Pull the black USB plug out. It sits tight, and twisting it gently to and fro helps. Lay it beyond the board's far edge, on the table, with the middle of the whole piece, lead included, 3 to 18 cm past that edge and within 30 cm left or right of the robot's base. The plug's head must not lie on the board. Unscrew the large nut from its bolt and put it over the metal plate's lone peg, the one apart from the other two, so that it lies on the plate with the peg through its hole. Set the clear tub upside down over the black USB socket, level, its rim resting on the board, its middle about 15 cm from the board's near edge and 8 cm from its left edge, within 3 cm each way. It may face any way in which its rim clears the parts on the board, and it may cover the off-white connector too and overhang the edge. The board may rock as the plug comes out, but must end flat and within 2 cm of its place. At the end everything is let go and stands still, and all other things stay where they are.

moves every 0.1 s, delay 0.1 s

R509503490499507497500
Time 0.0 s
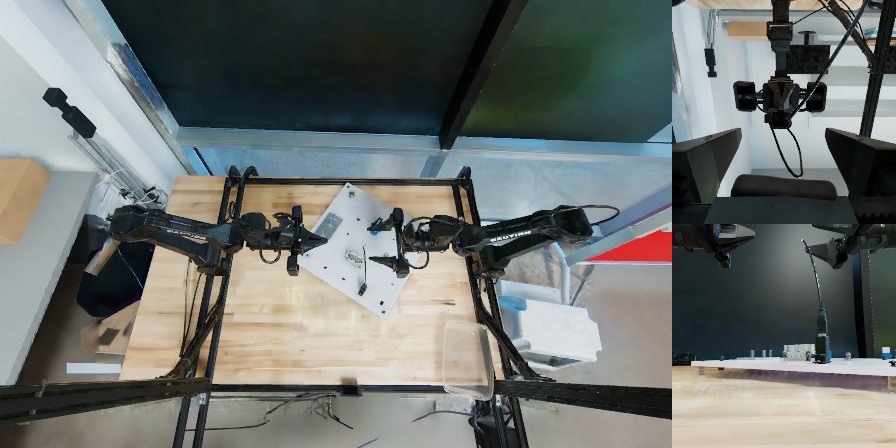C565 R523691326400507499501501400080

R519507480499514494500
R519518478499516492493
R514526481498516492493
R507532485498513494489
R503535488498511495493
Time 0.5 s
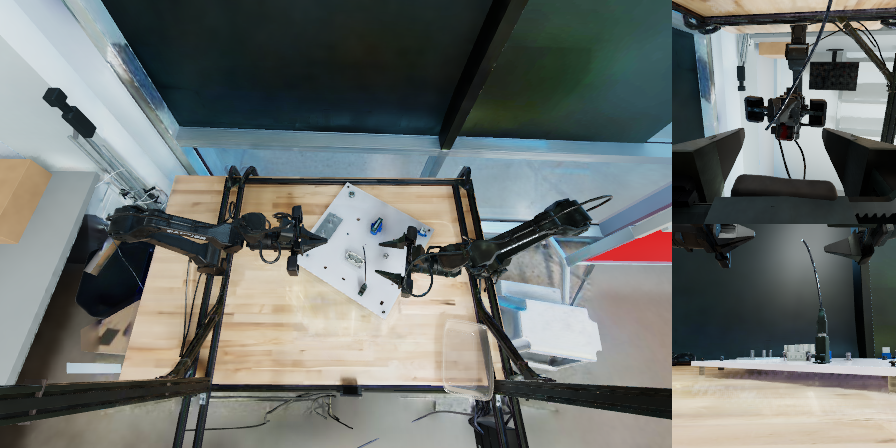C565 R530698317404517521479502402072

R500531493498508495500
R500531492498508495494
R499534493498509495494
R499533492498508496500
R499532492498508496493
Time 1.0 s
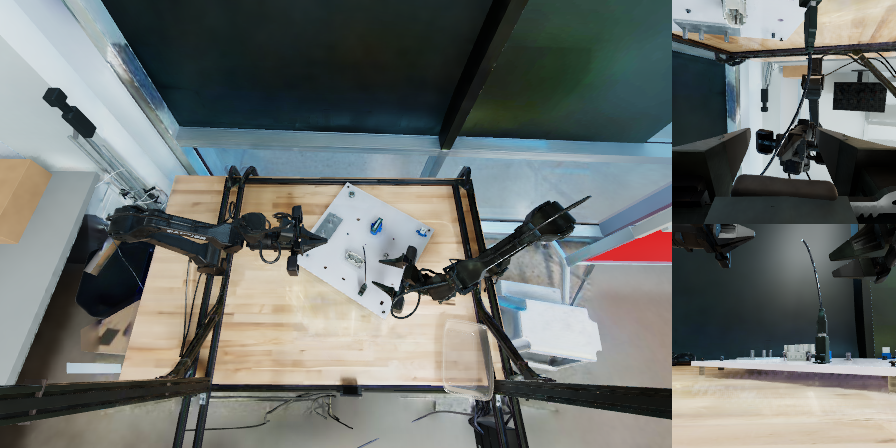C565 R530714313410525534465502406062

R499532491498508496493
R499531492498508496500
R499519496499505497500
R500515496499504498494
R500515496500504498494
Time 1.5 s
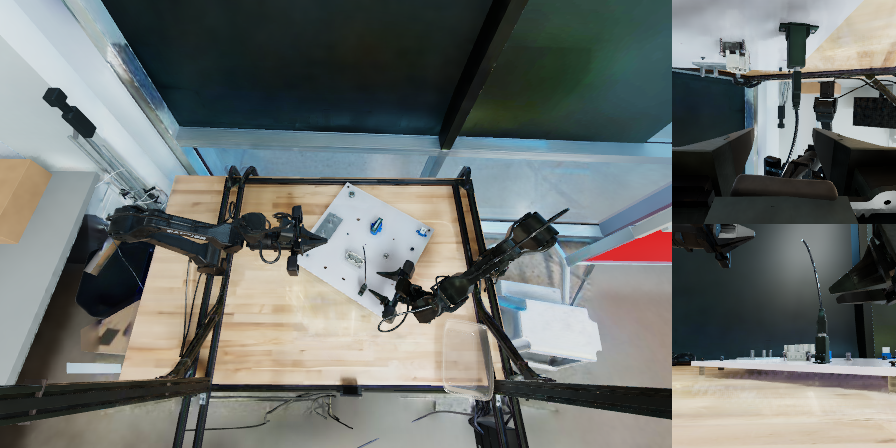C565 R530727309416531544454502411054

R500516496499504498500
R499512497499503498500
R499510498500503498500
R500508498
R500507498500502499500
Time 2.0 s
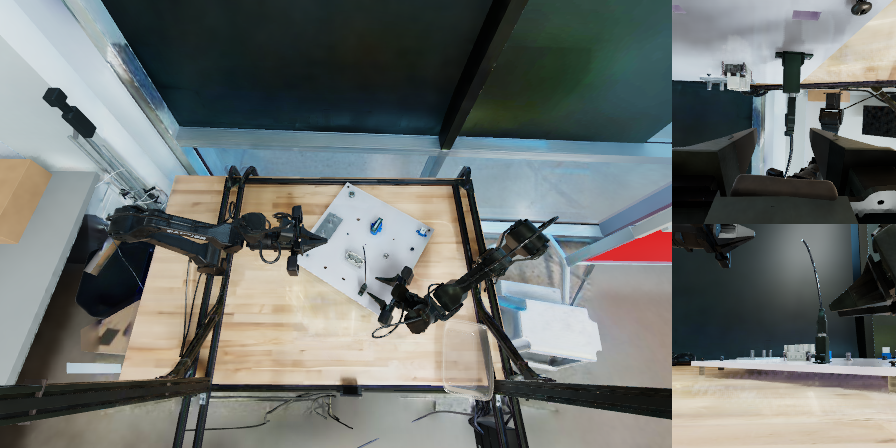C565 R530733308420534549449503414050

R500507499
R500506498499502500500
R501507499
R500505499500501499500
R500503500
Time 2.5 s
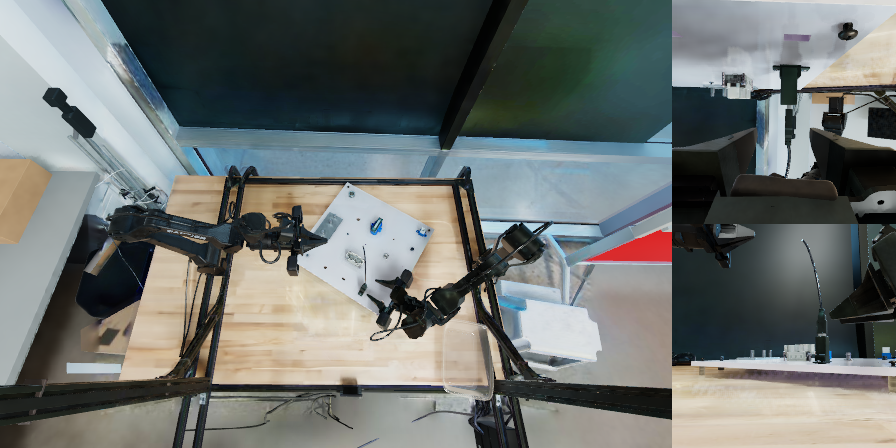C565 R530736307421535550447503415050

hold
hold
hold
R495501503500500500488
R491502505499500500488
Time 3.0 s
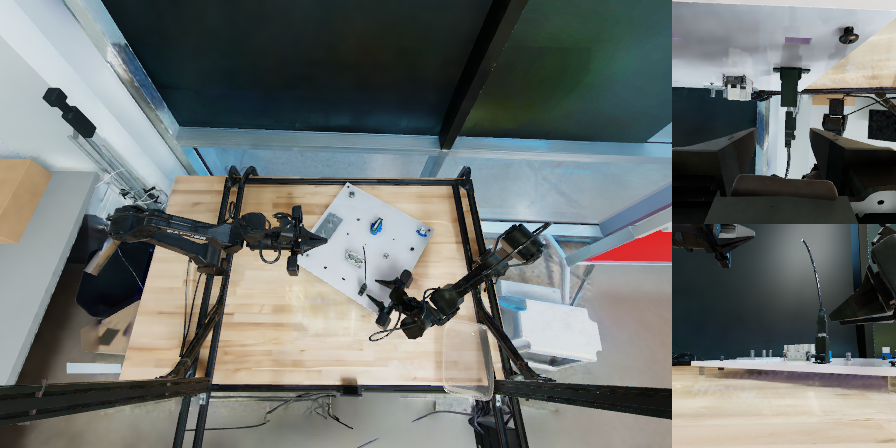C565 R529736307421535551447504415047

R489502505499500500493
R494501501
R495501501501500500489
R494501502501500500489
R494501503500500500493
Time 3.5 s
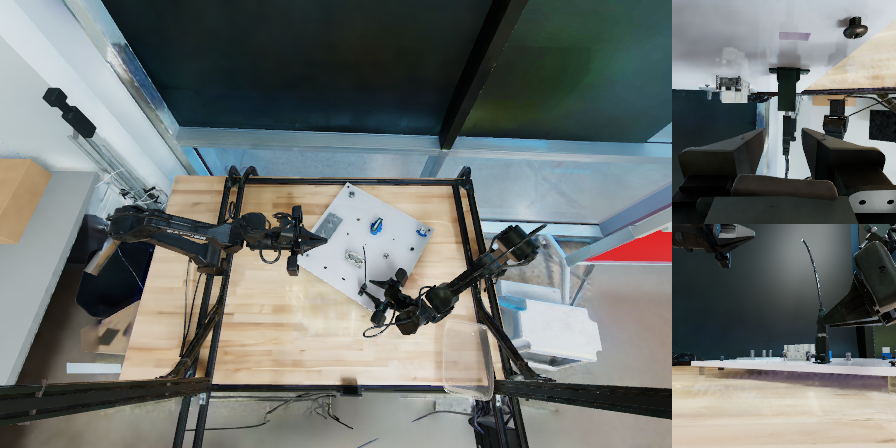C565 R526737308422536551447503415034

R494501502
R494502502
R494501502
R497500500500500500472
R499500499500500500472
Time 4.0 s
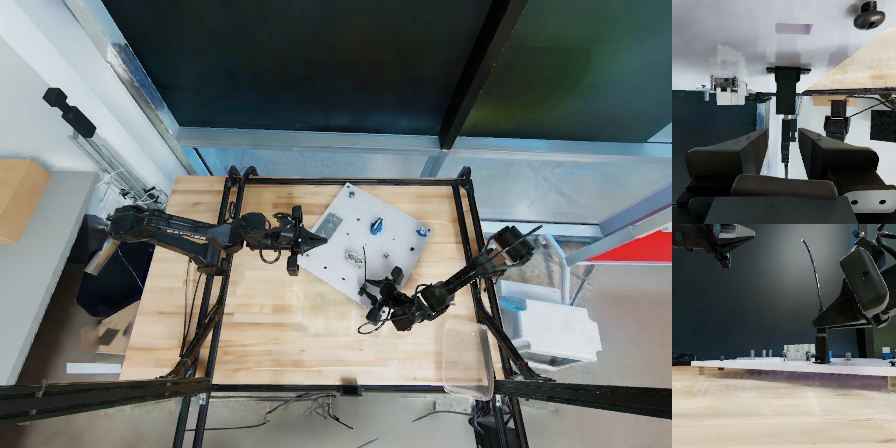C565 R523738310422536551446503416027

R500501499500500500485
R500500500501500499493
R500501500501500499493
R500500499500500500493
hold
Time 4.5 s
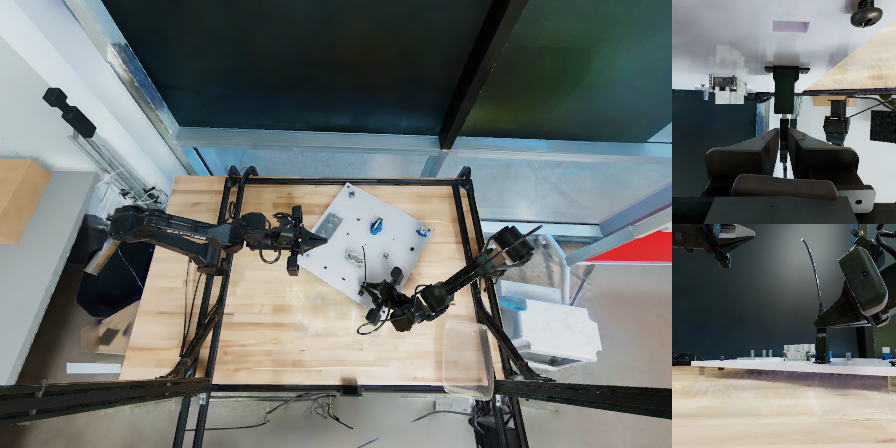C565 R523738310422536551446503416007

hold
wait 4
R500499500500496500493
R499499500500492500493
R500498500500502500493
R500498501500514500493
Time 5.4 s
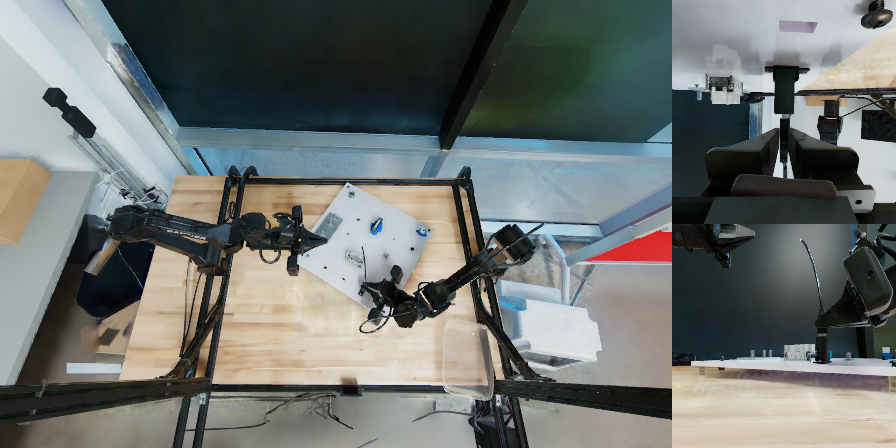C565 R523738310420536547450503413007

R500496500500504501493
R500497499500488501493
R499496500501496500493
R499496501500512500493
R499495500499504501493
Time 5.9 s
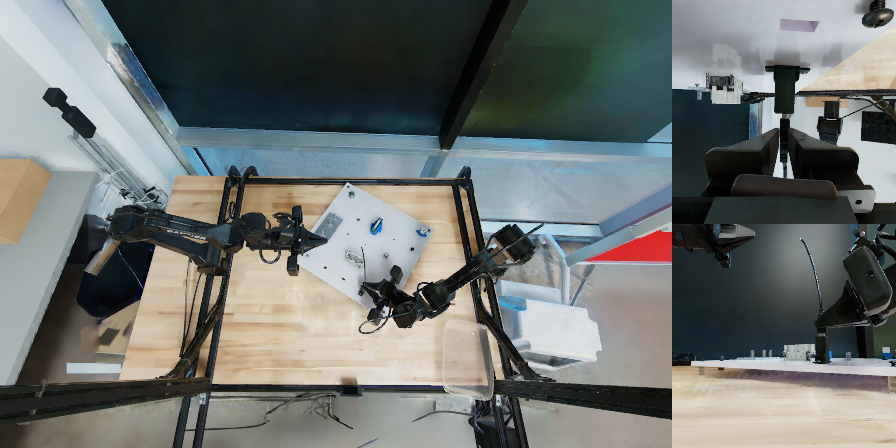C565 R523738310422537550447504415007

R499495500500488502493
R498494500501496502493
R499495501500513501493
R498492500499505501493
R499493500500489501493
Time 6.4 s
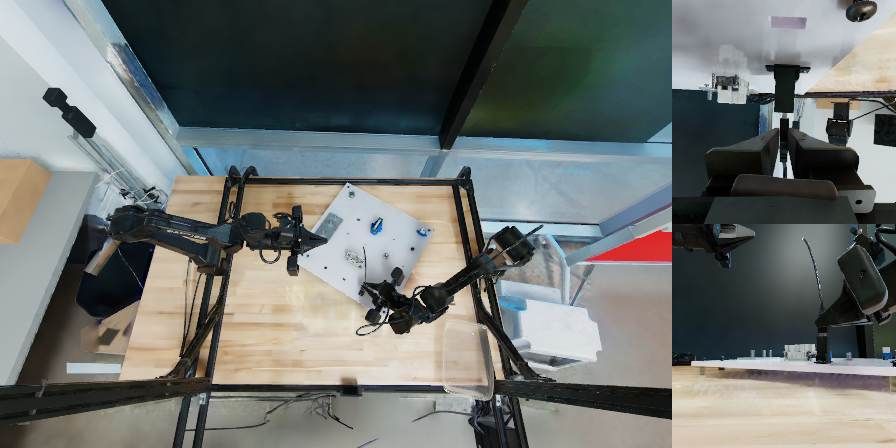C565 R524737310424537553444505417007

R498492499500495502493
R499492501500510502493
R498488500499508502493
R498488500499499502493
R497491500500496502493
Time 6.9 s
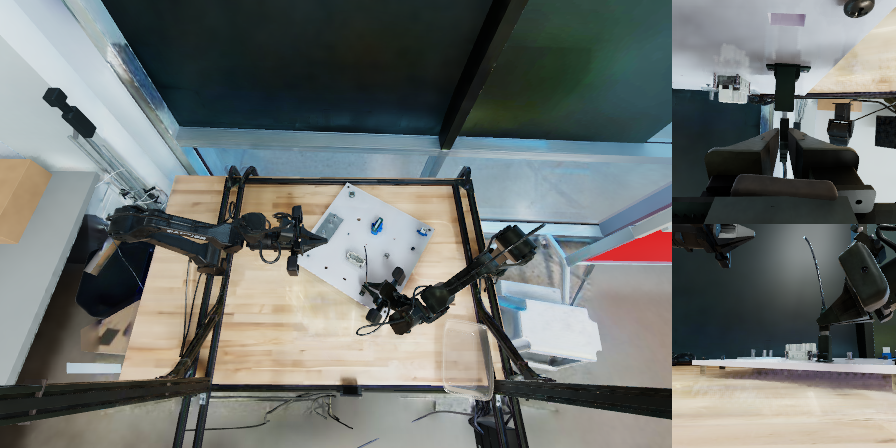C565 R524736310424538552445505416007

R498493500
R498494500
R498493499
R498494499
R498494500
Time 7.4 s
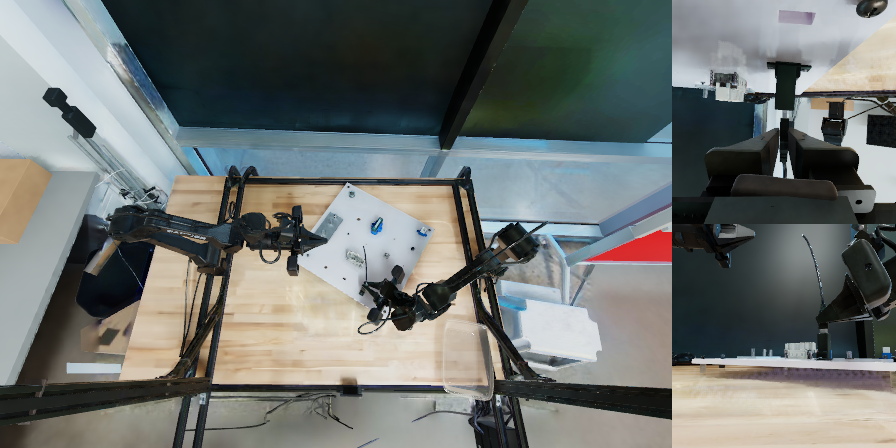C565 R523736310422538550448505415007

R498495500
R499497500
R499498499
hold
hold
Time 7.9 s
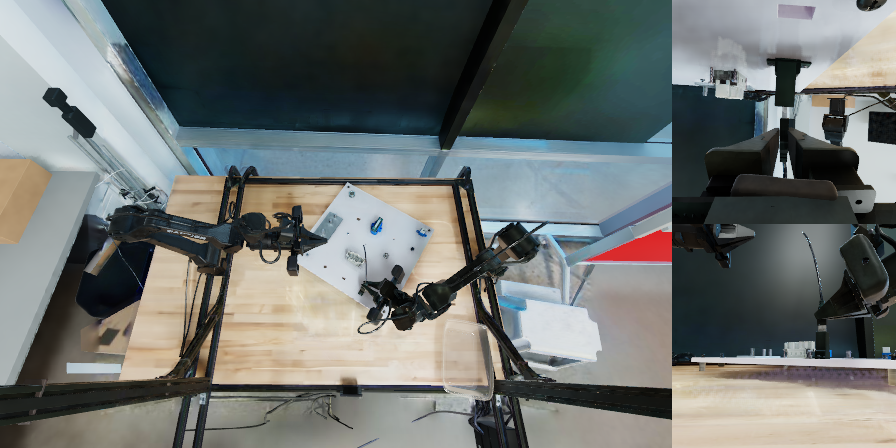C565 R523734310422537550447504415007

hold
R502505501
R501504500
R501503500
R501502501
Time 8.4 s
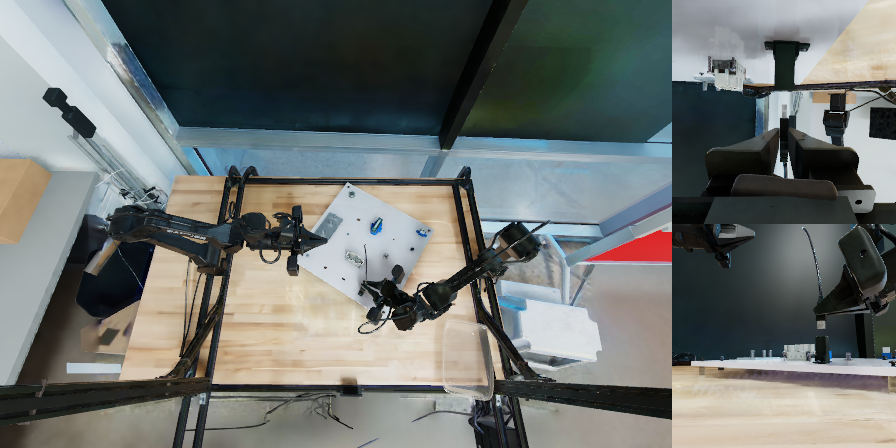C565 R523733310421535551447503415007

hold
hold
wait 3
R496495513498501497508
R492492527496501495500
R490489533496501494500
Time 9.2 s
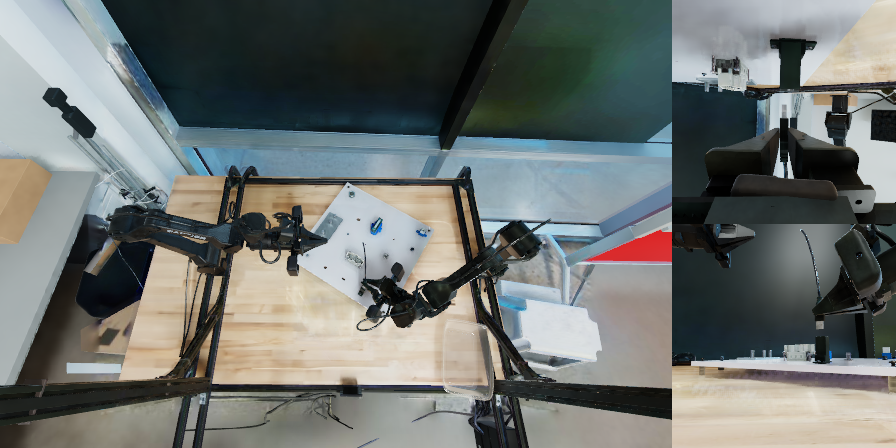C565 R522732313423538551446503416007

R490495532496499494500
R489499534497500494500
R489503536496500494500
R493501521498500497500
R492502520498500497500
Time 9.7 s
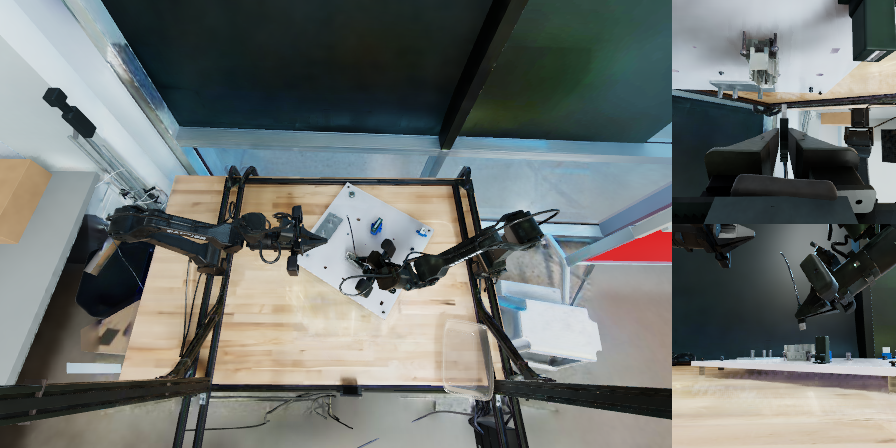C565 R517731329428550548446503416007

R489502527497500496500
R486503535496500495500
R484505532496500494500
R481504531497500494500
R481505530497500494500
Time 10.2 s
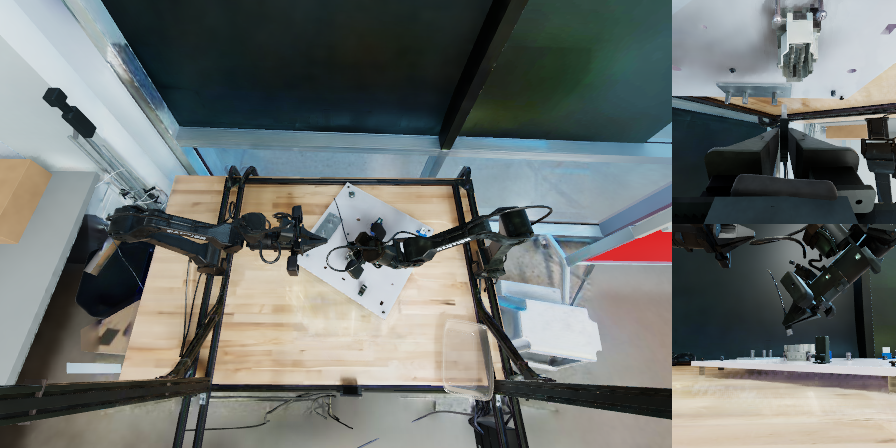C565 R511732342431557545446502416007

R480505529496500495500
R478506527496500494500
R477506527496500494500
R476506526496499494500
R475507526496499494500
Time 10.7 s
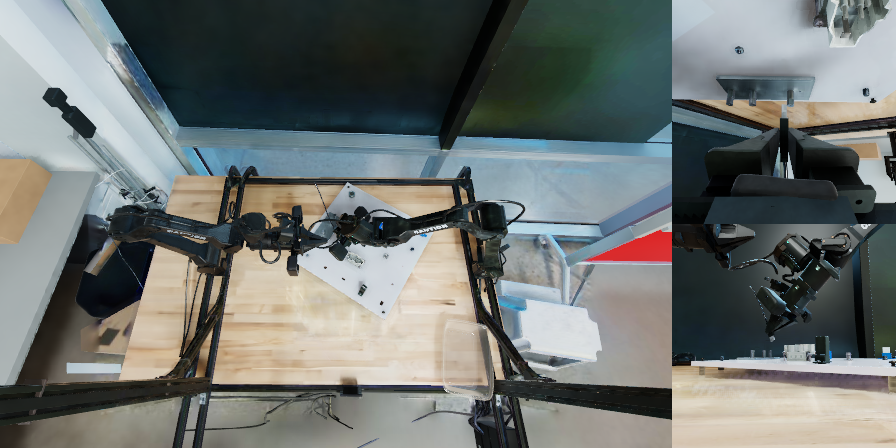C565 R500736357439568541446502416007

R475506527496500495500
R485503516498500497500
R485506515498500497500
R479510519498500495500
R476511524497500494500
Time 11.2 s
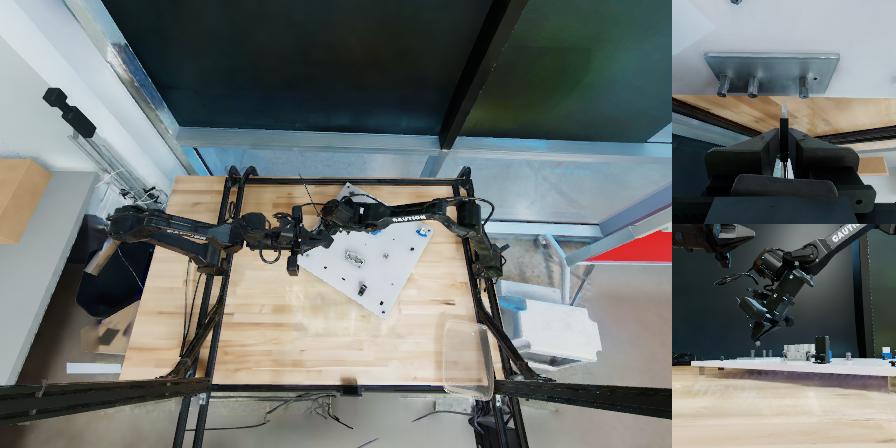C565 R489739367444574537446502416007

R476515520497500496500
R476520518498500497500
R480519514
R486519509
R491520506
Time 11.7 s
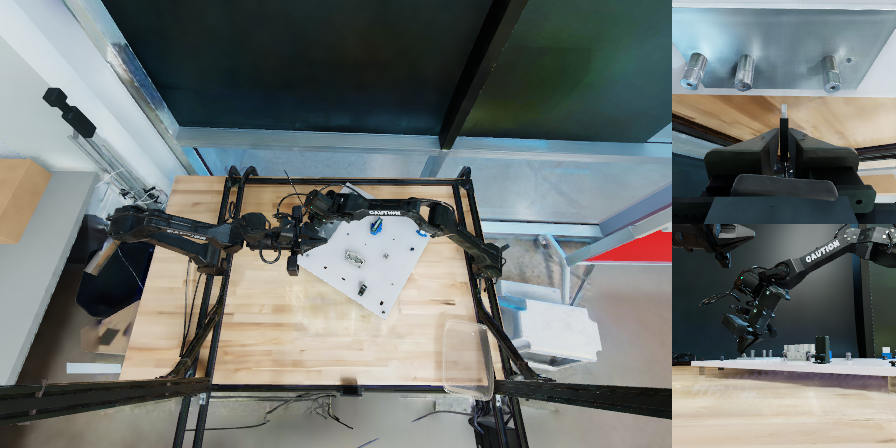C565 R479747376449579534446502416007

R493519505
R496511503
R496508502
R496509502
R496509503
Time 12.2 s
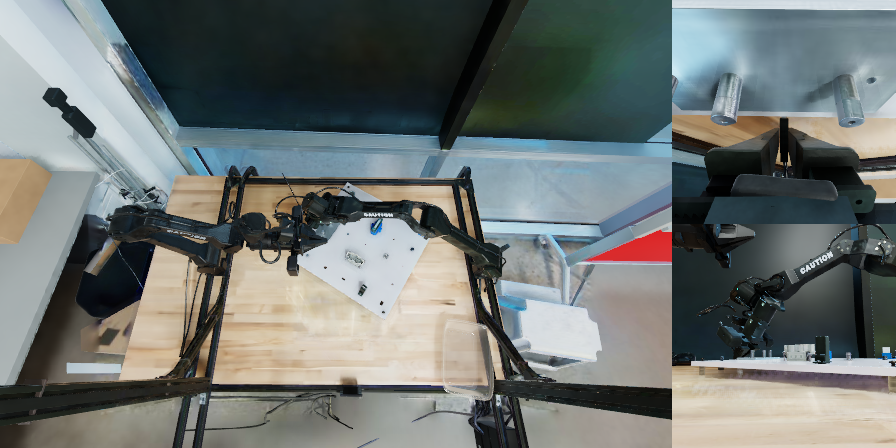C565 R475754378448578534446502416007

R497509503
R498508503
R498508502
R499509501
R499508500
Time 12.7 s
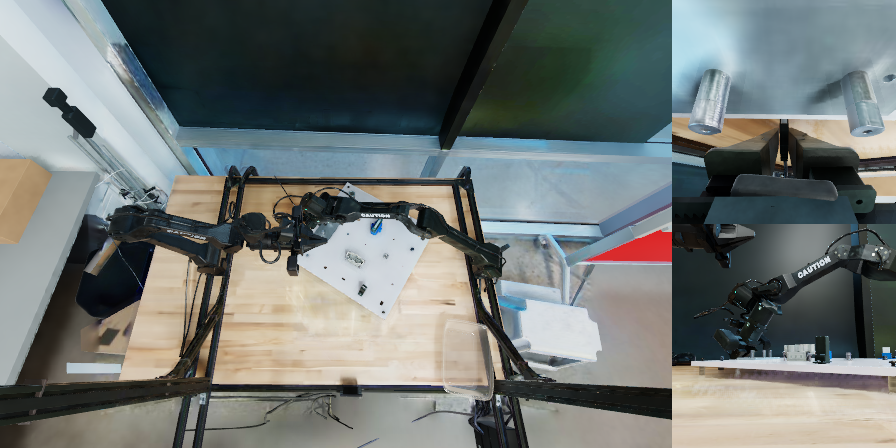C565 R473756379447578535446501416008

R499510501
R500508502
R501506500
R502505499
R502505499
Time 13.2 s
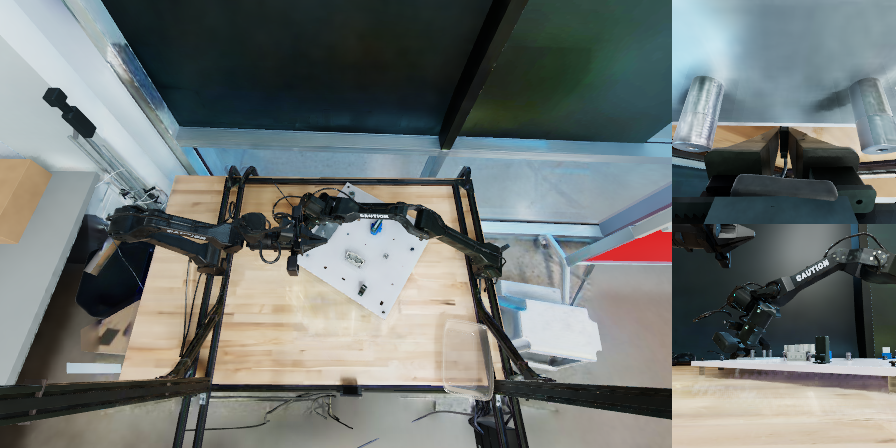C565 R472757380447578535446501416008

R502505500
R502505500
R501503499
R502503500
R501503499
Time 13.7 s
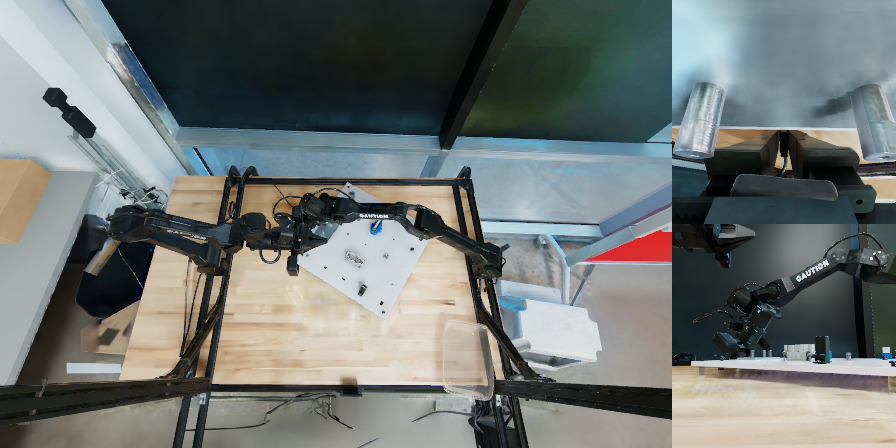C565 R473758380448578535446502416008

hold
hold
hold
hold
hold
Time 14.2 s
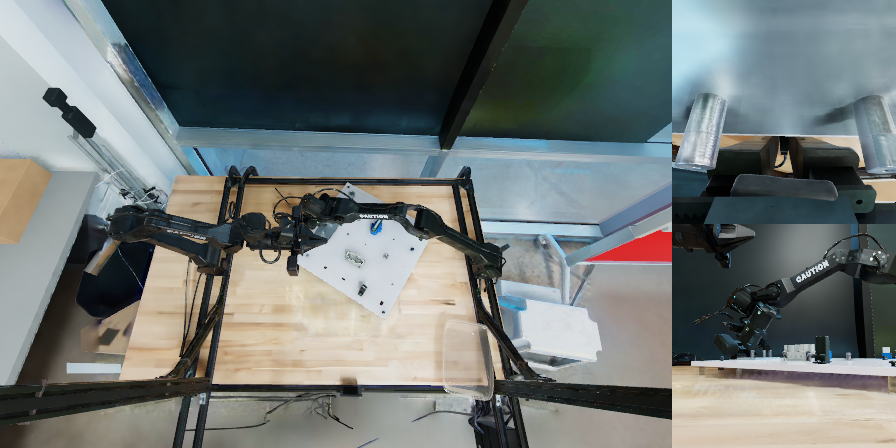C565 R473759380448578535446502416008

hold
R500499501499500499514
R500498501499500500512
R501494499500500500522
R501489498500500500514
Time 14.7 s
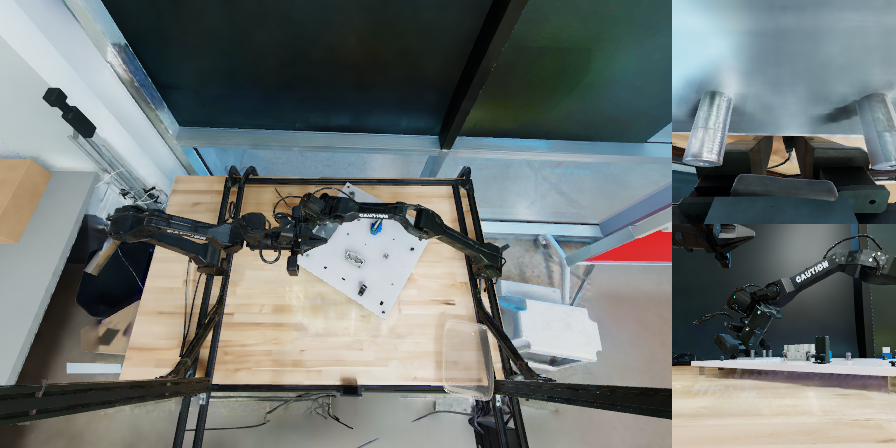C565 R473759380449579534446502416021

R511474491501505501516
R522460488502511503509
R528463496503515504508
R529472508503516504500
R529484519502516503500
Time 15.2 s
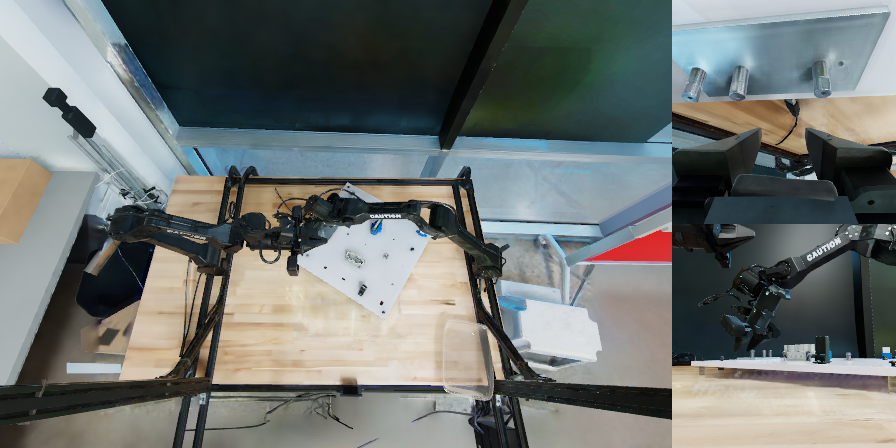C565 R482746377452577543435503424042

R529490525502516502500
R520493520502512502500
R521493520502513502500
R524493522503516503500
R519495518502512502500
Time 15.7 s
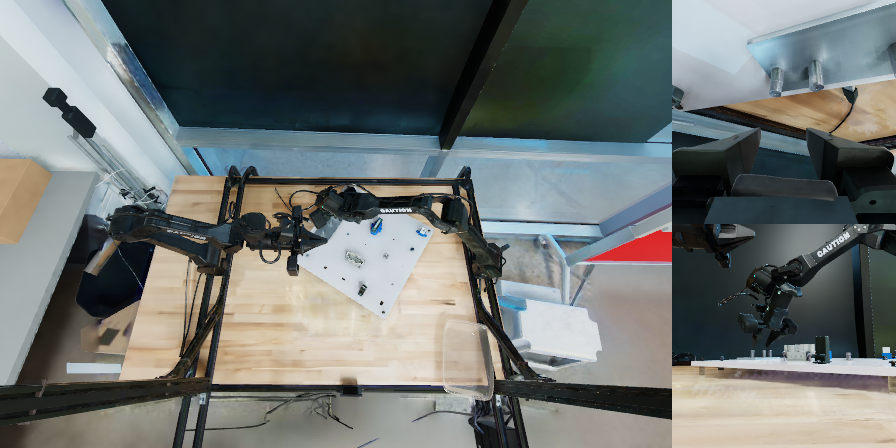C565 R494742386463573557419503442043

R518497517502513502500
R522497517502516501500
R526499519502519501500
R525499517501519501500
R515499510500512501500
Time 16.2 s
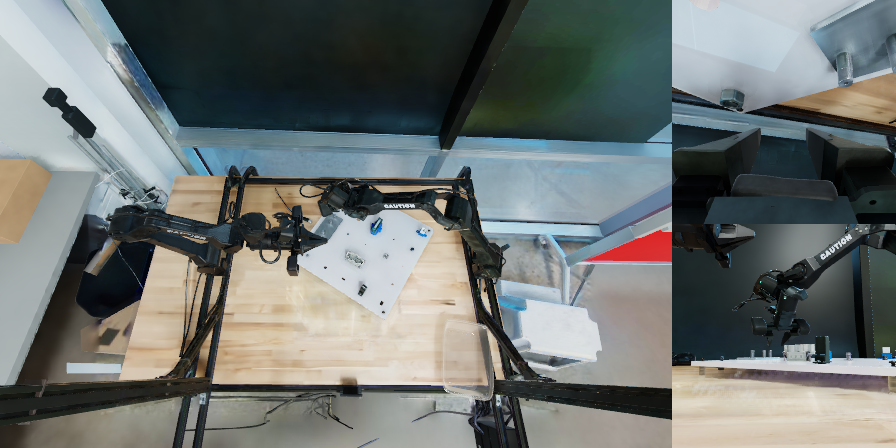C565 R506742395479570568406504467043

R512501508500510501500
R513501508501511501500
R513501507501512501500
R508500505500507500500
R506499504500506500506
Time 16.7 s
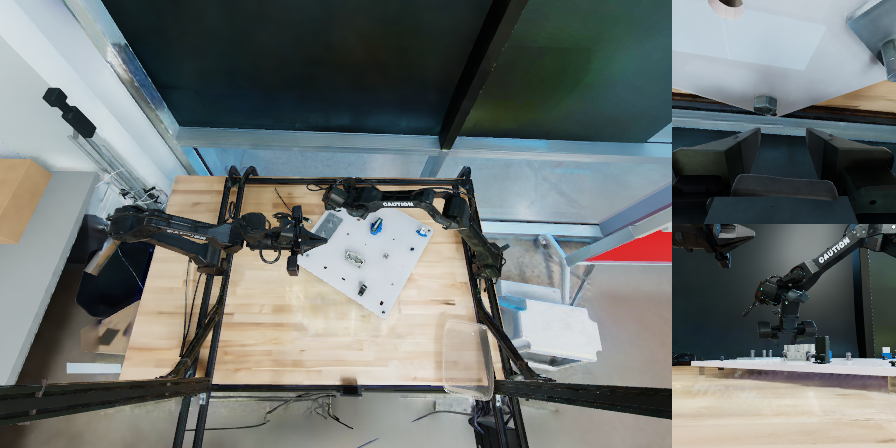C565 R513744399492569572401504486043

R506499504501506500506
R506500504501506501500
R505500504500505501500
R505498504500505501500
R505498504500505500500
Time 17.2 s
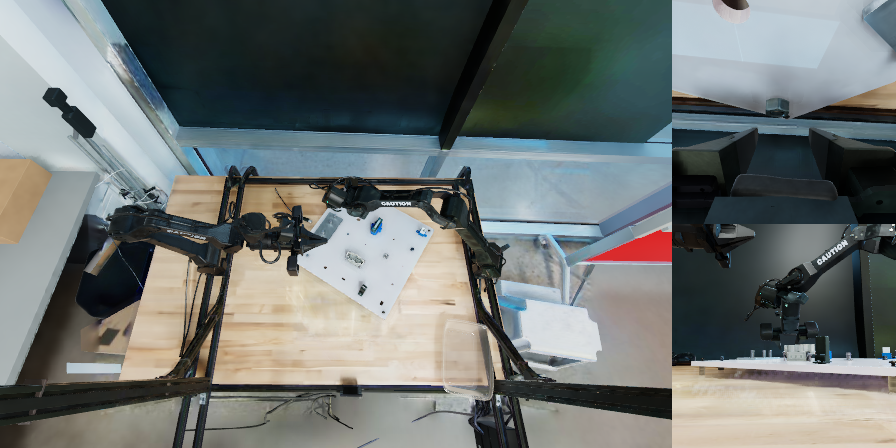C565 R516744400498569573400504494048

R505500504501505500500
R503499503501504501500
hold
R499497501
R499497500
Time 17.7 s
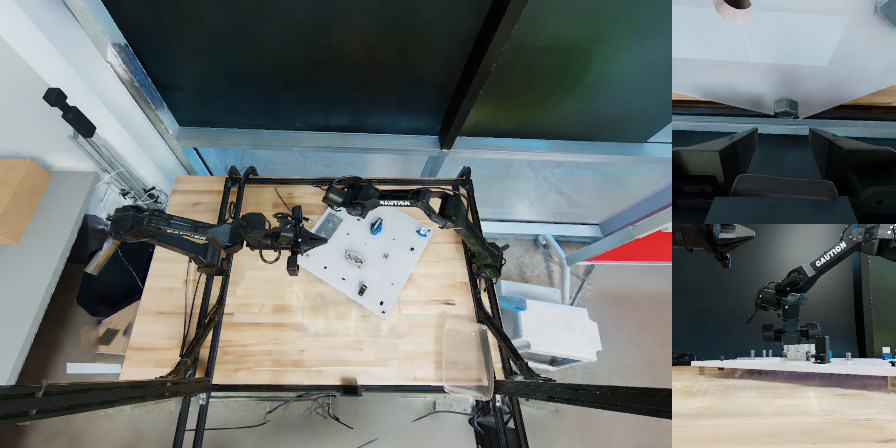C565 R518745401503568573400504500048

hold
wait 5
R500502501
R500505501
R501507501
R502507501
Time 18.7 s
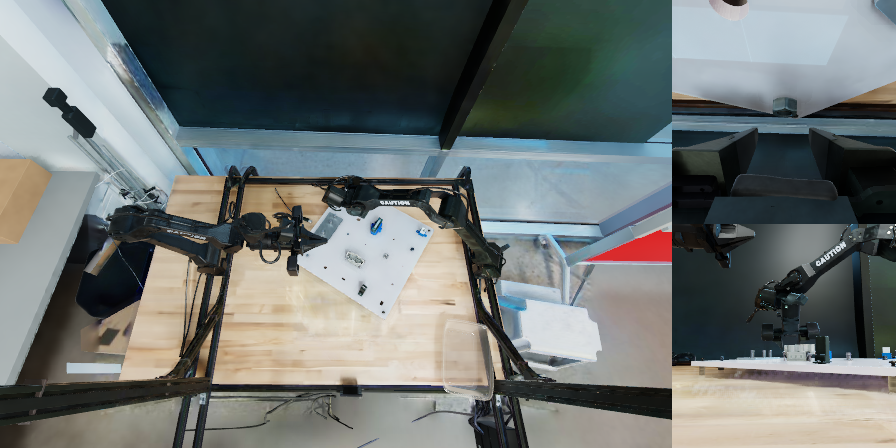C565 R517745401502568574400503500048

R501506501
R500507501
R500507500
R501507501
R501507501
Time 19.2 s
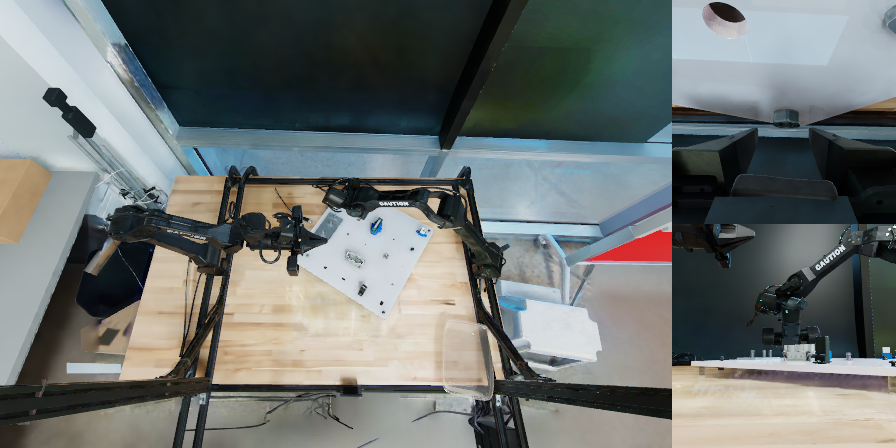C565 R518748402502568574400503501049

R500507500499500499495
R500507500500500499495
R500507500
R500507500
R500507500
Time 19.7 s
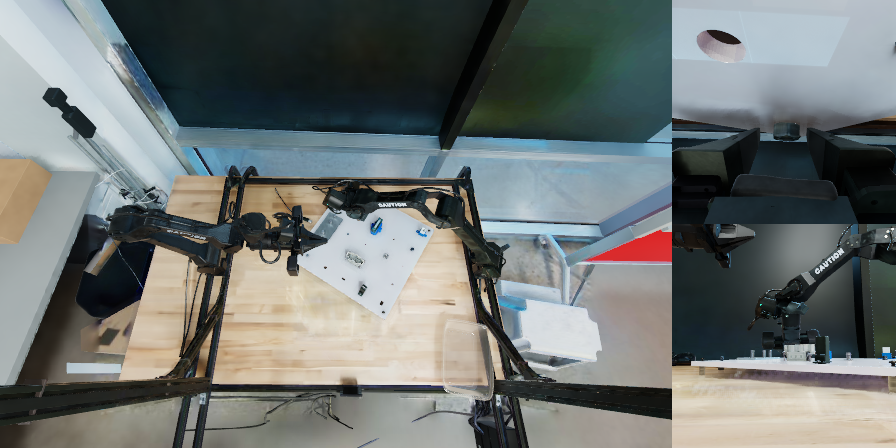C565 R518751402503568573400503501044

R500504500
R501505500
R501507499
R500500500
R500500500500500500500
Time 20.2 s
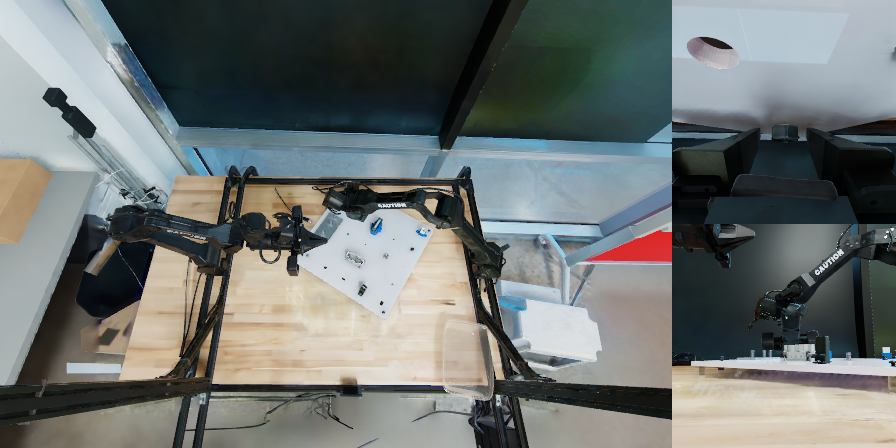C565 R518752402502567574400503501044

R501502501
R501503500
R501502500
R502501499499500499492
R503500499498500498492
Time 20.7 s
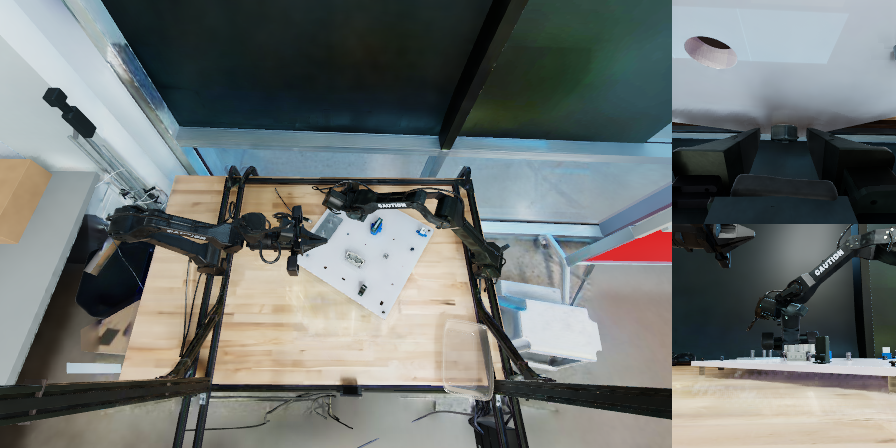C565 R517752402502567574400502501043

R501500499498499499460
R500500500499499500463
R500501500500500500476
R501501499500500499477
R501501500500500499477
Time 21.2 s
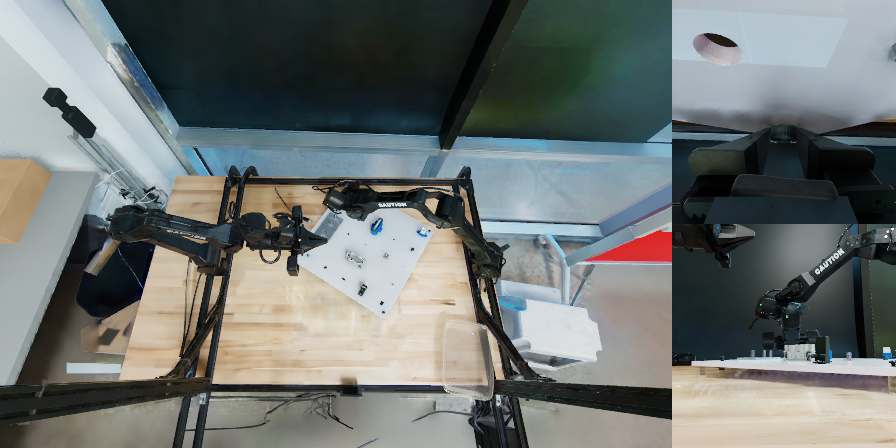C565 R518752402502568573400503500023

hold
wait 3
R499500500500492500490
R498500500500484500490
R498501500500479500490
R498500500500479500490
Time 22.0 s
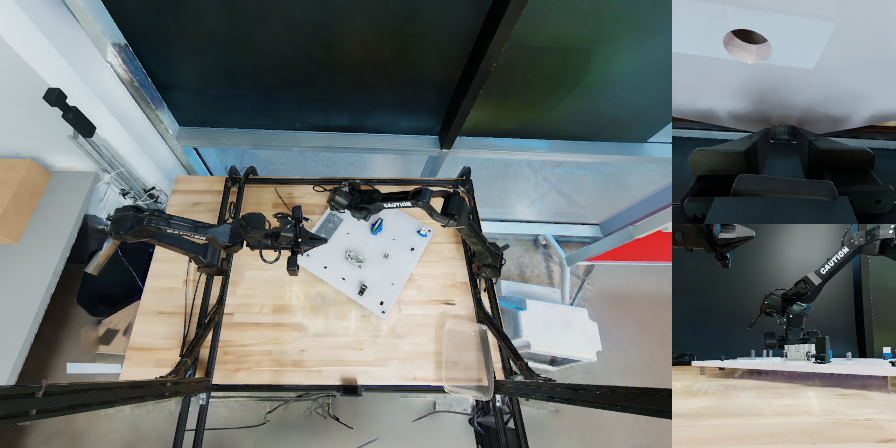C565 R518752402495568573401504490023

R498500500500479501490
R499500501500479500490
R499500500500479500490
R500500500500500500490
R500500500500500500490
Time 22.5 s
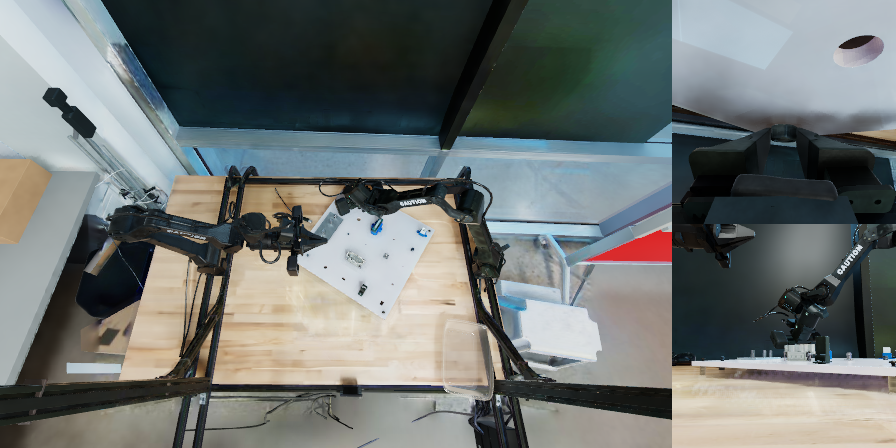C565 R517752402470569566411504455023

hold
R498499500500495500490
hold
hold
R501499499500493501490
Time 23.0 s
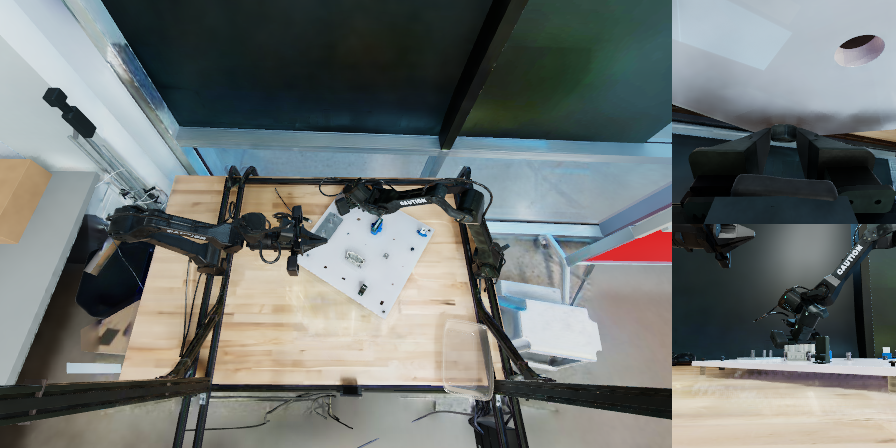C565 R518752402470569565411504455023

R501498498500485502490
R501499499500480501490
R501499499500480500490
R500499498500480500490
R500500498500480500490
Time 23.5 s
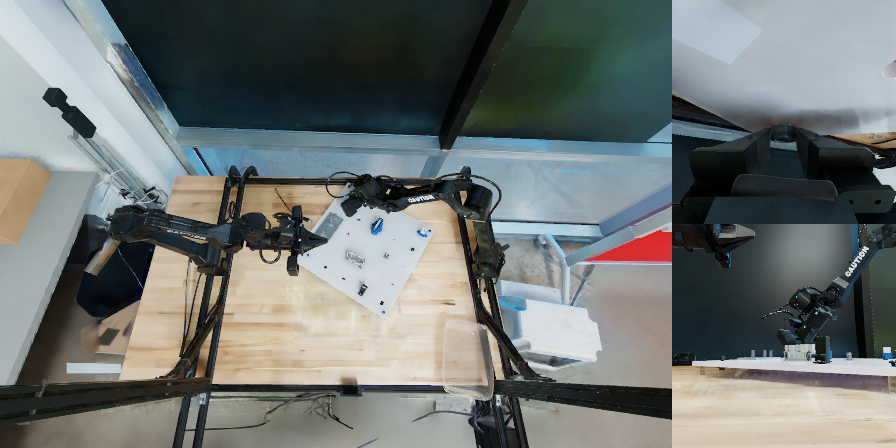C565 R518751402452569554426501433023

R499500498500479500490
R500499499500479500490
R500499498499479500490
R499499498500480500490
R499499499500480500490
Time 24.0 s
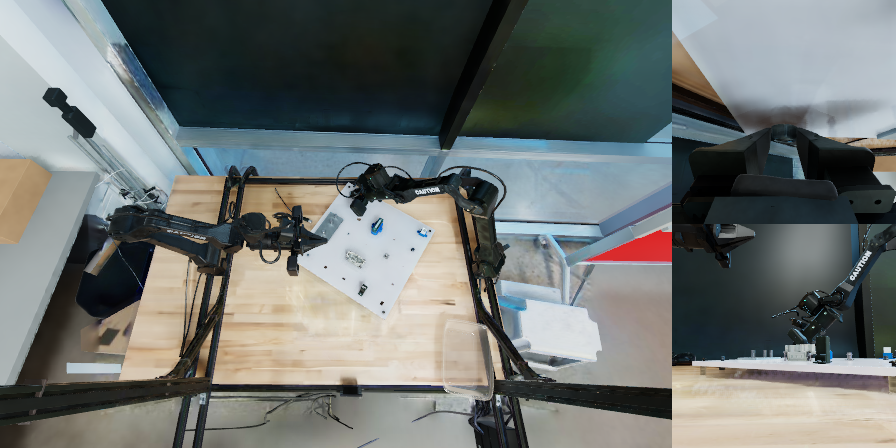C565 R518751402436569533454500411023

R499499499500480500490
R500499499500479500490
R499499499500479501490
R499499499500480501490
R499500498500480500490
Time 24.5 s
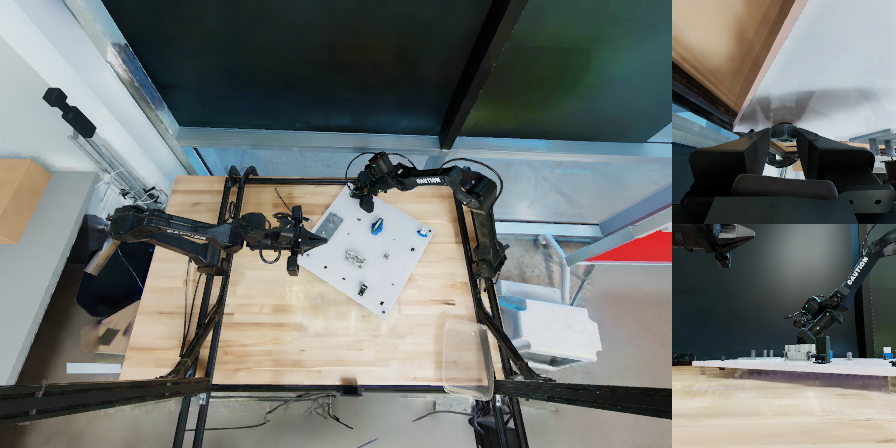C565 R518751402428569508487499401023

R499499498500488499490
R499497498499495500490
R500496499
R499494499
R499496499
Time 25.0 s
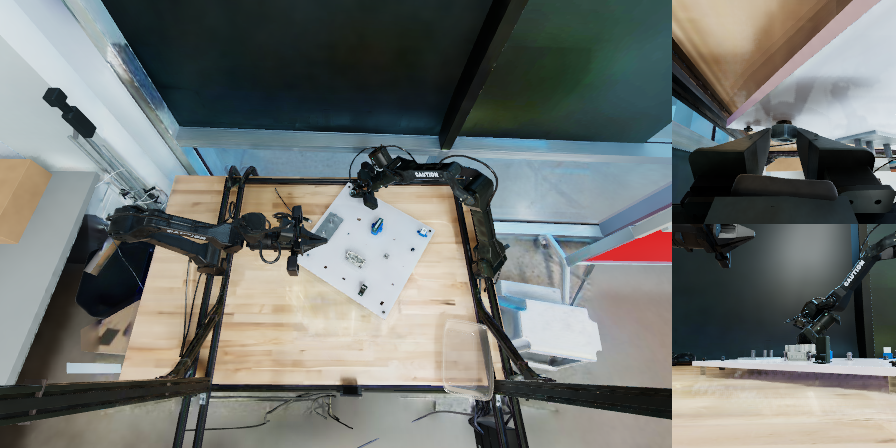C565 R518750402428569498502498400023

R499499499
R499499499
R499499499
R499498499
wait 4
R498487497
R497475495500499500490
R489478484
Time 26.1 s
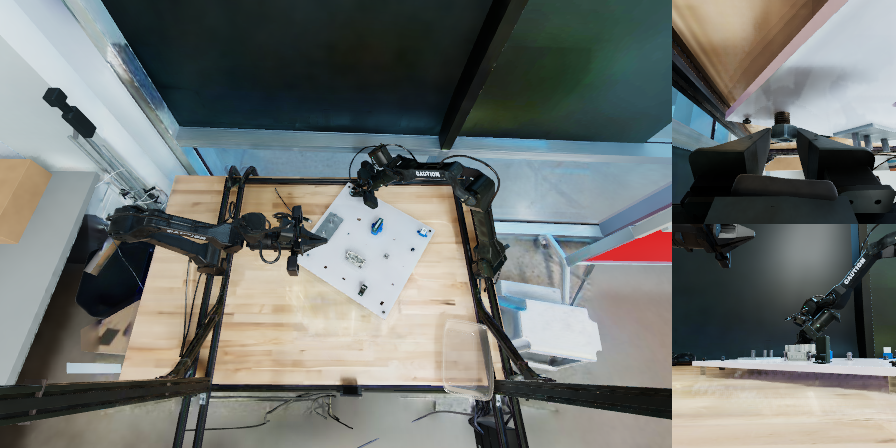C565 R518748402428569497502498400023

R483487477
R485496477
R485498478
R484499476
R481499472
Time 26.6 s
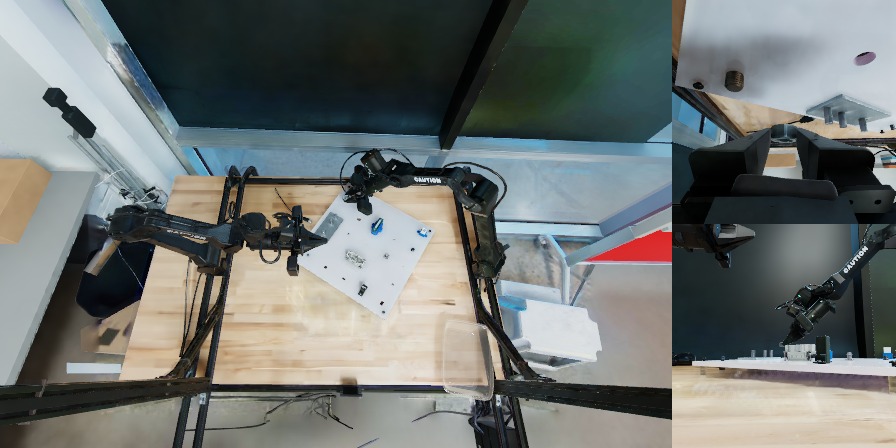C565 R510742390428569496503498400023

R481499472
R481499472
R481500472
R481500472
R483500475
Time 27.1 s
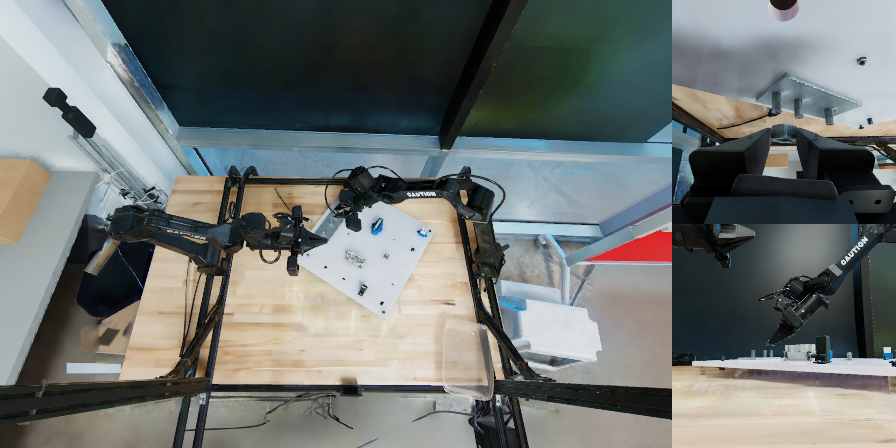C565 R501741376428570496504498400023

R486501480
R490501486
R491501489
R492502491
R493503492
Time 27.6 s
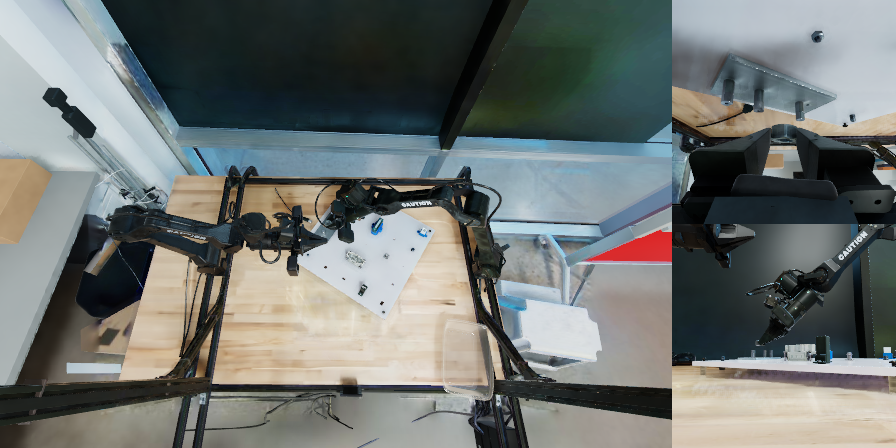C565 R494742365428570496504499400023

R495502495
R496502496
R497501497
R497501497
R497501497
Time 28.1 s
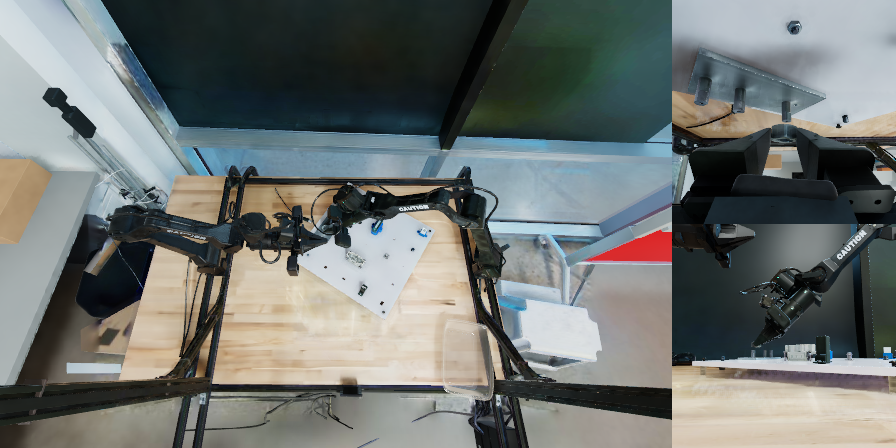C565 R492743361428570496504499400023

R496501496
R497501498
hold
R500499503
R500499503
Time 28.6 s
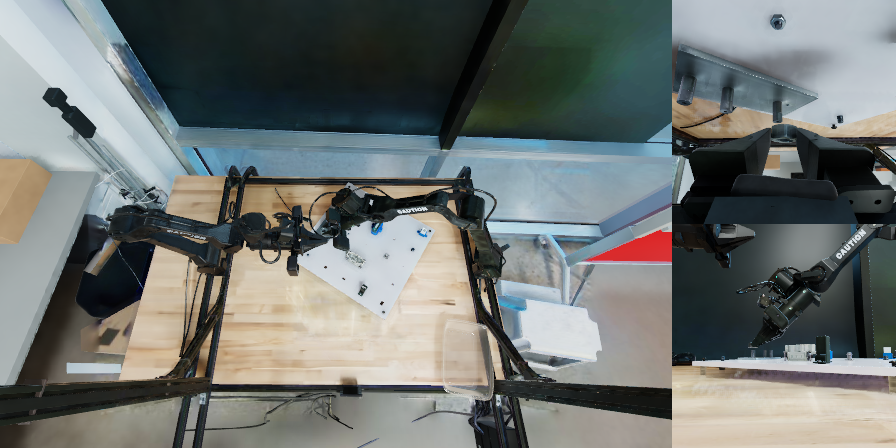C565 R491744359428570496504499400023

hold
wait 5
R499501501
R498502503
R499504503
R500506501
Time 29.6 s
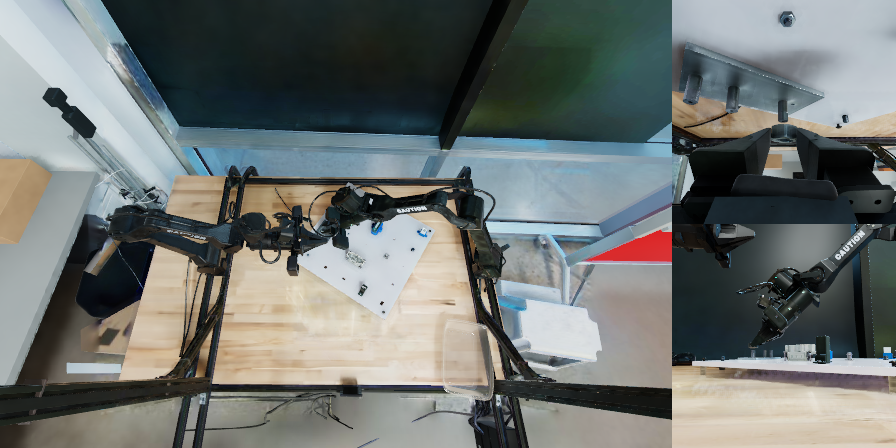C565 R490744361428570497503499400023

R501505500
R500504500
R500506501
R500507500
R500506500
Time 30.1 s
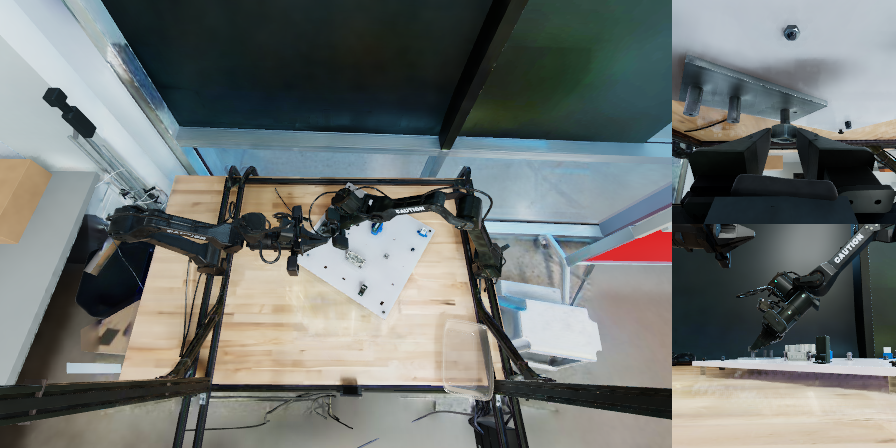C565 R490746361428570497503499400023

R500505500
R500506500
R501506500
R501507500
R501505500
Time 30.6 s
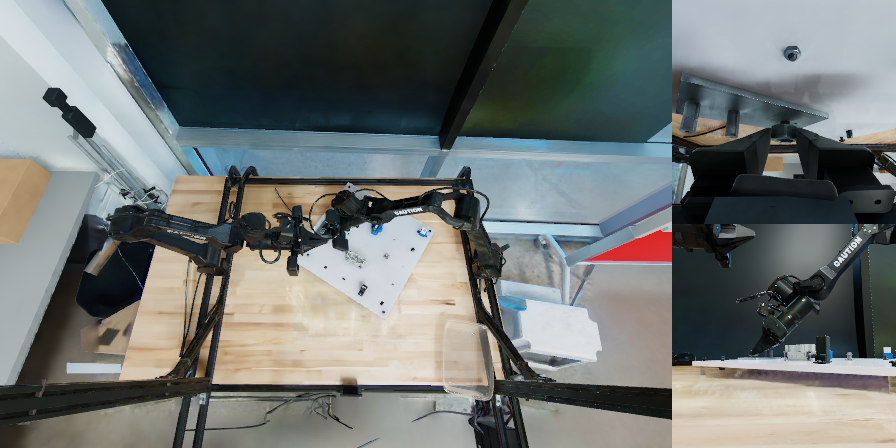C565 R490749361428570497503499400023

R501505501
R500504499
R500505499
R500500500
R500500500
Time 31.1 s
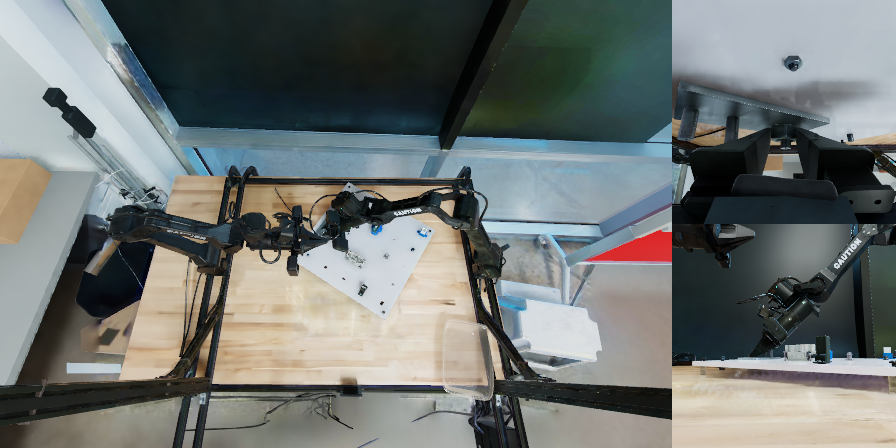C565 R490750361428569497503499400023

hold
hold
hold
R500500500500500501514
R500499500500500500511
R503493500500500500517
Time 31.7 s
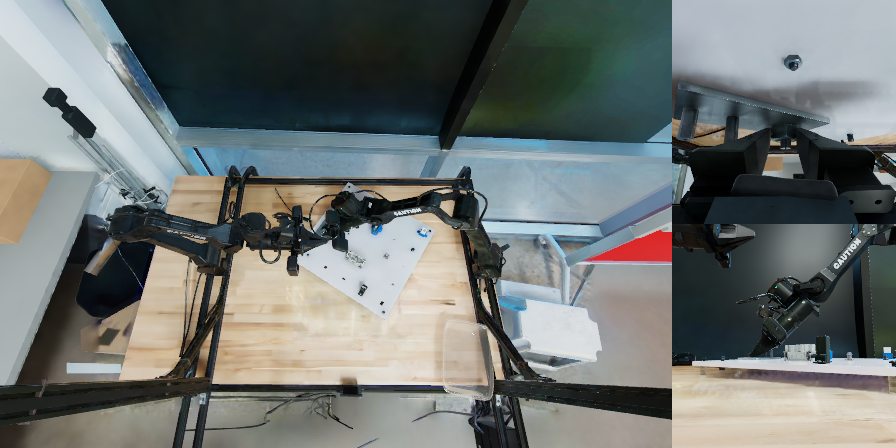C565 R490750361428569497503499400028

R505484500500500500508
R513472500500500500507
R522464501
R528478491499501497506
R528492481497501495505
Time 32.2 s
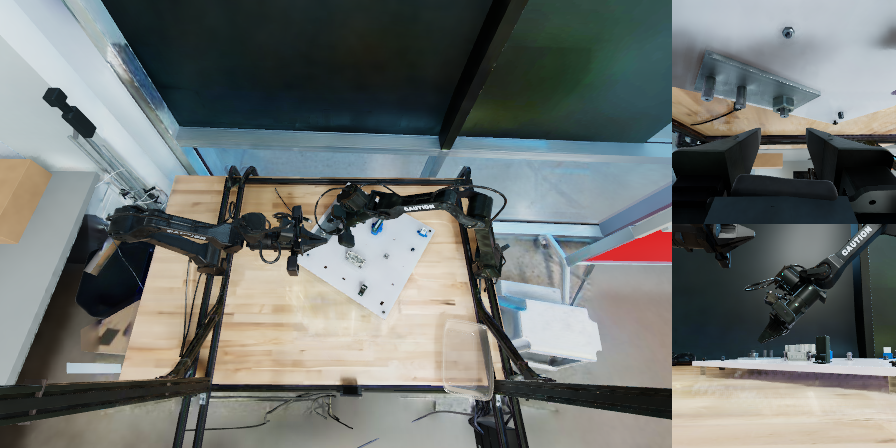C565 R496740361428570497503499400043

R528501474496501493500
R528501475496501493506
R529501475496501493505
R528501475496501493500
R529501476496501493505
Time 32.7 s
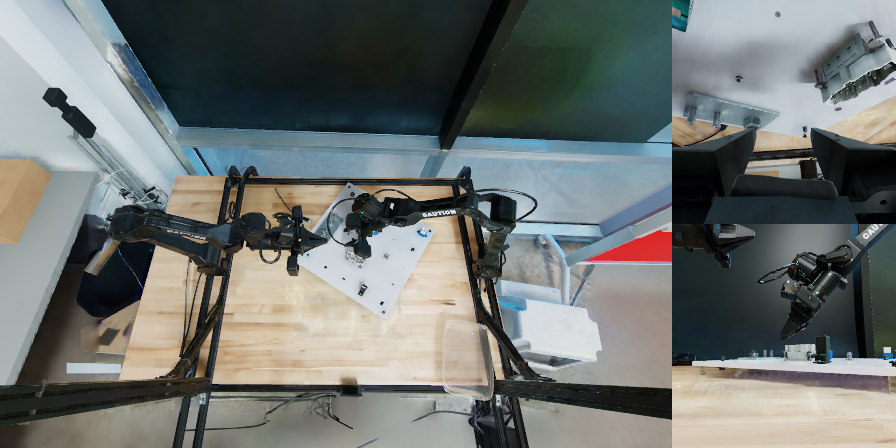C565 R511739349437578494500492400052

R529501476496501494505
R528501476496501494500
R528502476496501494505
R529501476496501494505
R529501475496501494500
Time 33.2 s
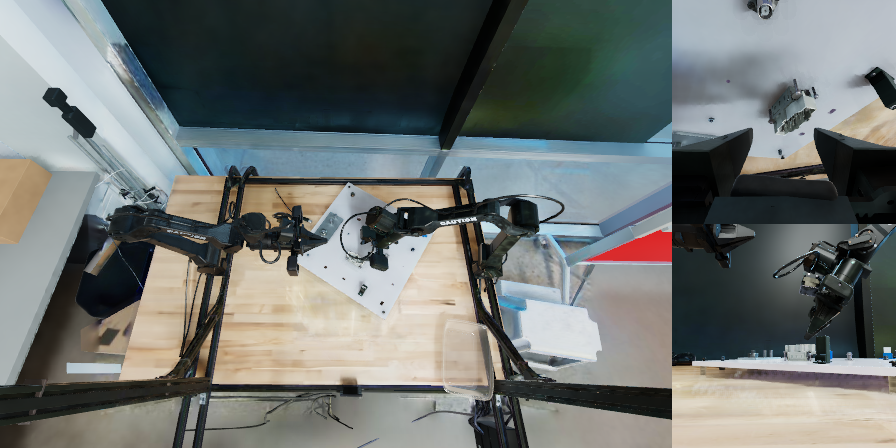C565 R525739337446584489498486401059

R529501476496501494505
R529502476496501494505
R529502477496501494500
R528501477495501494505
R529501477495500494505
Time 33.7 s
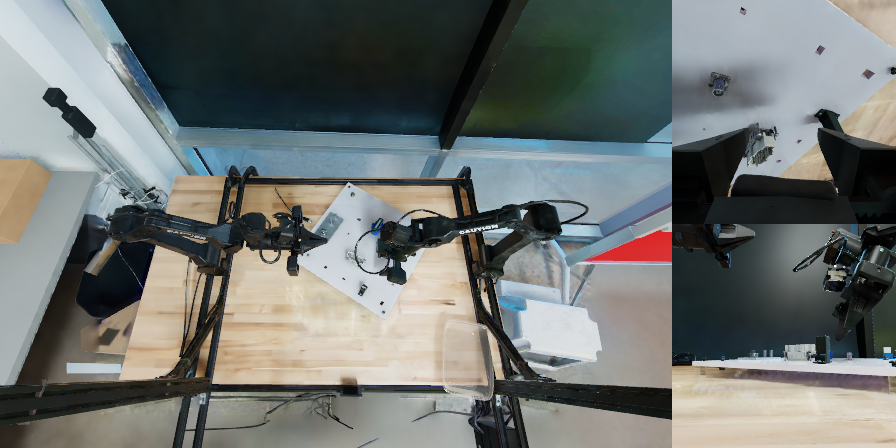C565 R540740325455588485494480402066

R529501476496500495500
R530501477496500495505
R530500477495500494505
R530500478495501494500
R530501478495501495505
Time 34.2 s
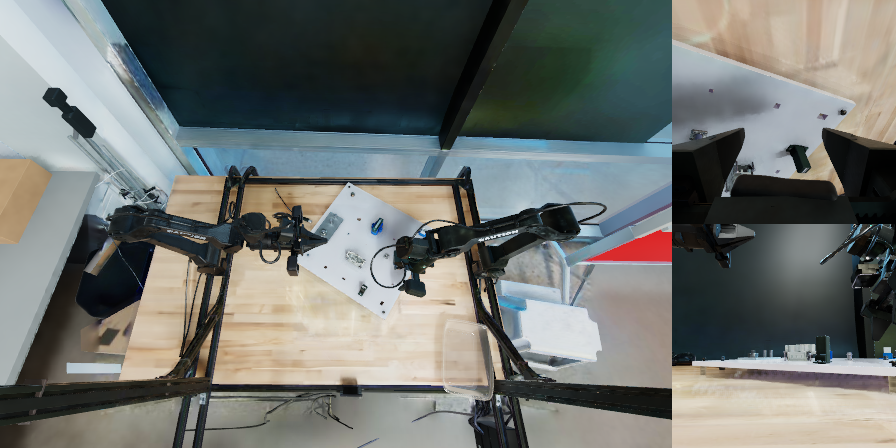C565 R555740314464591478492473404074

R531501478495500495505
R531500479496500494500
R532500479496500494500
R531499479495500495500
R531500480495499495500
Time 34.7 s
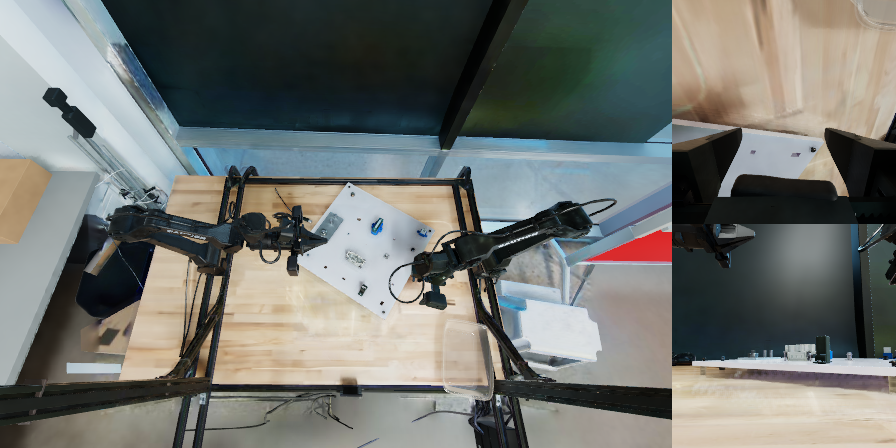C565 R569740304472592472489468406079

R532500480495499495500
R533500481495499495500
R533500482495500495500
R533501482494499494500
R534501482494498494500
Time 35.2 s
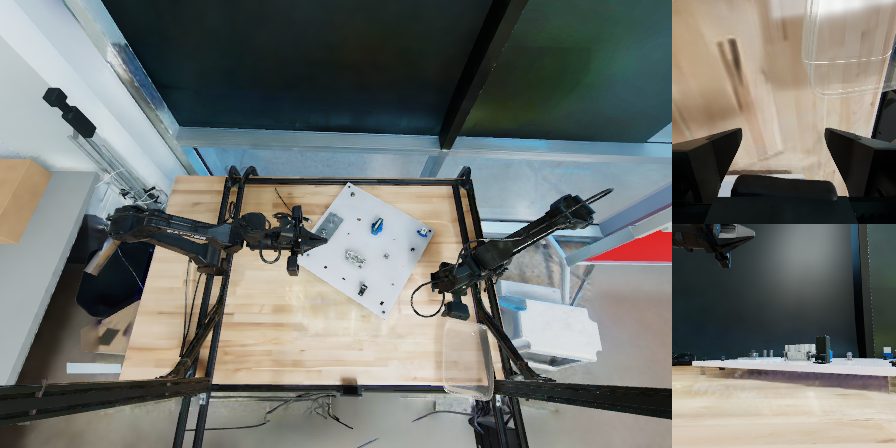C565 R586740294481591464486461409079

R531501484495499495500
R520500490497499497500
R516501493497500498500
R516501493497499498500
R516502493497499498500
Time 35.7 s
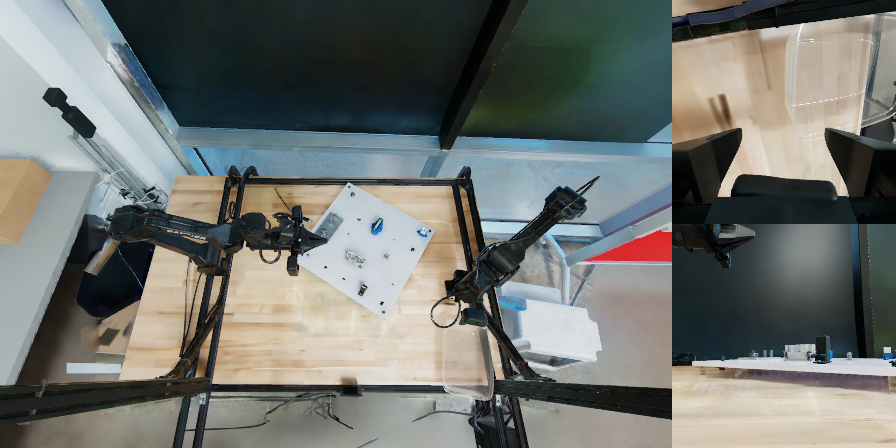C565 R597740288487590458486456411079

R512501494497500498500
R510501496
R508500496498500499500
R506501497
R506501498
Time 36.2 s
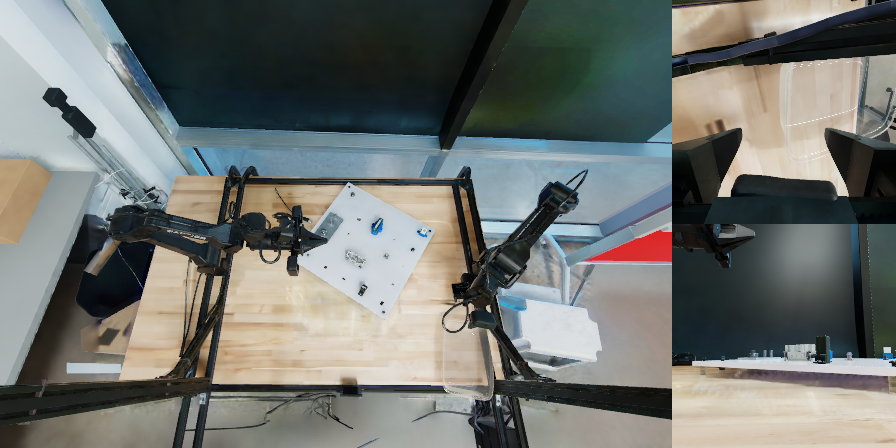C565 R604741286490588454485453413079

R506500498499499499500
R506500497
R505501497
R503501498
hold
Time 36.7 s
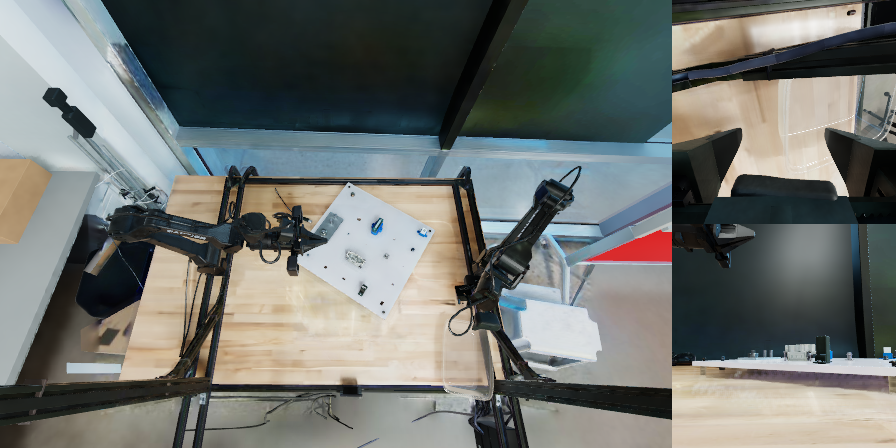C565 R607741285492588453485453413079

hold
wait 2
R499506497
R498513493
R498515492499500500492
R499513493499501499492
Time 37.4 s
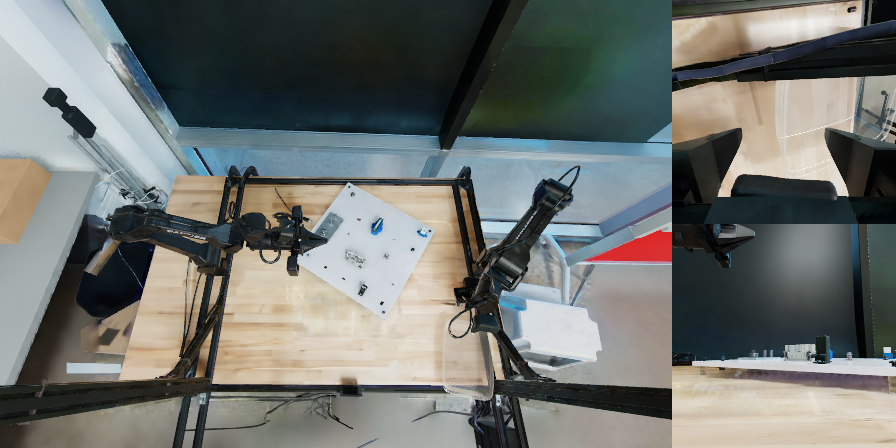C565 R606744283491588453486452414078

R499510494500501500495
R499505496
R499504498
R500505498
R499506497
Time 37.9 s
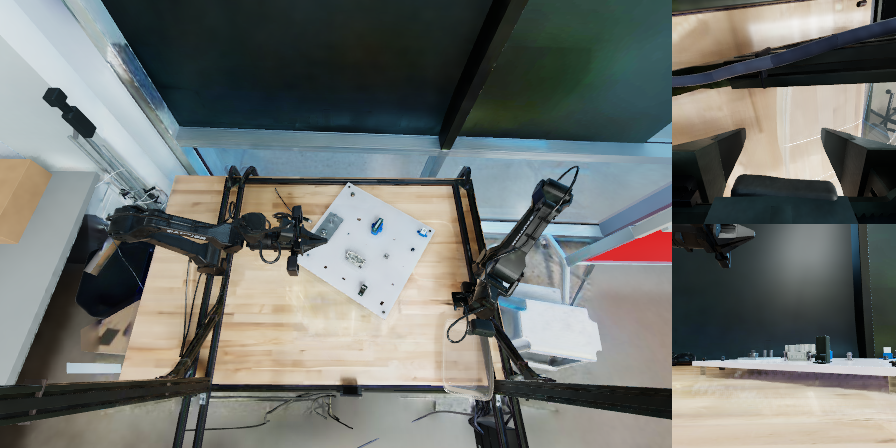C565 R606748281491588453484452413072

R499506497
R500506497
R500505497
R499503499500500500460
R499501500500500500460
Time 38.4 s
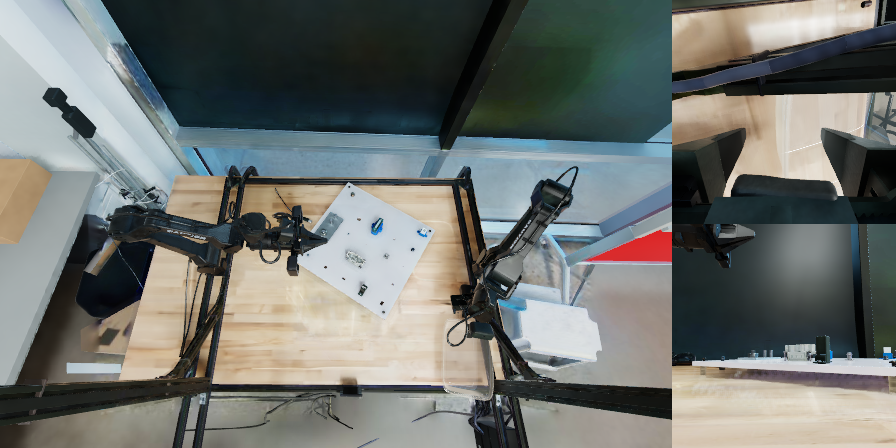C565 R606751279491588453485452414065

R500500500500500500460
R500499499500500500460
R500500500500500500472
R499500500500500500490
hold
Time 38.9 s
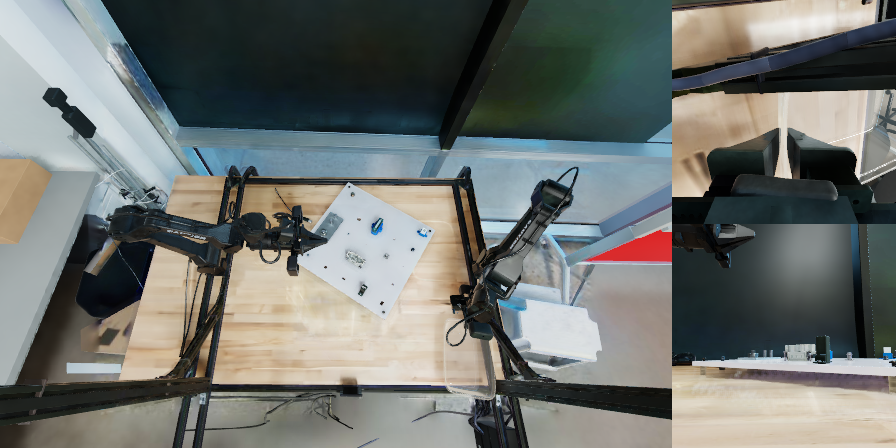C565 R605751279491588453485452414005

hold
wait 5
R497493501
R493487502
R482476504
R473467504
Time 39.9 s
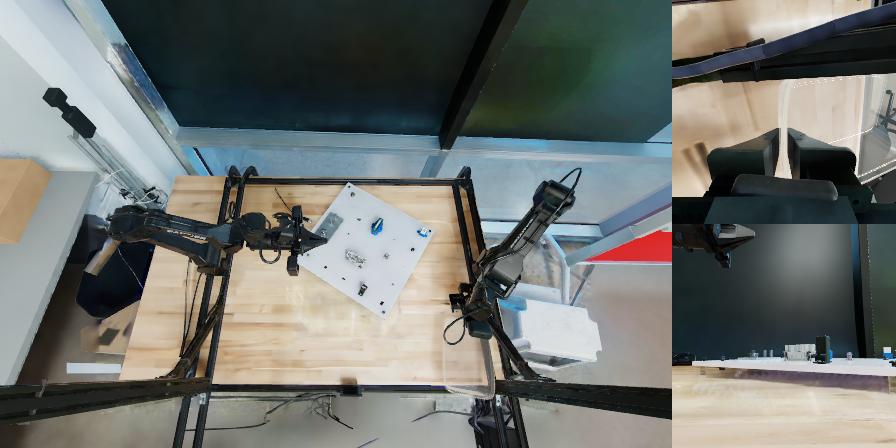C565 R604749280491588453484453413005

R469472506504499507496
R469481506508497513496
R468486508511497516496
R468485508511496516496
R468486509512496516496
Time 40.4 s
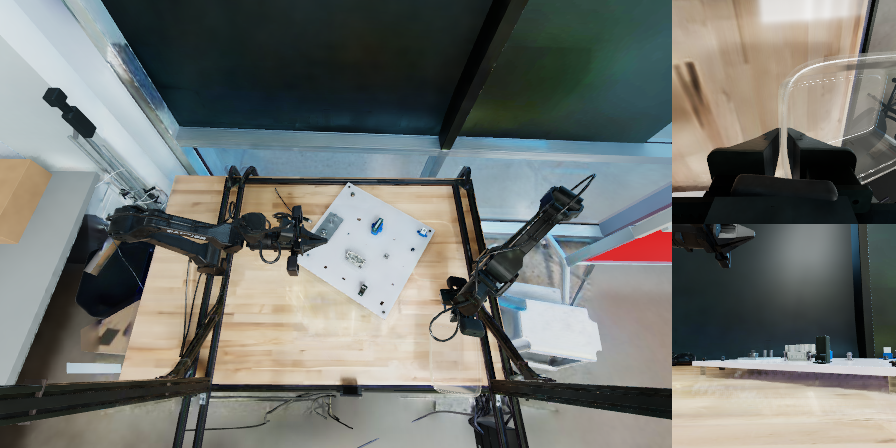C565 R590737282481590460493459409005

R468486510513497516496
R469486511513497515496
R470486511513497514496
R470486512514497514496
R470485512514497514496
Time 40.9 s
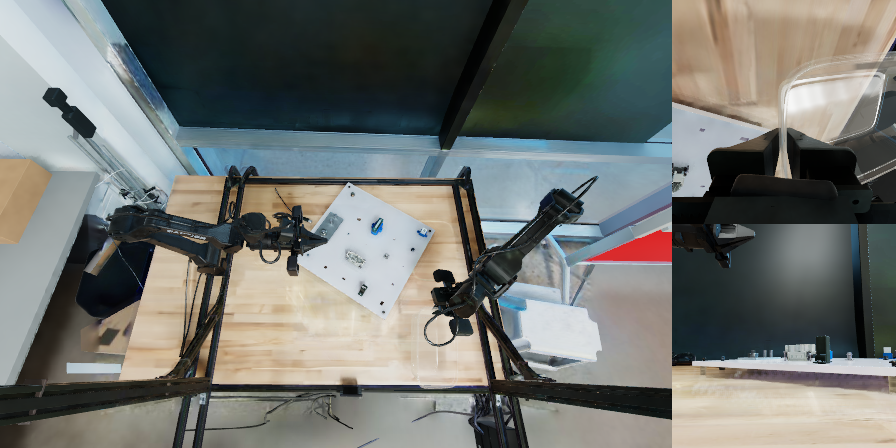C565 R573729288458588479509482402005

R470484511515497514496
R470485510515497513496
R471484510515498513496
R471484510515498512496
R471484511516498512496
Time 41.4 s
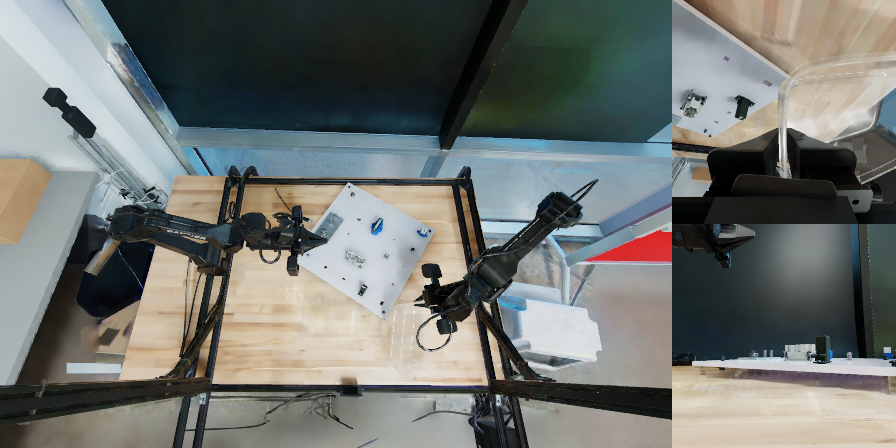C565 R558722293439579498516510402005

R471484510516498512496
R472484508517498511496
R472484508517498511496
R472484507517499511496
R472484505517499511496
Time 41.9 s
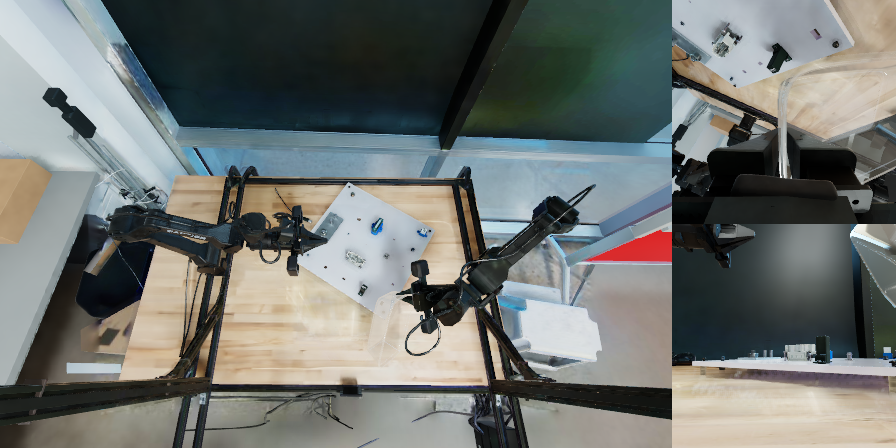C565 R543714297424564515516540410005

R472483503517499510496
R472484503517499510496
R472484500517499510496
R472486498517498510496
R472486498517499510496
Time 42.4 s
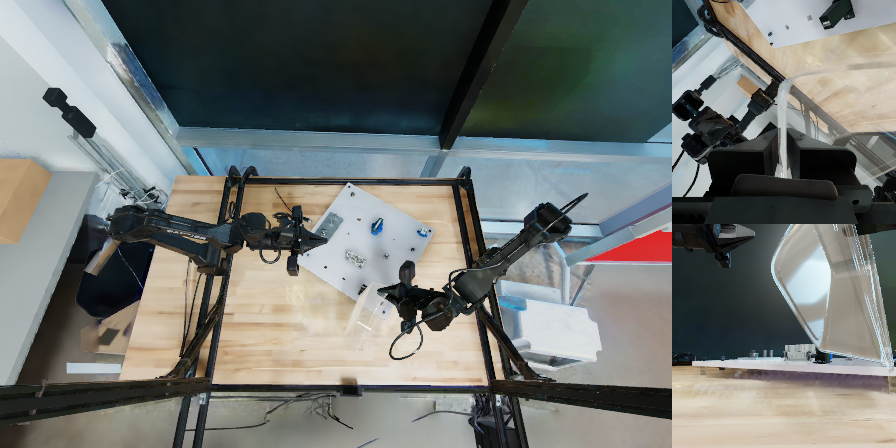C565 R529707297414542529509567426005

R473486497517499510496
R475487499518500509496
R477487500518500509496
R481490507519502507496
R485492512519503506496
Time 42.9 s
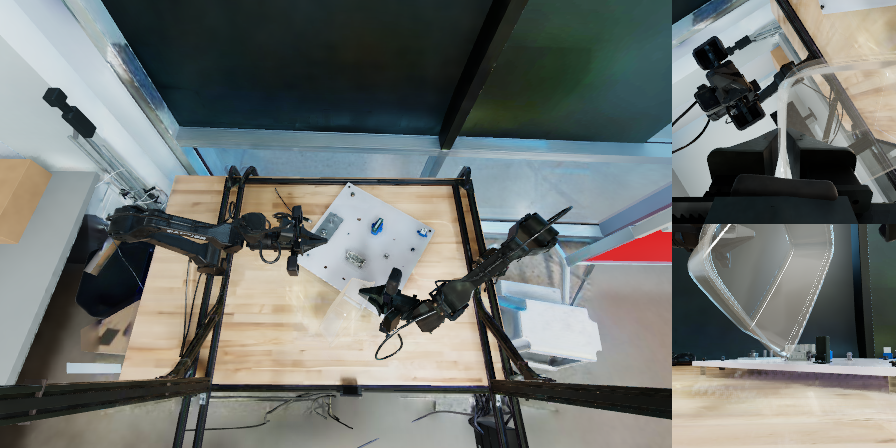C565 R516700297408518536497587450005

R490496520518506503496
R494498526518508501496
R499501531517510498496
R501503533516511496496
R504504533513512495496
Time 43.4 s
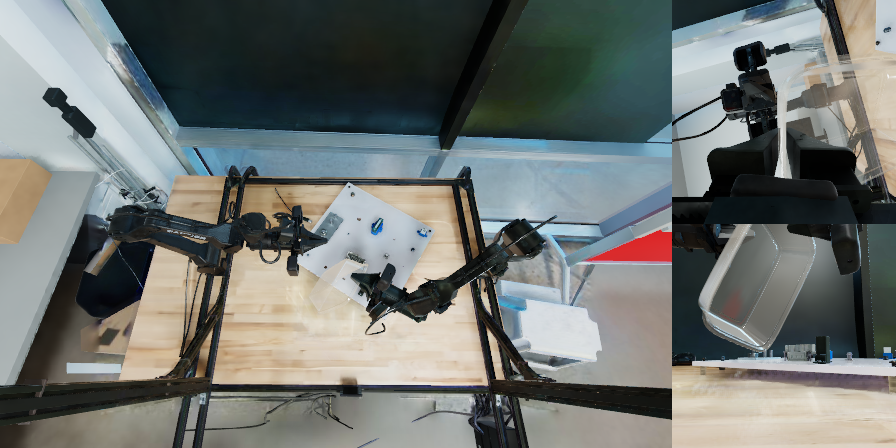C565 R512699308413502550491598480005

R505505529510511495496
R505504523508509495496
R503503512505504497496
R503503509504503497496
R504503512503504497496
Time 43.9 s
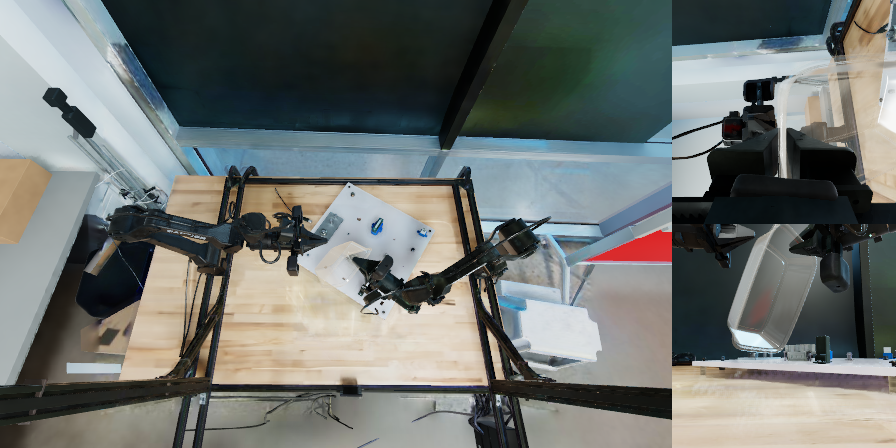C565 R513700319421500561496600495005

R504504513503505497496
R505505511503505497496
R504504508503503497496
R502502506502502498496
R502501506502502499496
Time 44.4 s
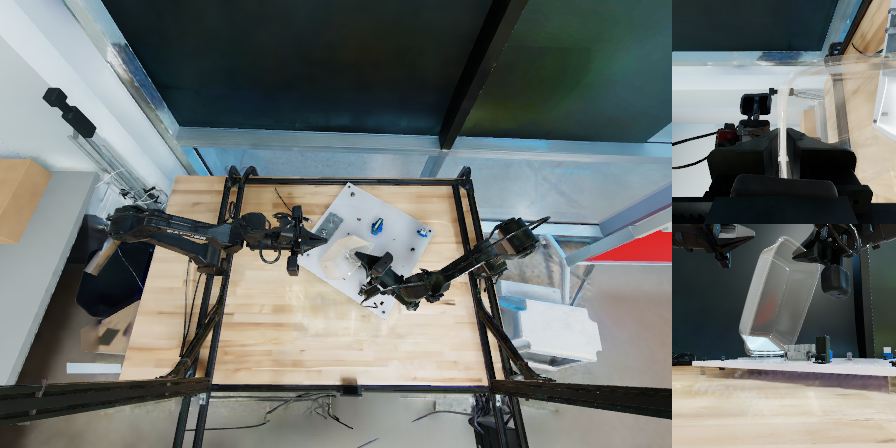C565 R515702324425500566501600501005

R502501507502503499496
R502501506502503499496
R502501505
hold
hold
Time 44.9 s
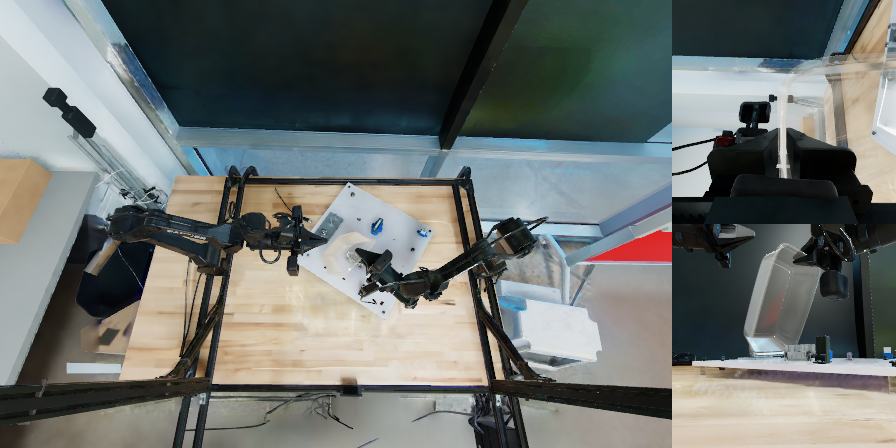C565 R516702327427499569502600503005

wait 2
R499501501500499501496
R498504502501498502496
R497505503502497503496
R497503502502498503496
R497503503502498503496
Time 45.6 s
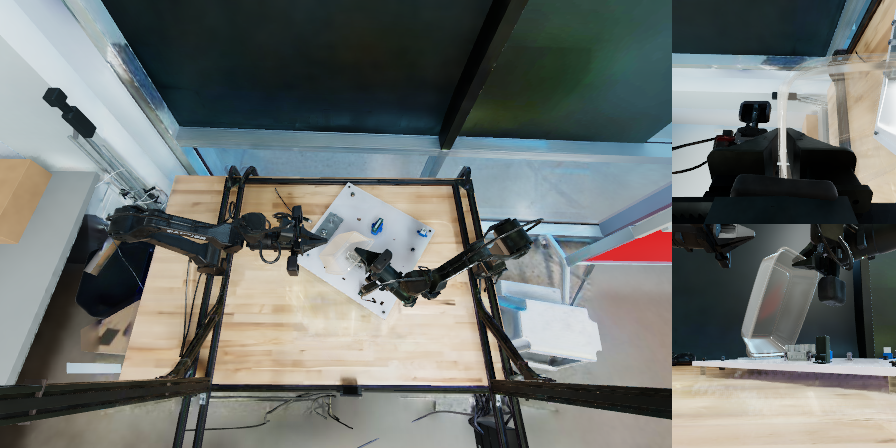C565 R515703328426496567499600505005

R497503503501498503496
R496504503502498503496
R497503503501498503496
R499503501
R500505500
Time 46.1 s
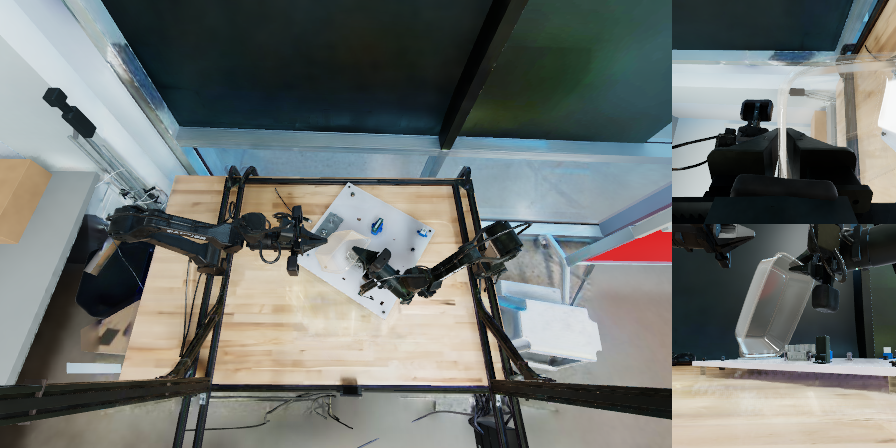C565 R514705329424491564494600507005

R500505500
R500505500
R500503500
R500504500
R500500500
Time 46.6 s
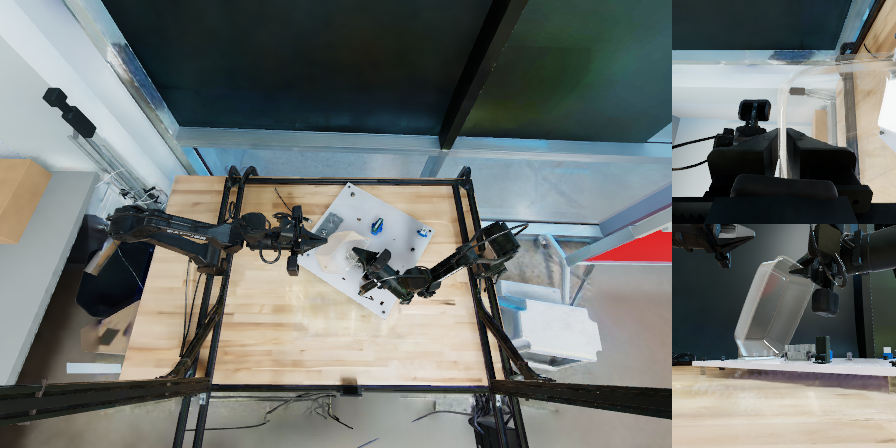C565 R514706329424490564493600506005

R500500500
hold
hold
hold
R505502496499500499514
R510504492498500497510
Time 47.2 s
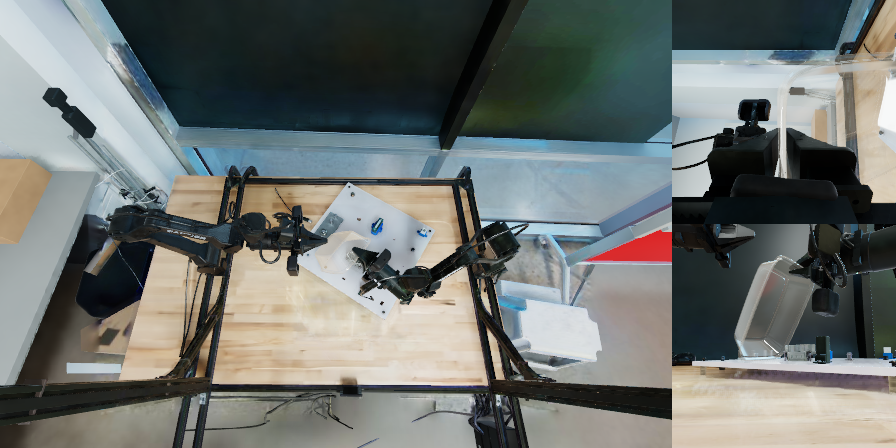C565 R514706329424491564493600506005

R515507488496499494519
R517509487495499492511
R518512485495499492521
R519515485495499492515
R518518486494499491523
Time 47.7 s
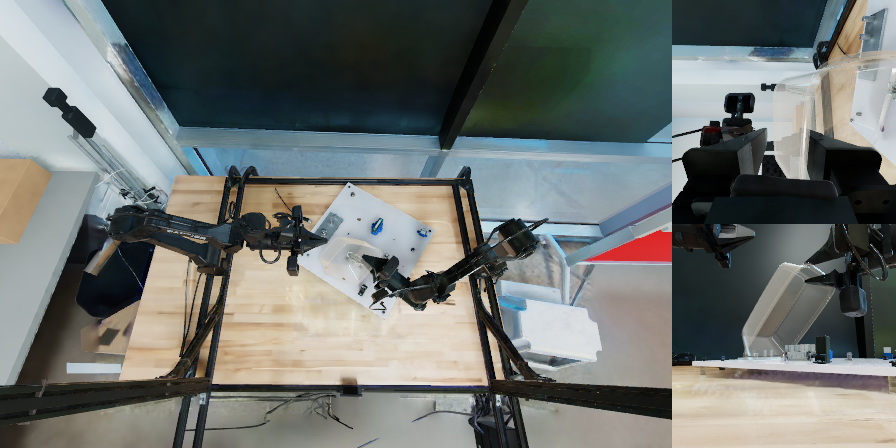C565 R522711322422504563505600500034

R517520487493499490515
R514521489494499491523
R512521491494500492515
R509523492493500492521
R508525494492500491513
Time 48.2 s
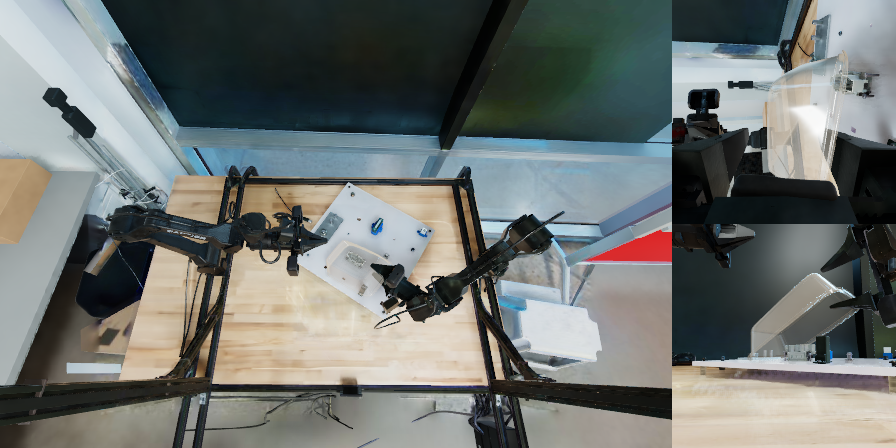C565 R530721317424522561520597490069

R506529495492500491508
R505532495492500490500
R503530496492500491500
R502527498493500492500
R502520498494500493500
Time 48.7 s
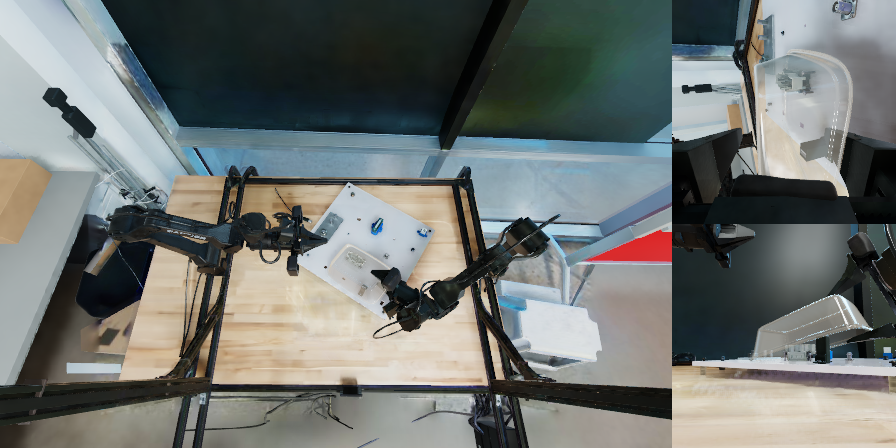C565 R533735315430542557535591477079

R503515497494500492500
R505510495495500494500
R508508493496500495500
R509504492498500498500
R509502493
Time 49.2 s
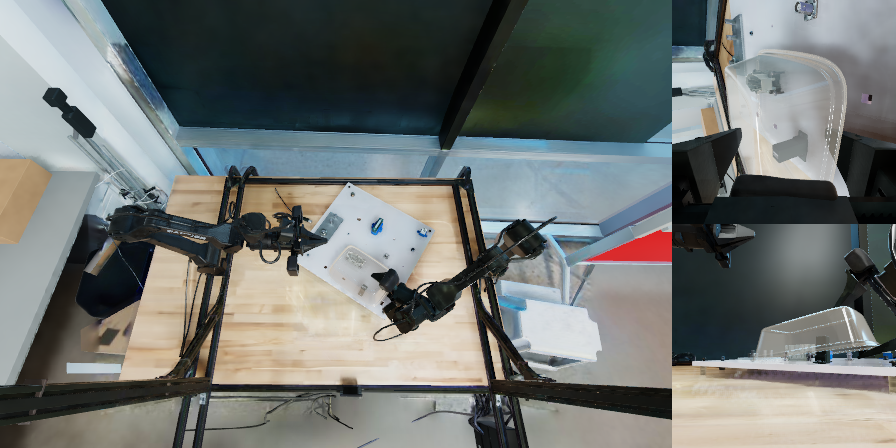C565 R535741313435553554544584470080

R507502494
R506501495
R506500495
R506500496
R505500496
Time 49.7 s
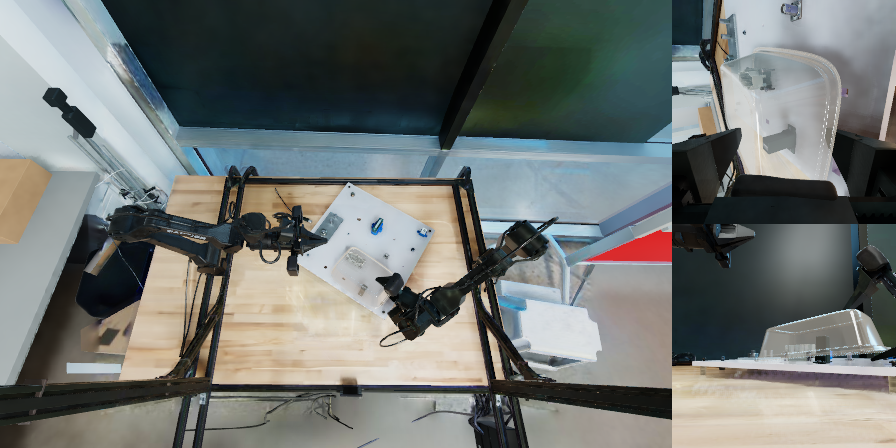C565 R539742310435554553545584470080

R504500496
R504500498
R502500498
hold
hold
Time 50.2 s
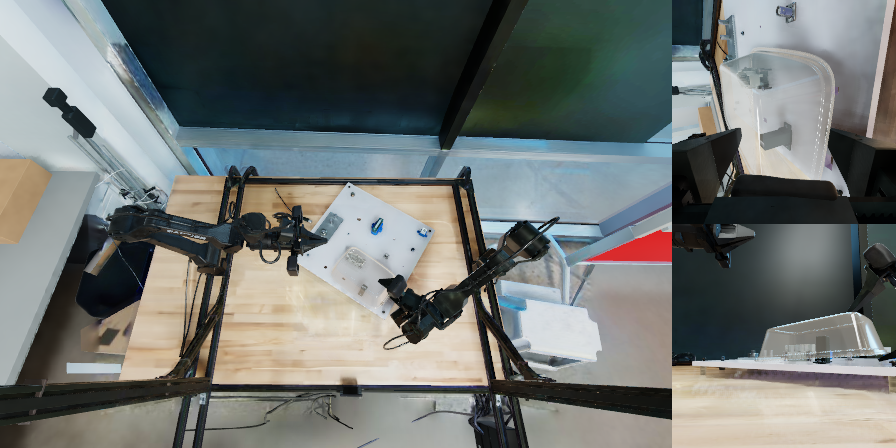C565 R540742309435554554545584470080

hold
R506497495
R512493490
R517481486
R519472486
R516461486
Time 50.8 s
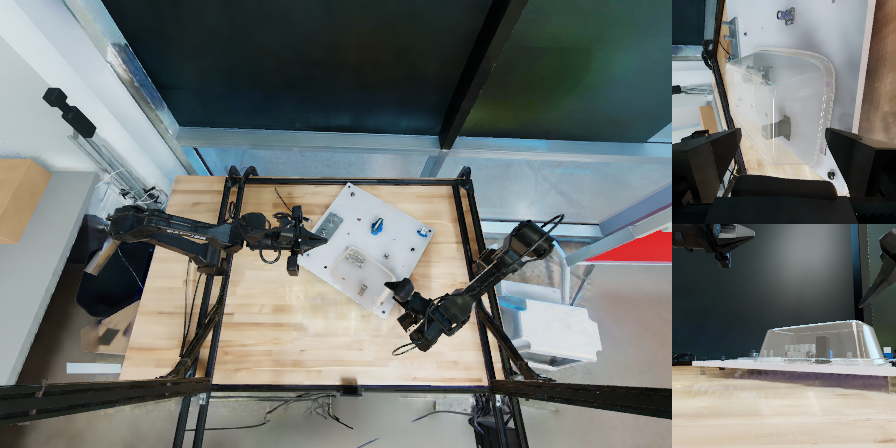C565 R545737305435554554545584470080

R515456488
R508472494
R503491498
hold
hold
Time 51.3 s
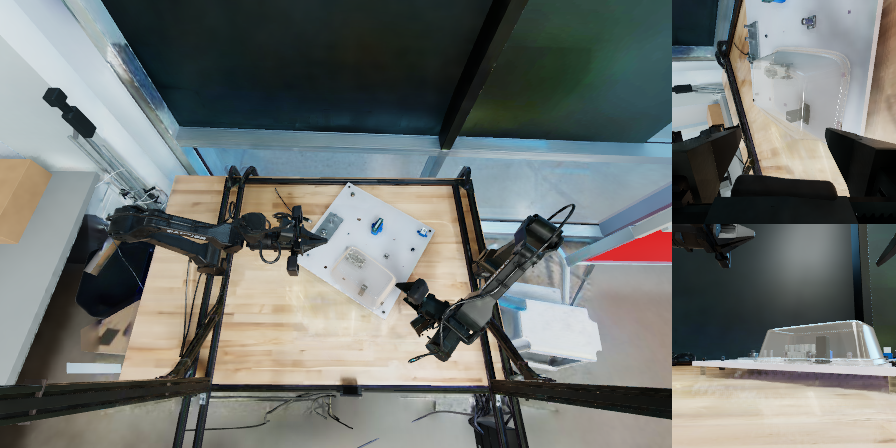C565 R550724301435553554544585469080

hold
hold
hold
hold
hold
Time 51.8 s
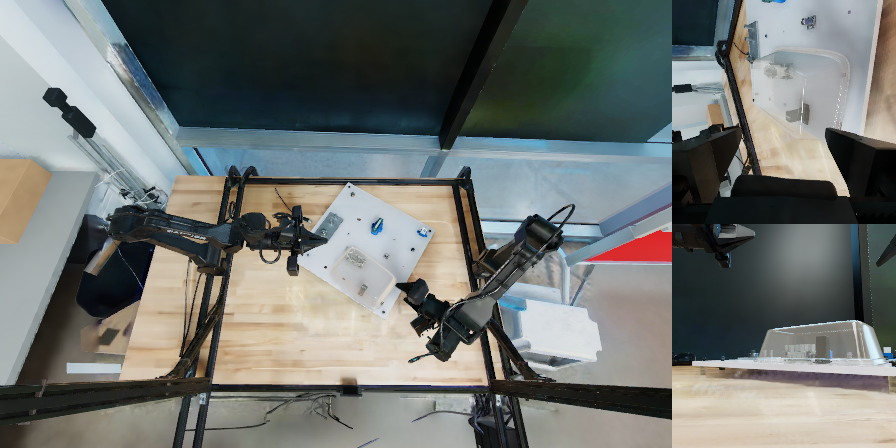C565 R550724301435553554544585470080

hold
hold
hold
hold
hold
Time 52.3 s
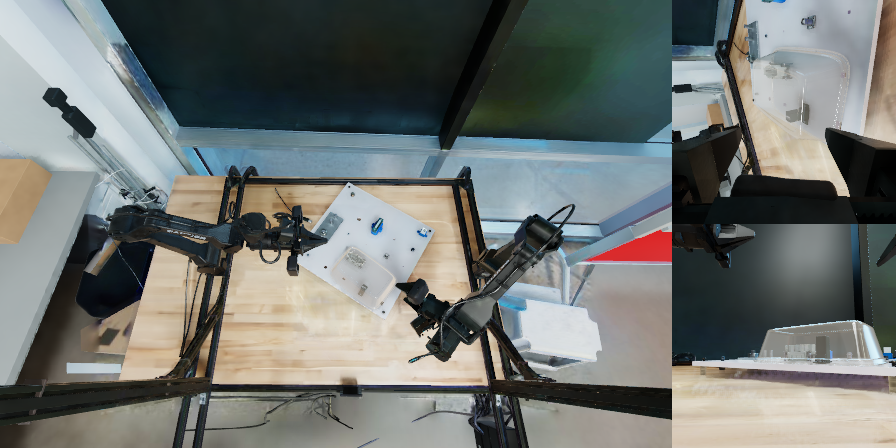C565 R550724301435553554544585470080

hold
hold
hold
hold
hold
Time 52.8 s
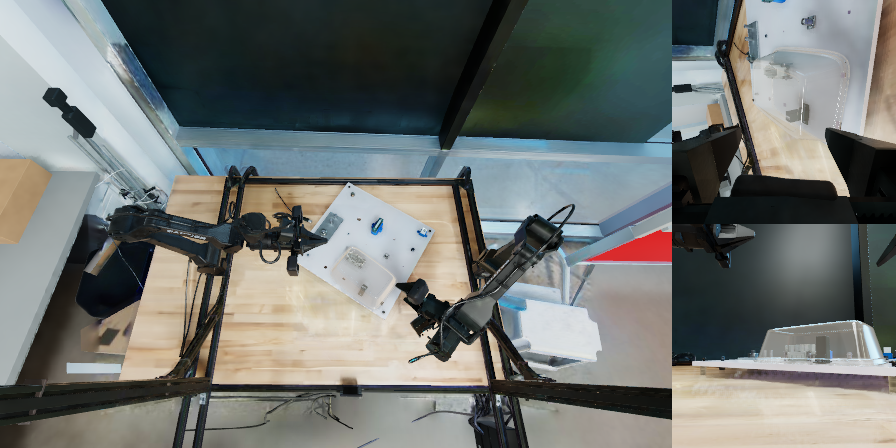C565 R550724301435553554544585470080

done
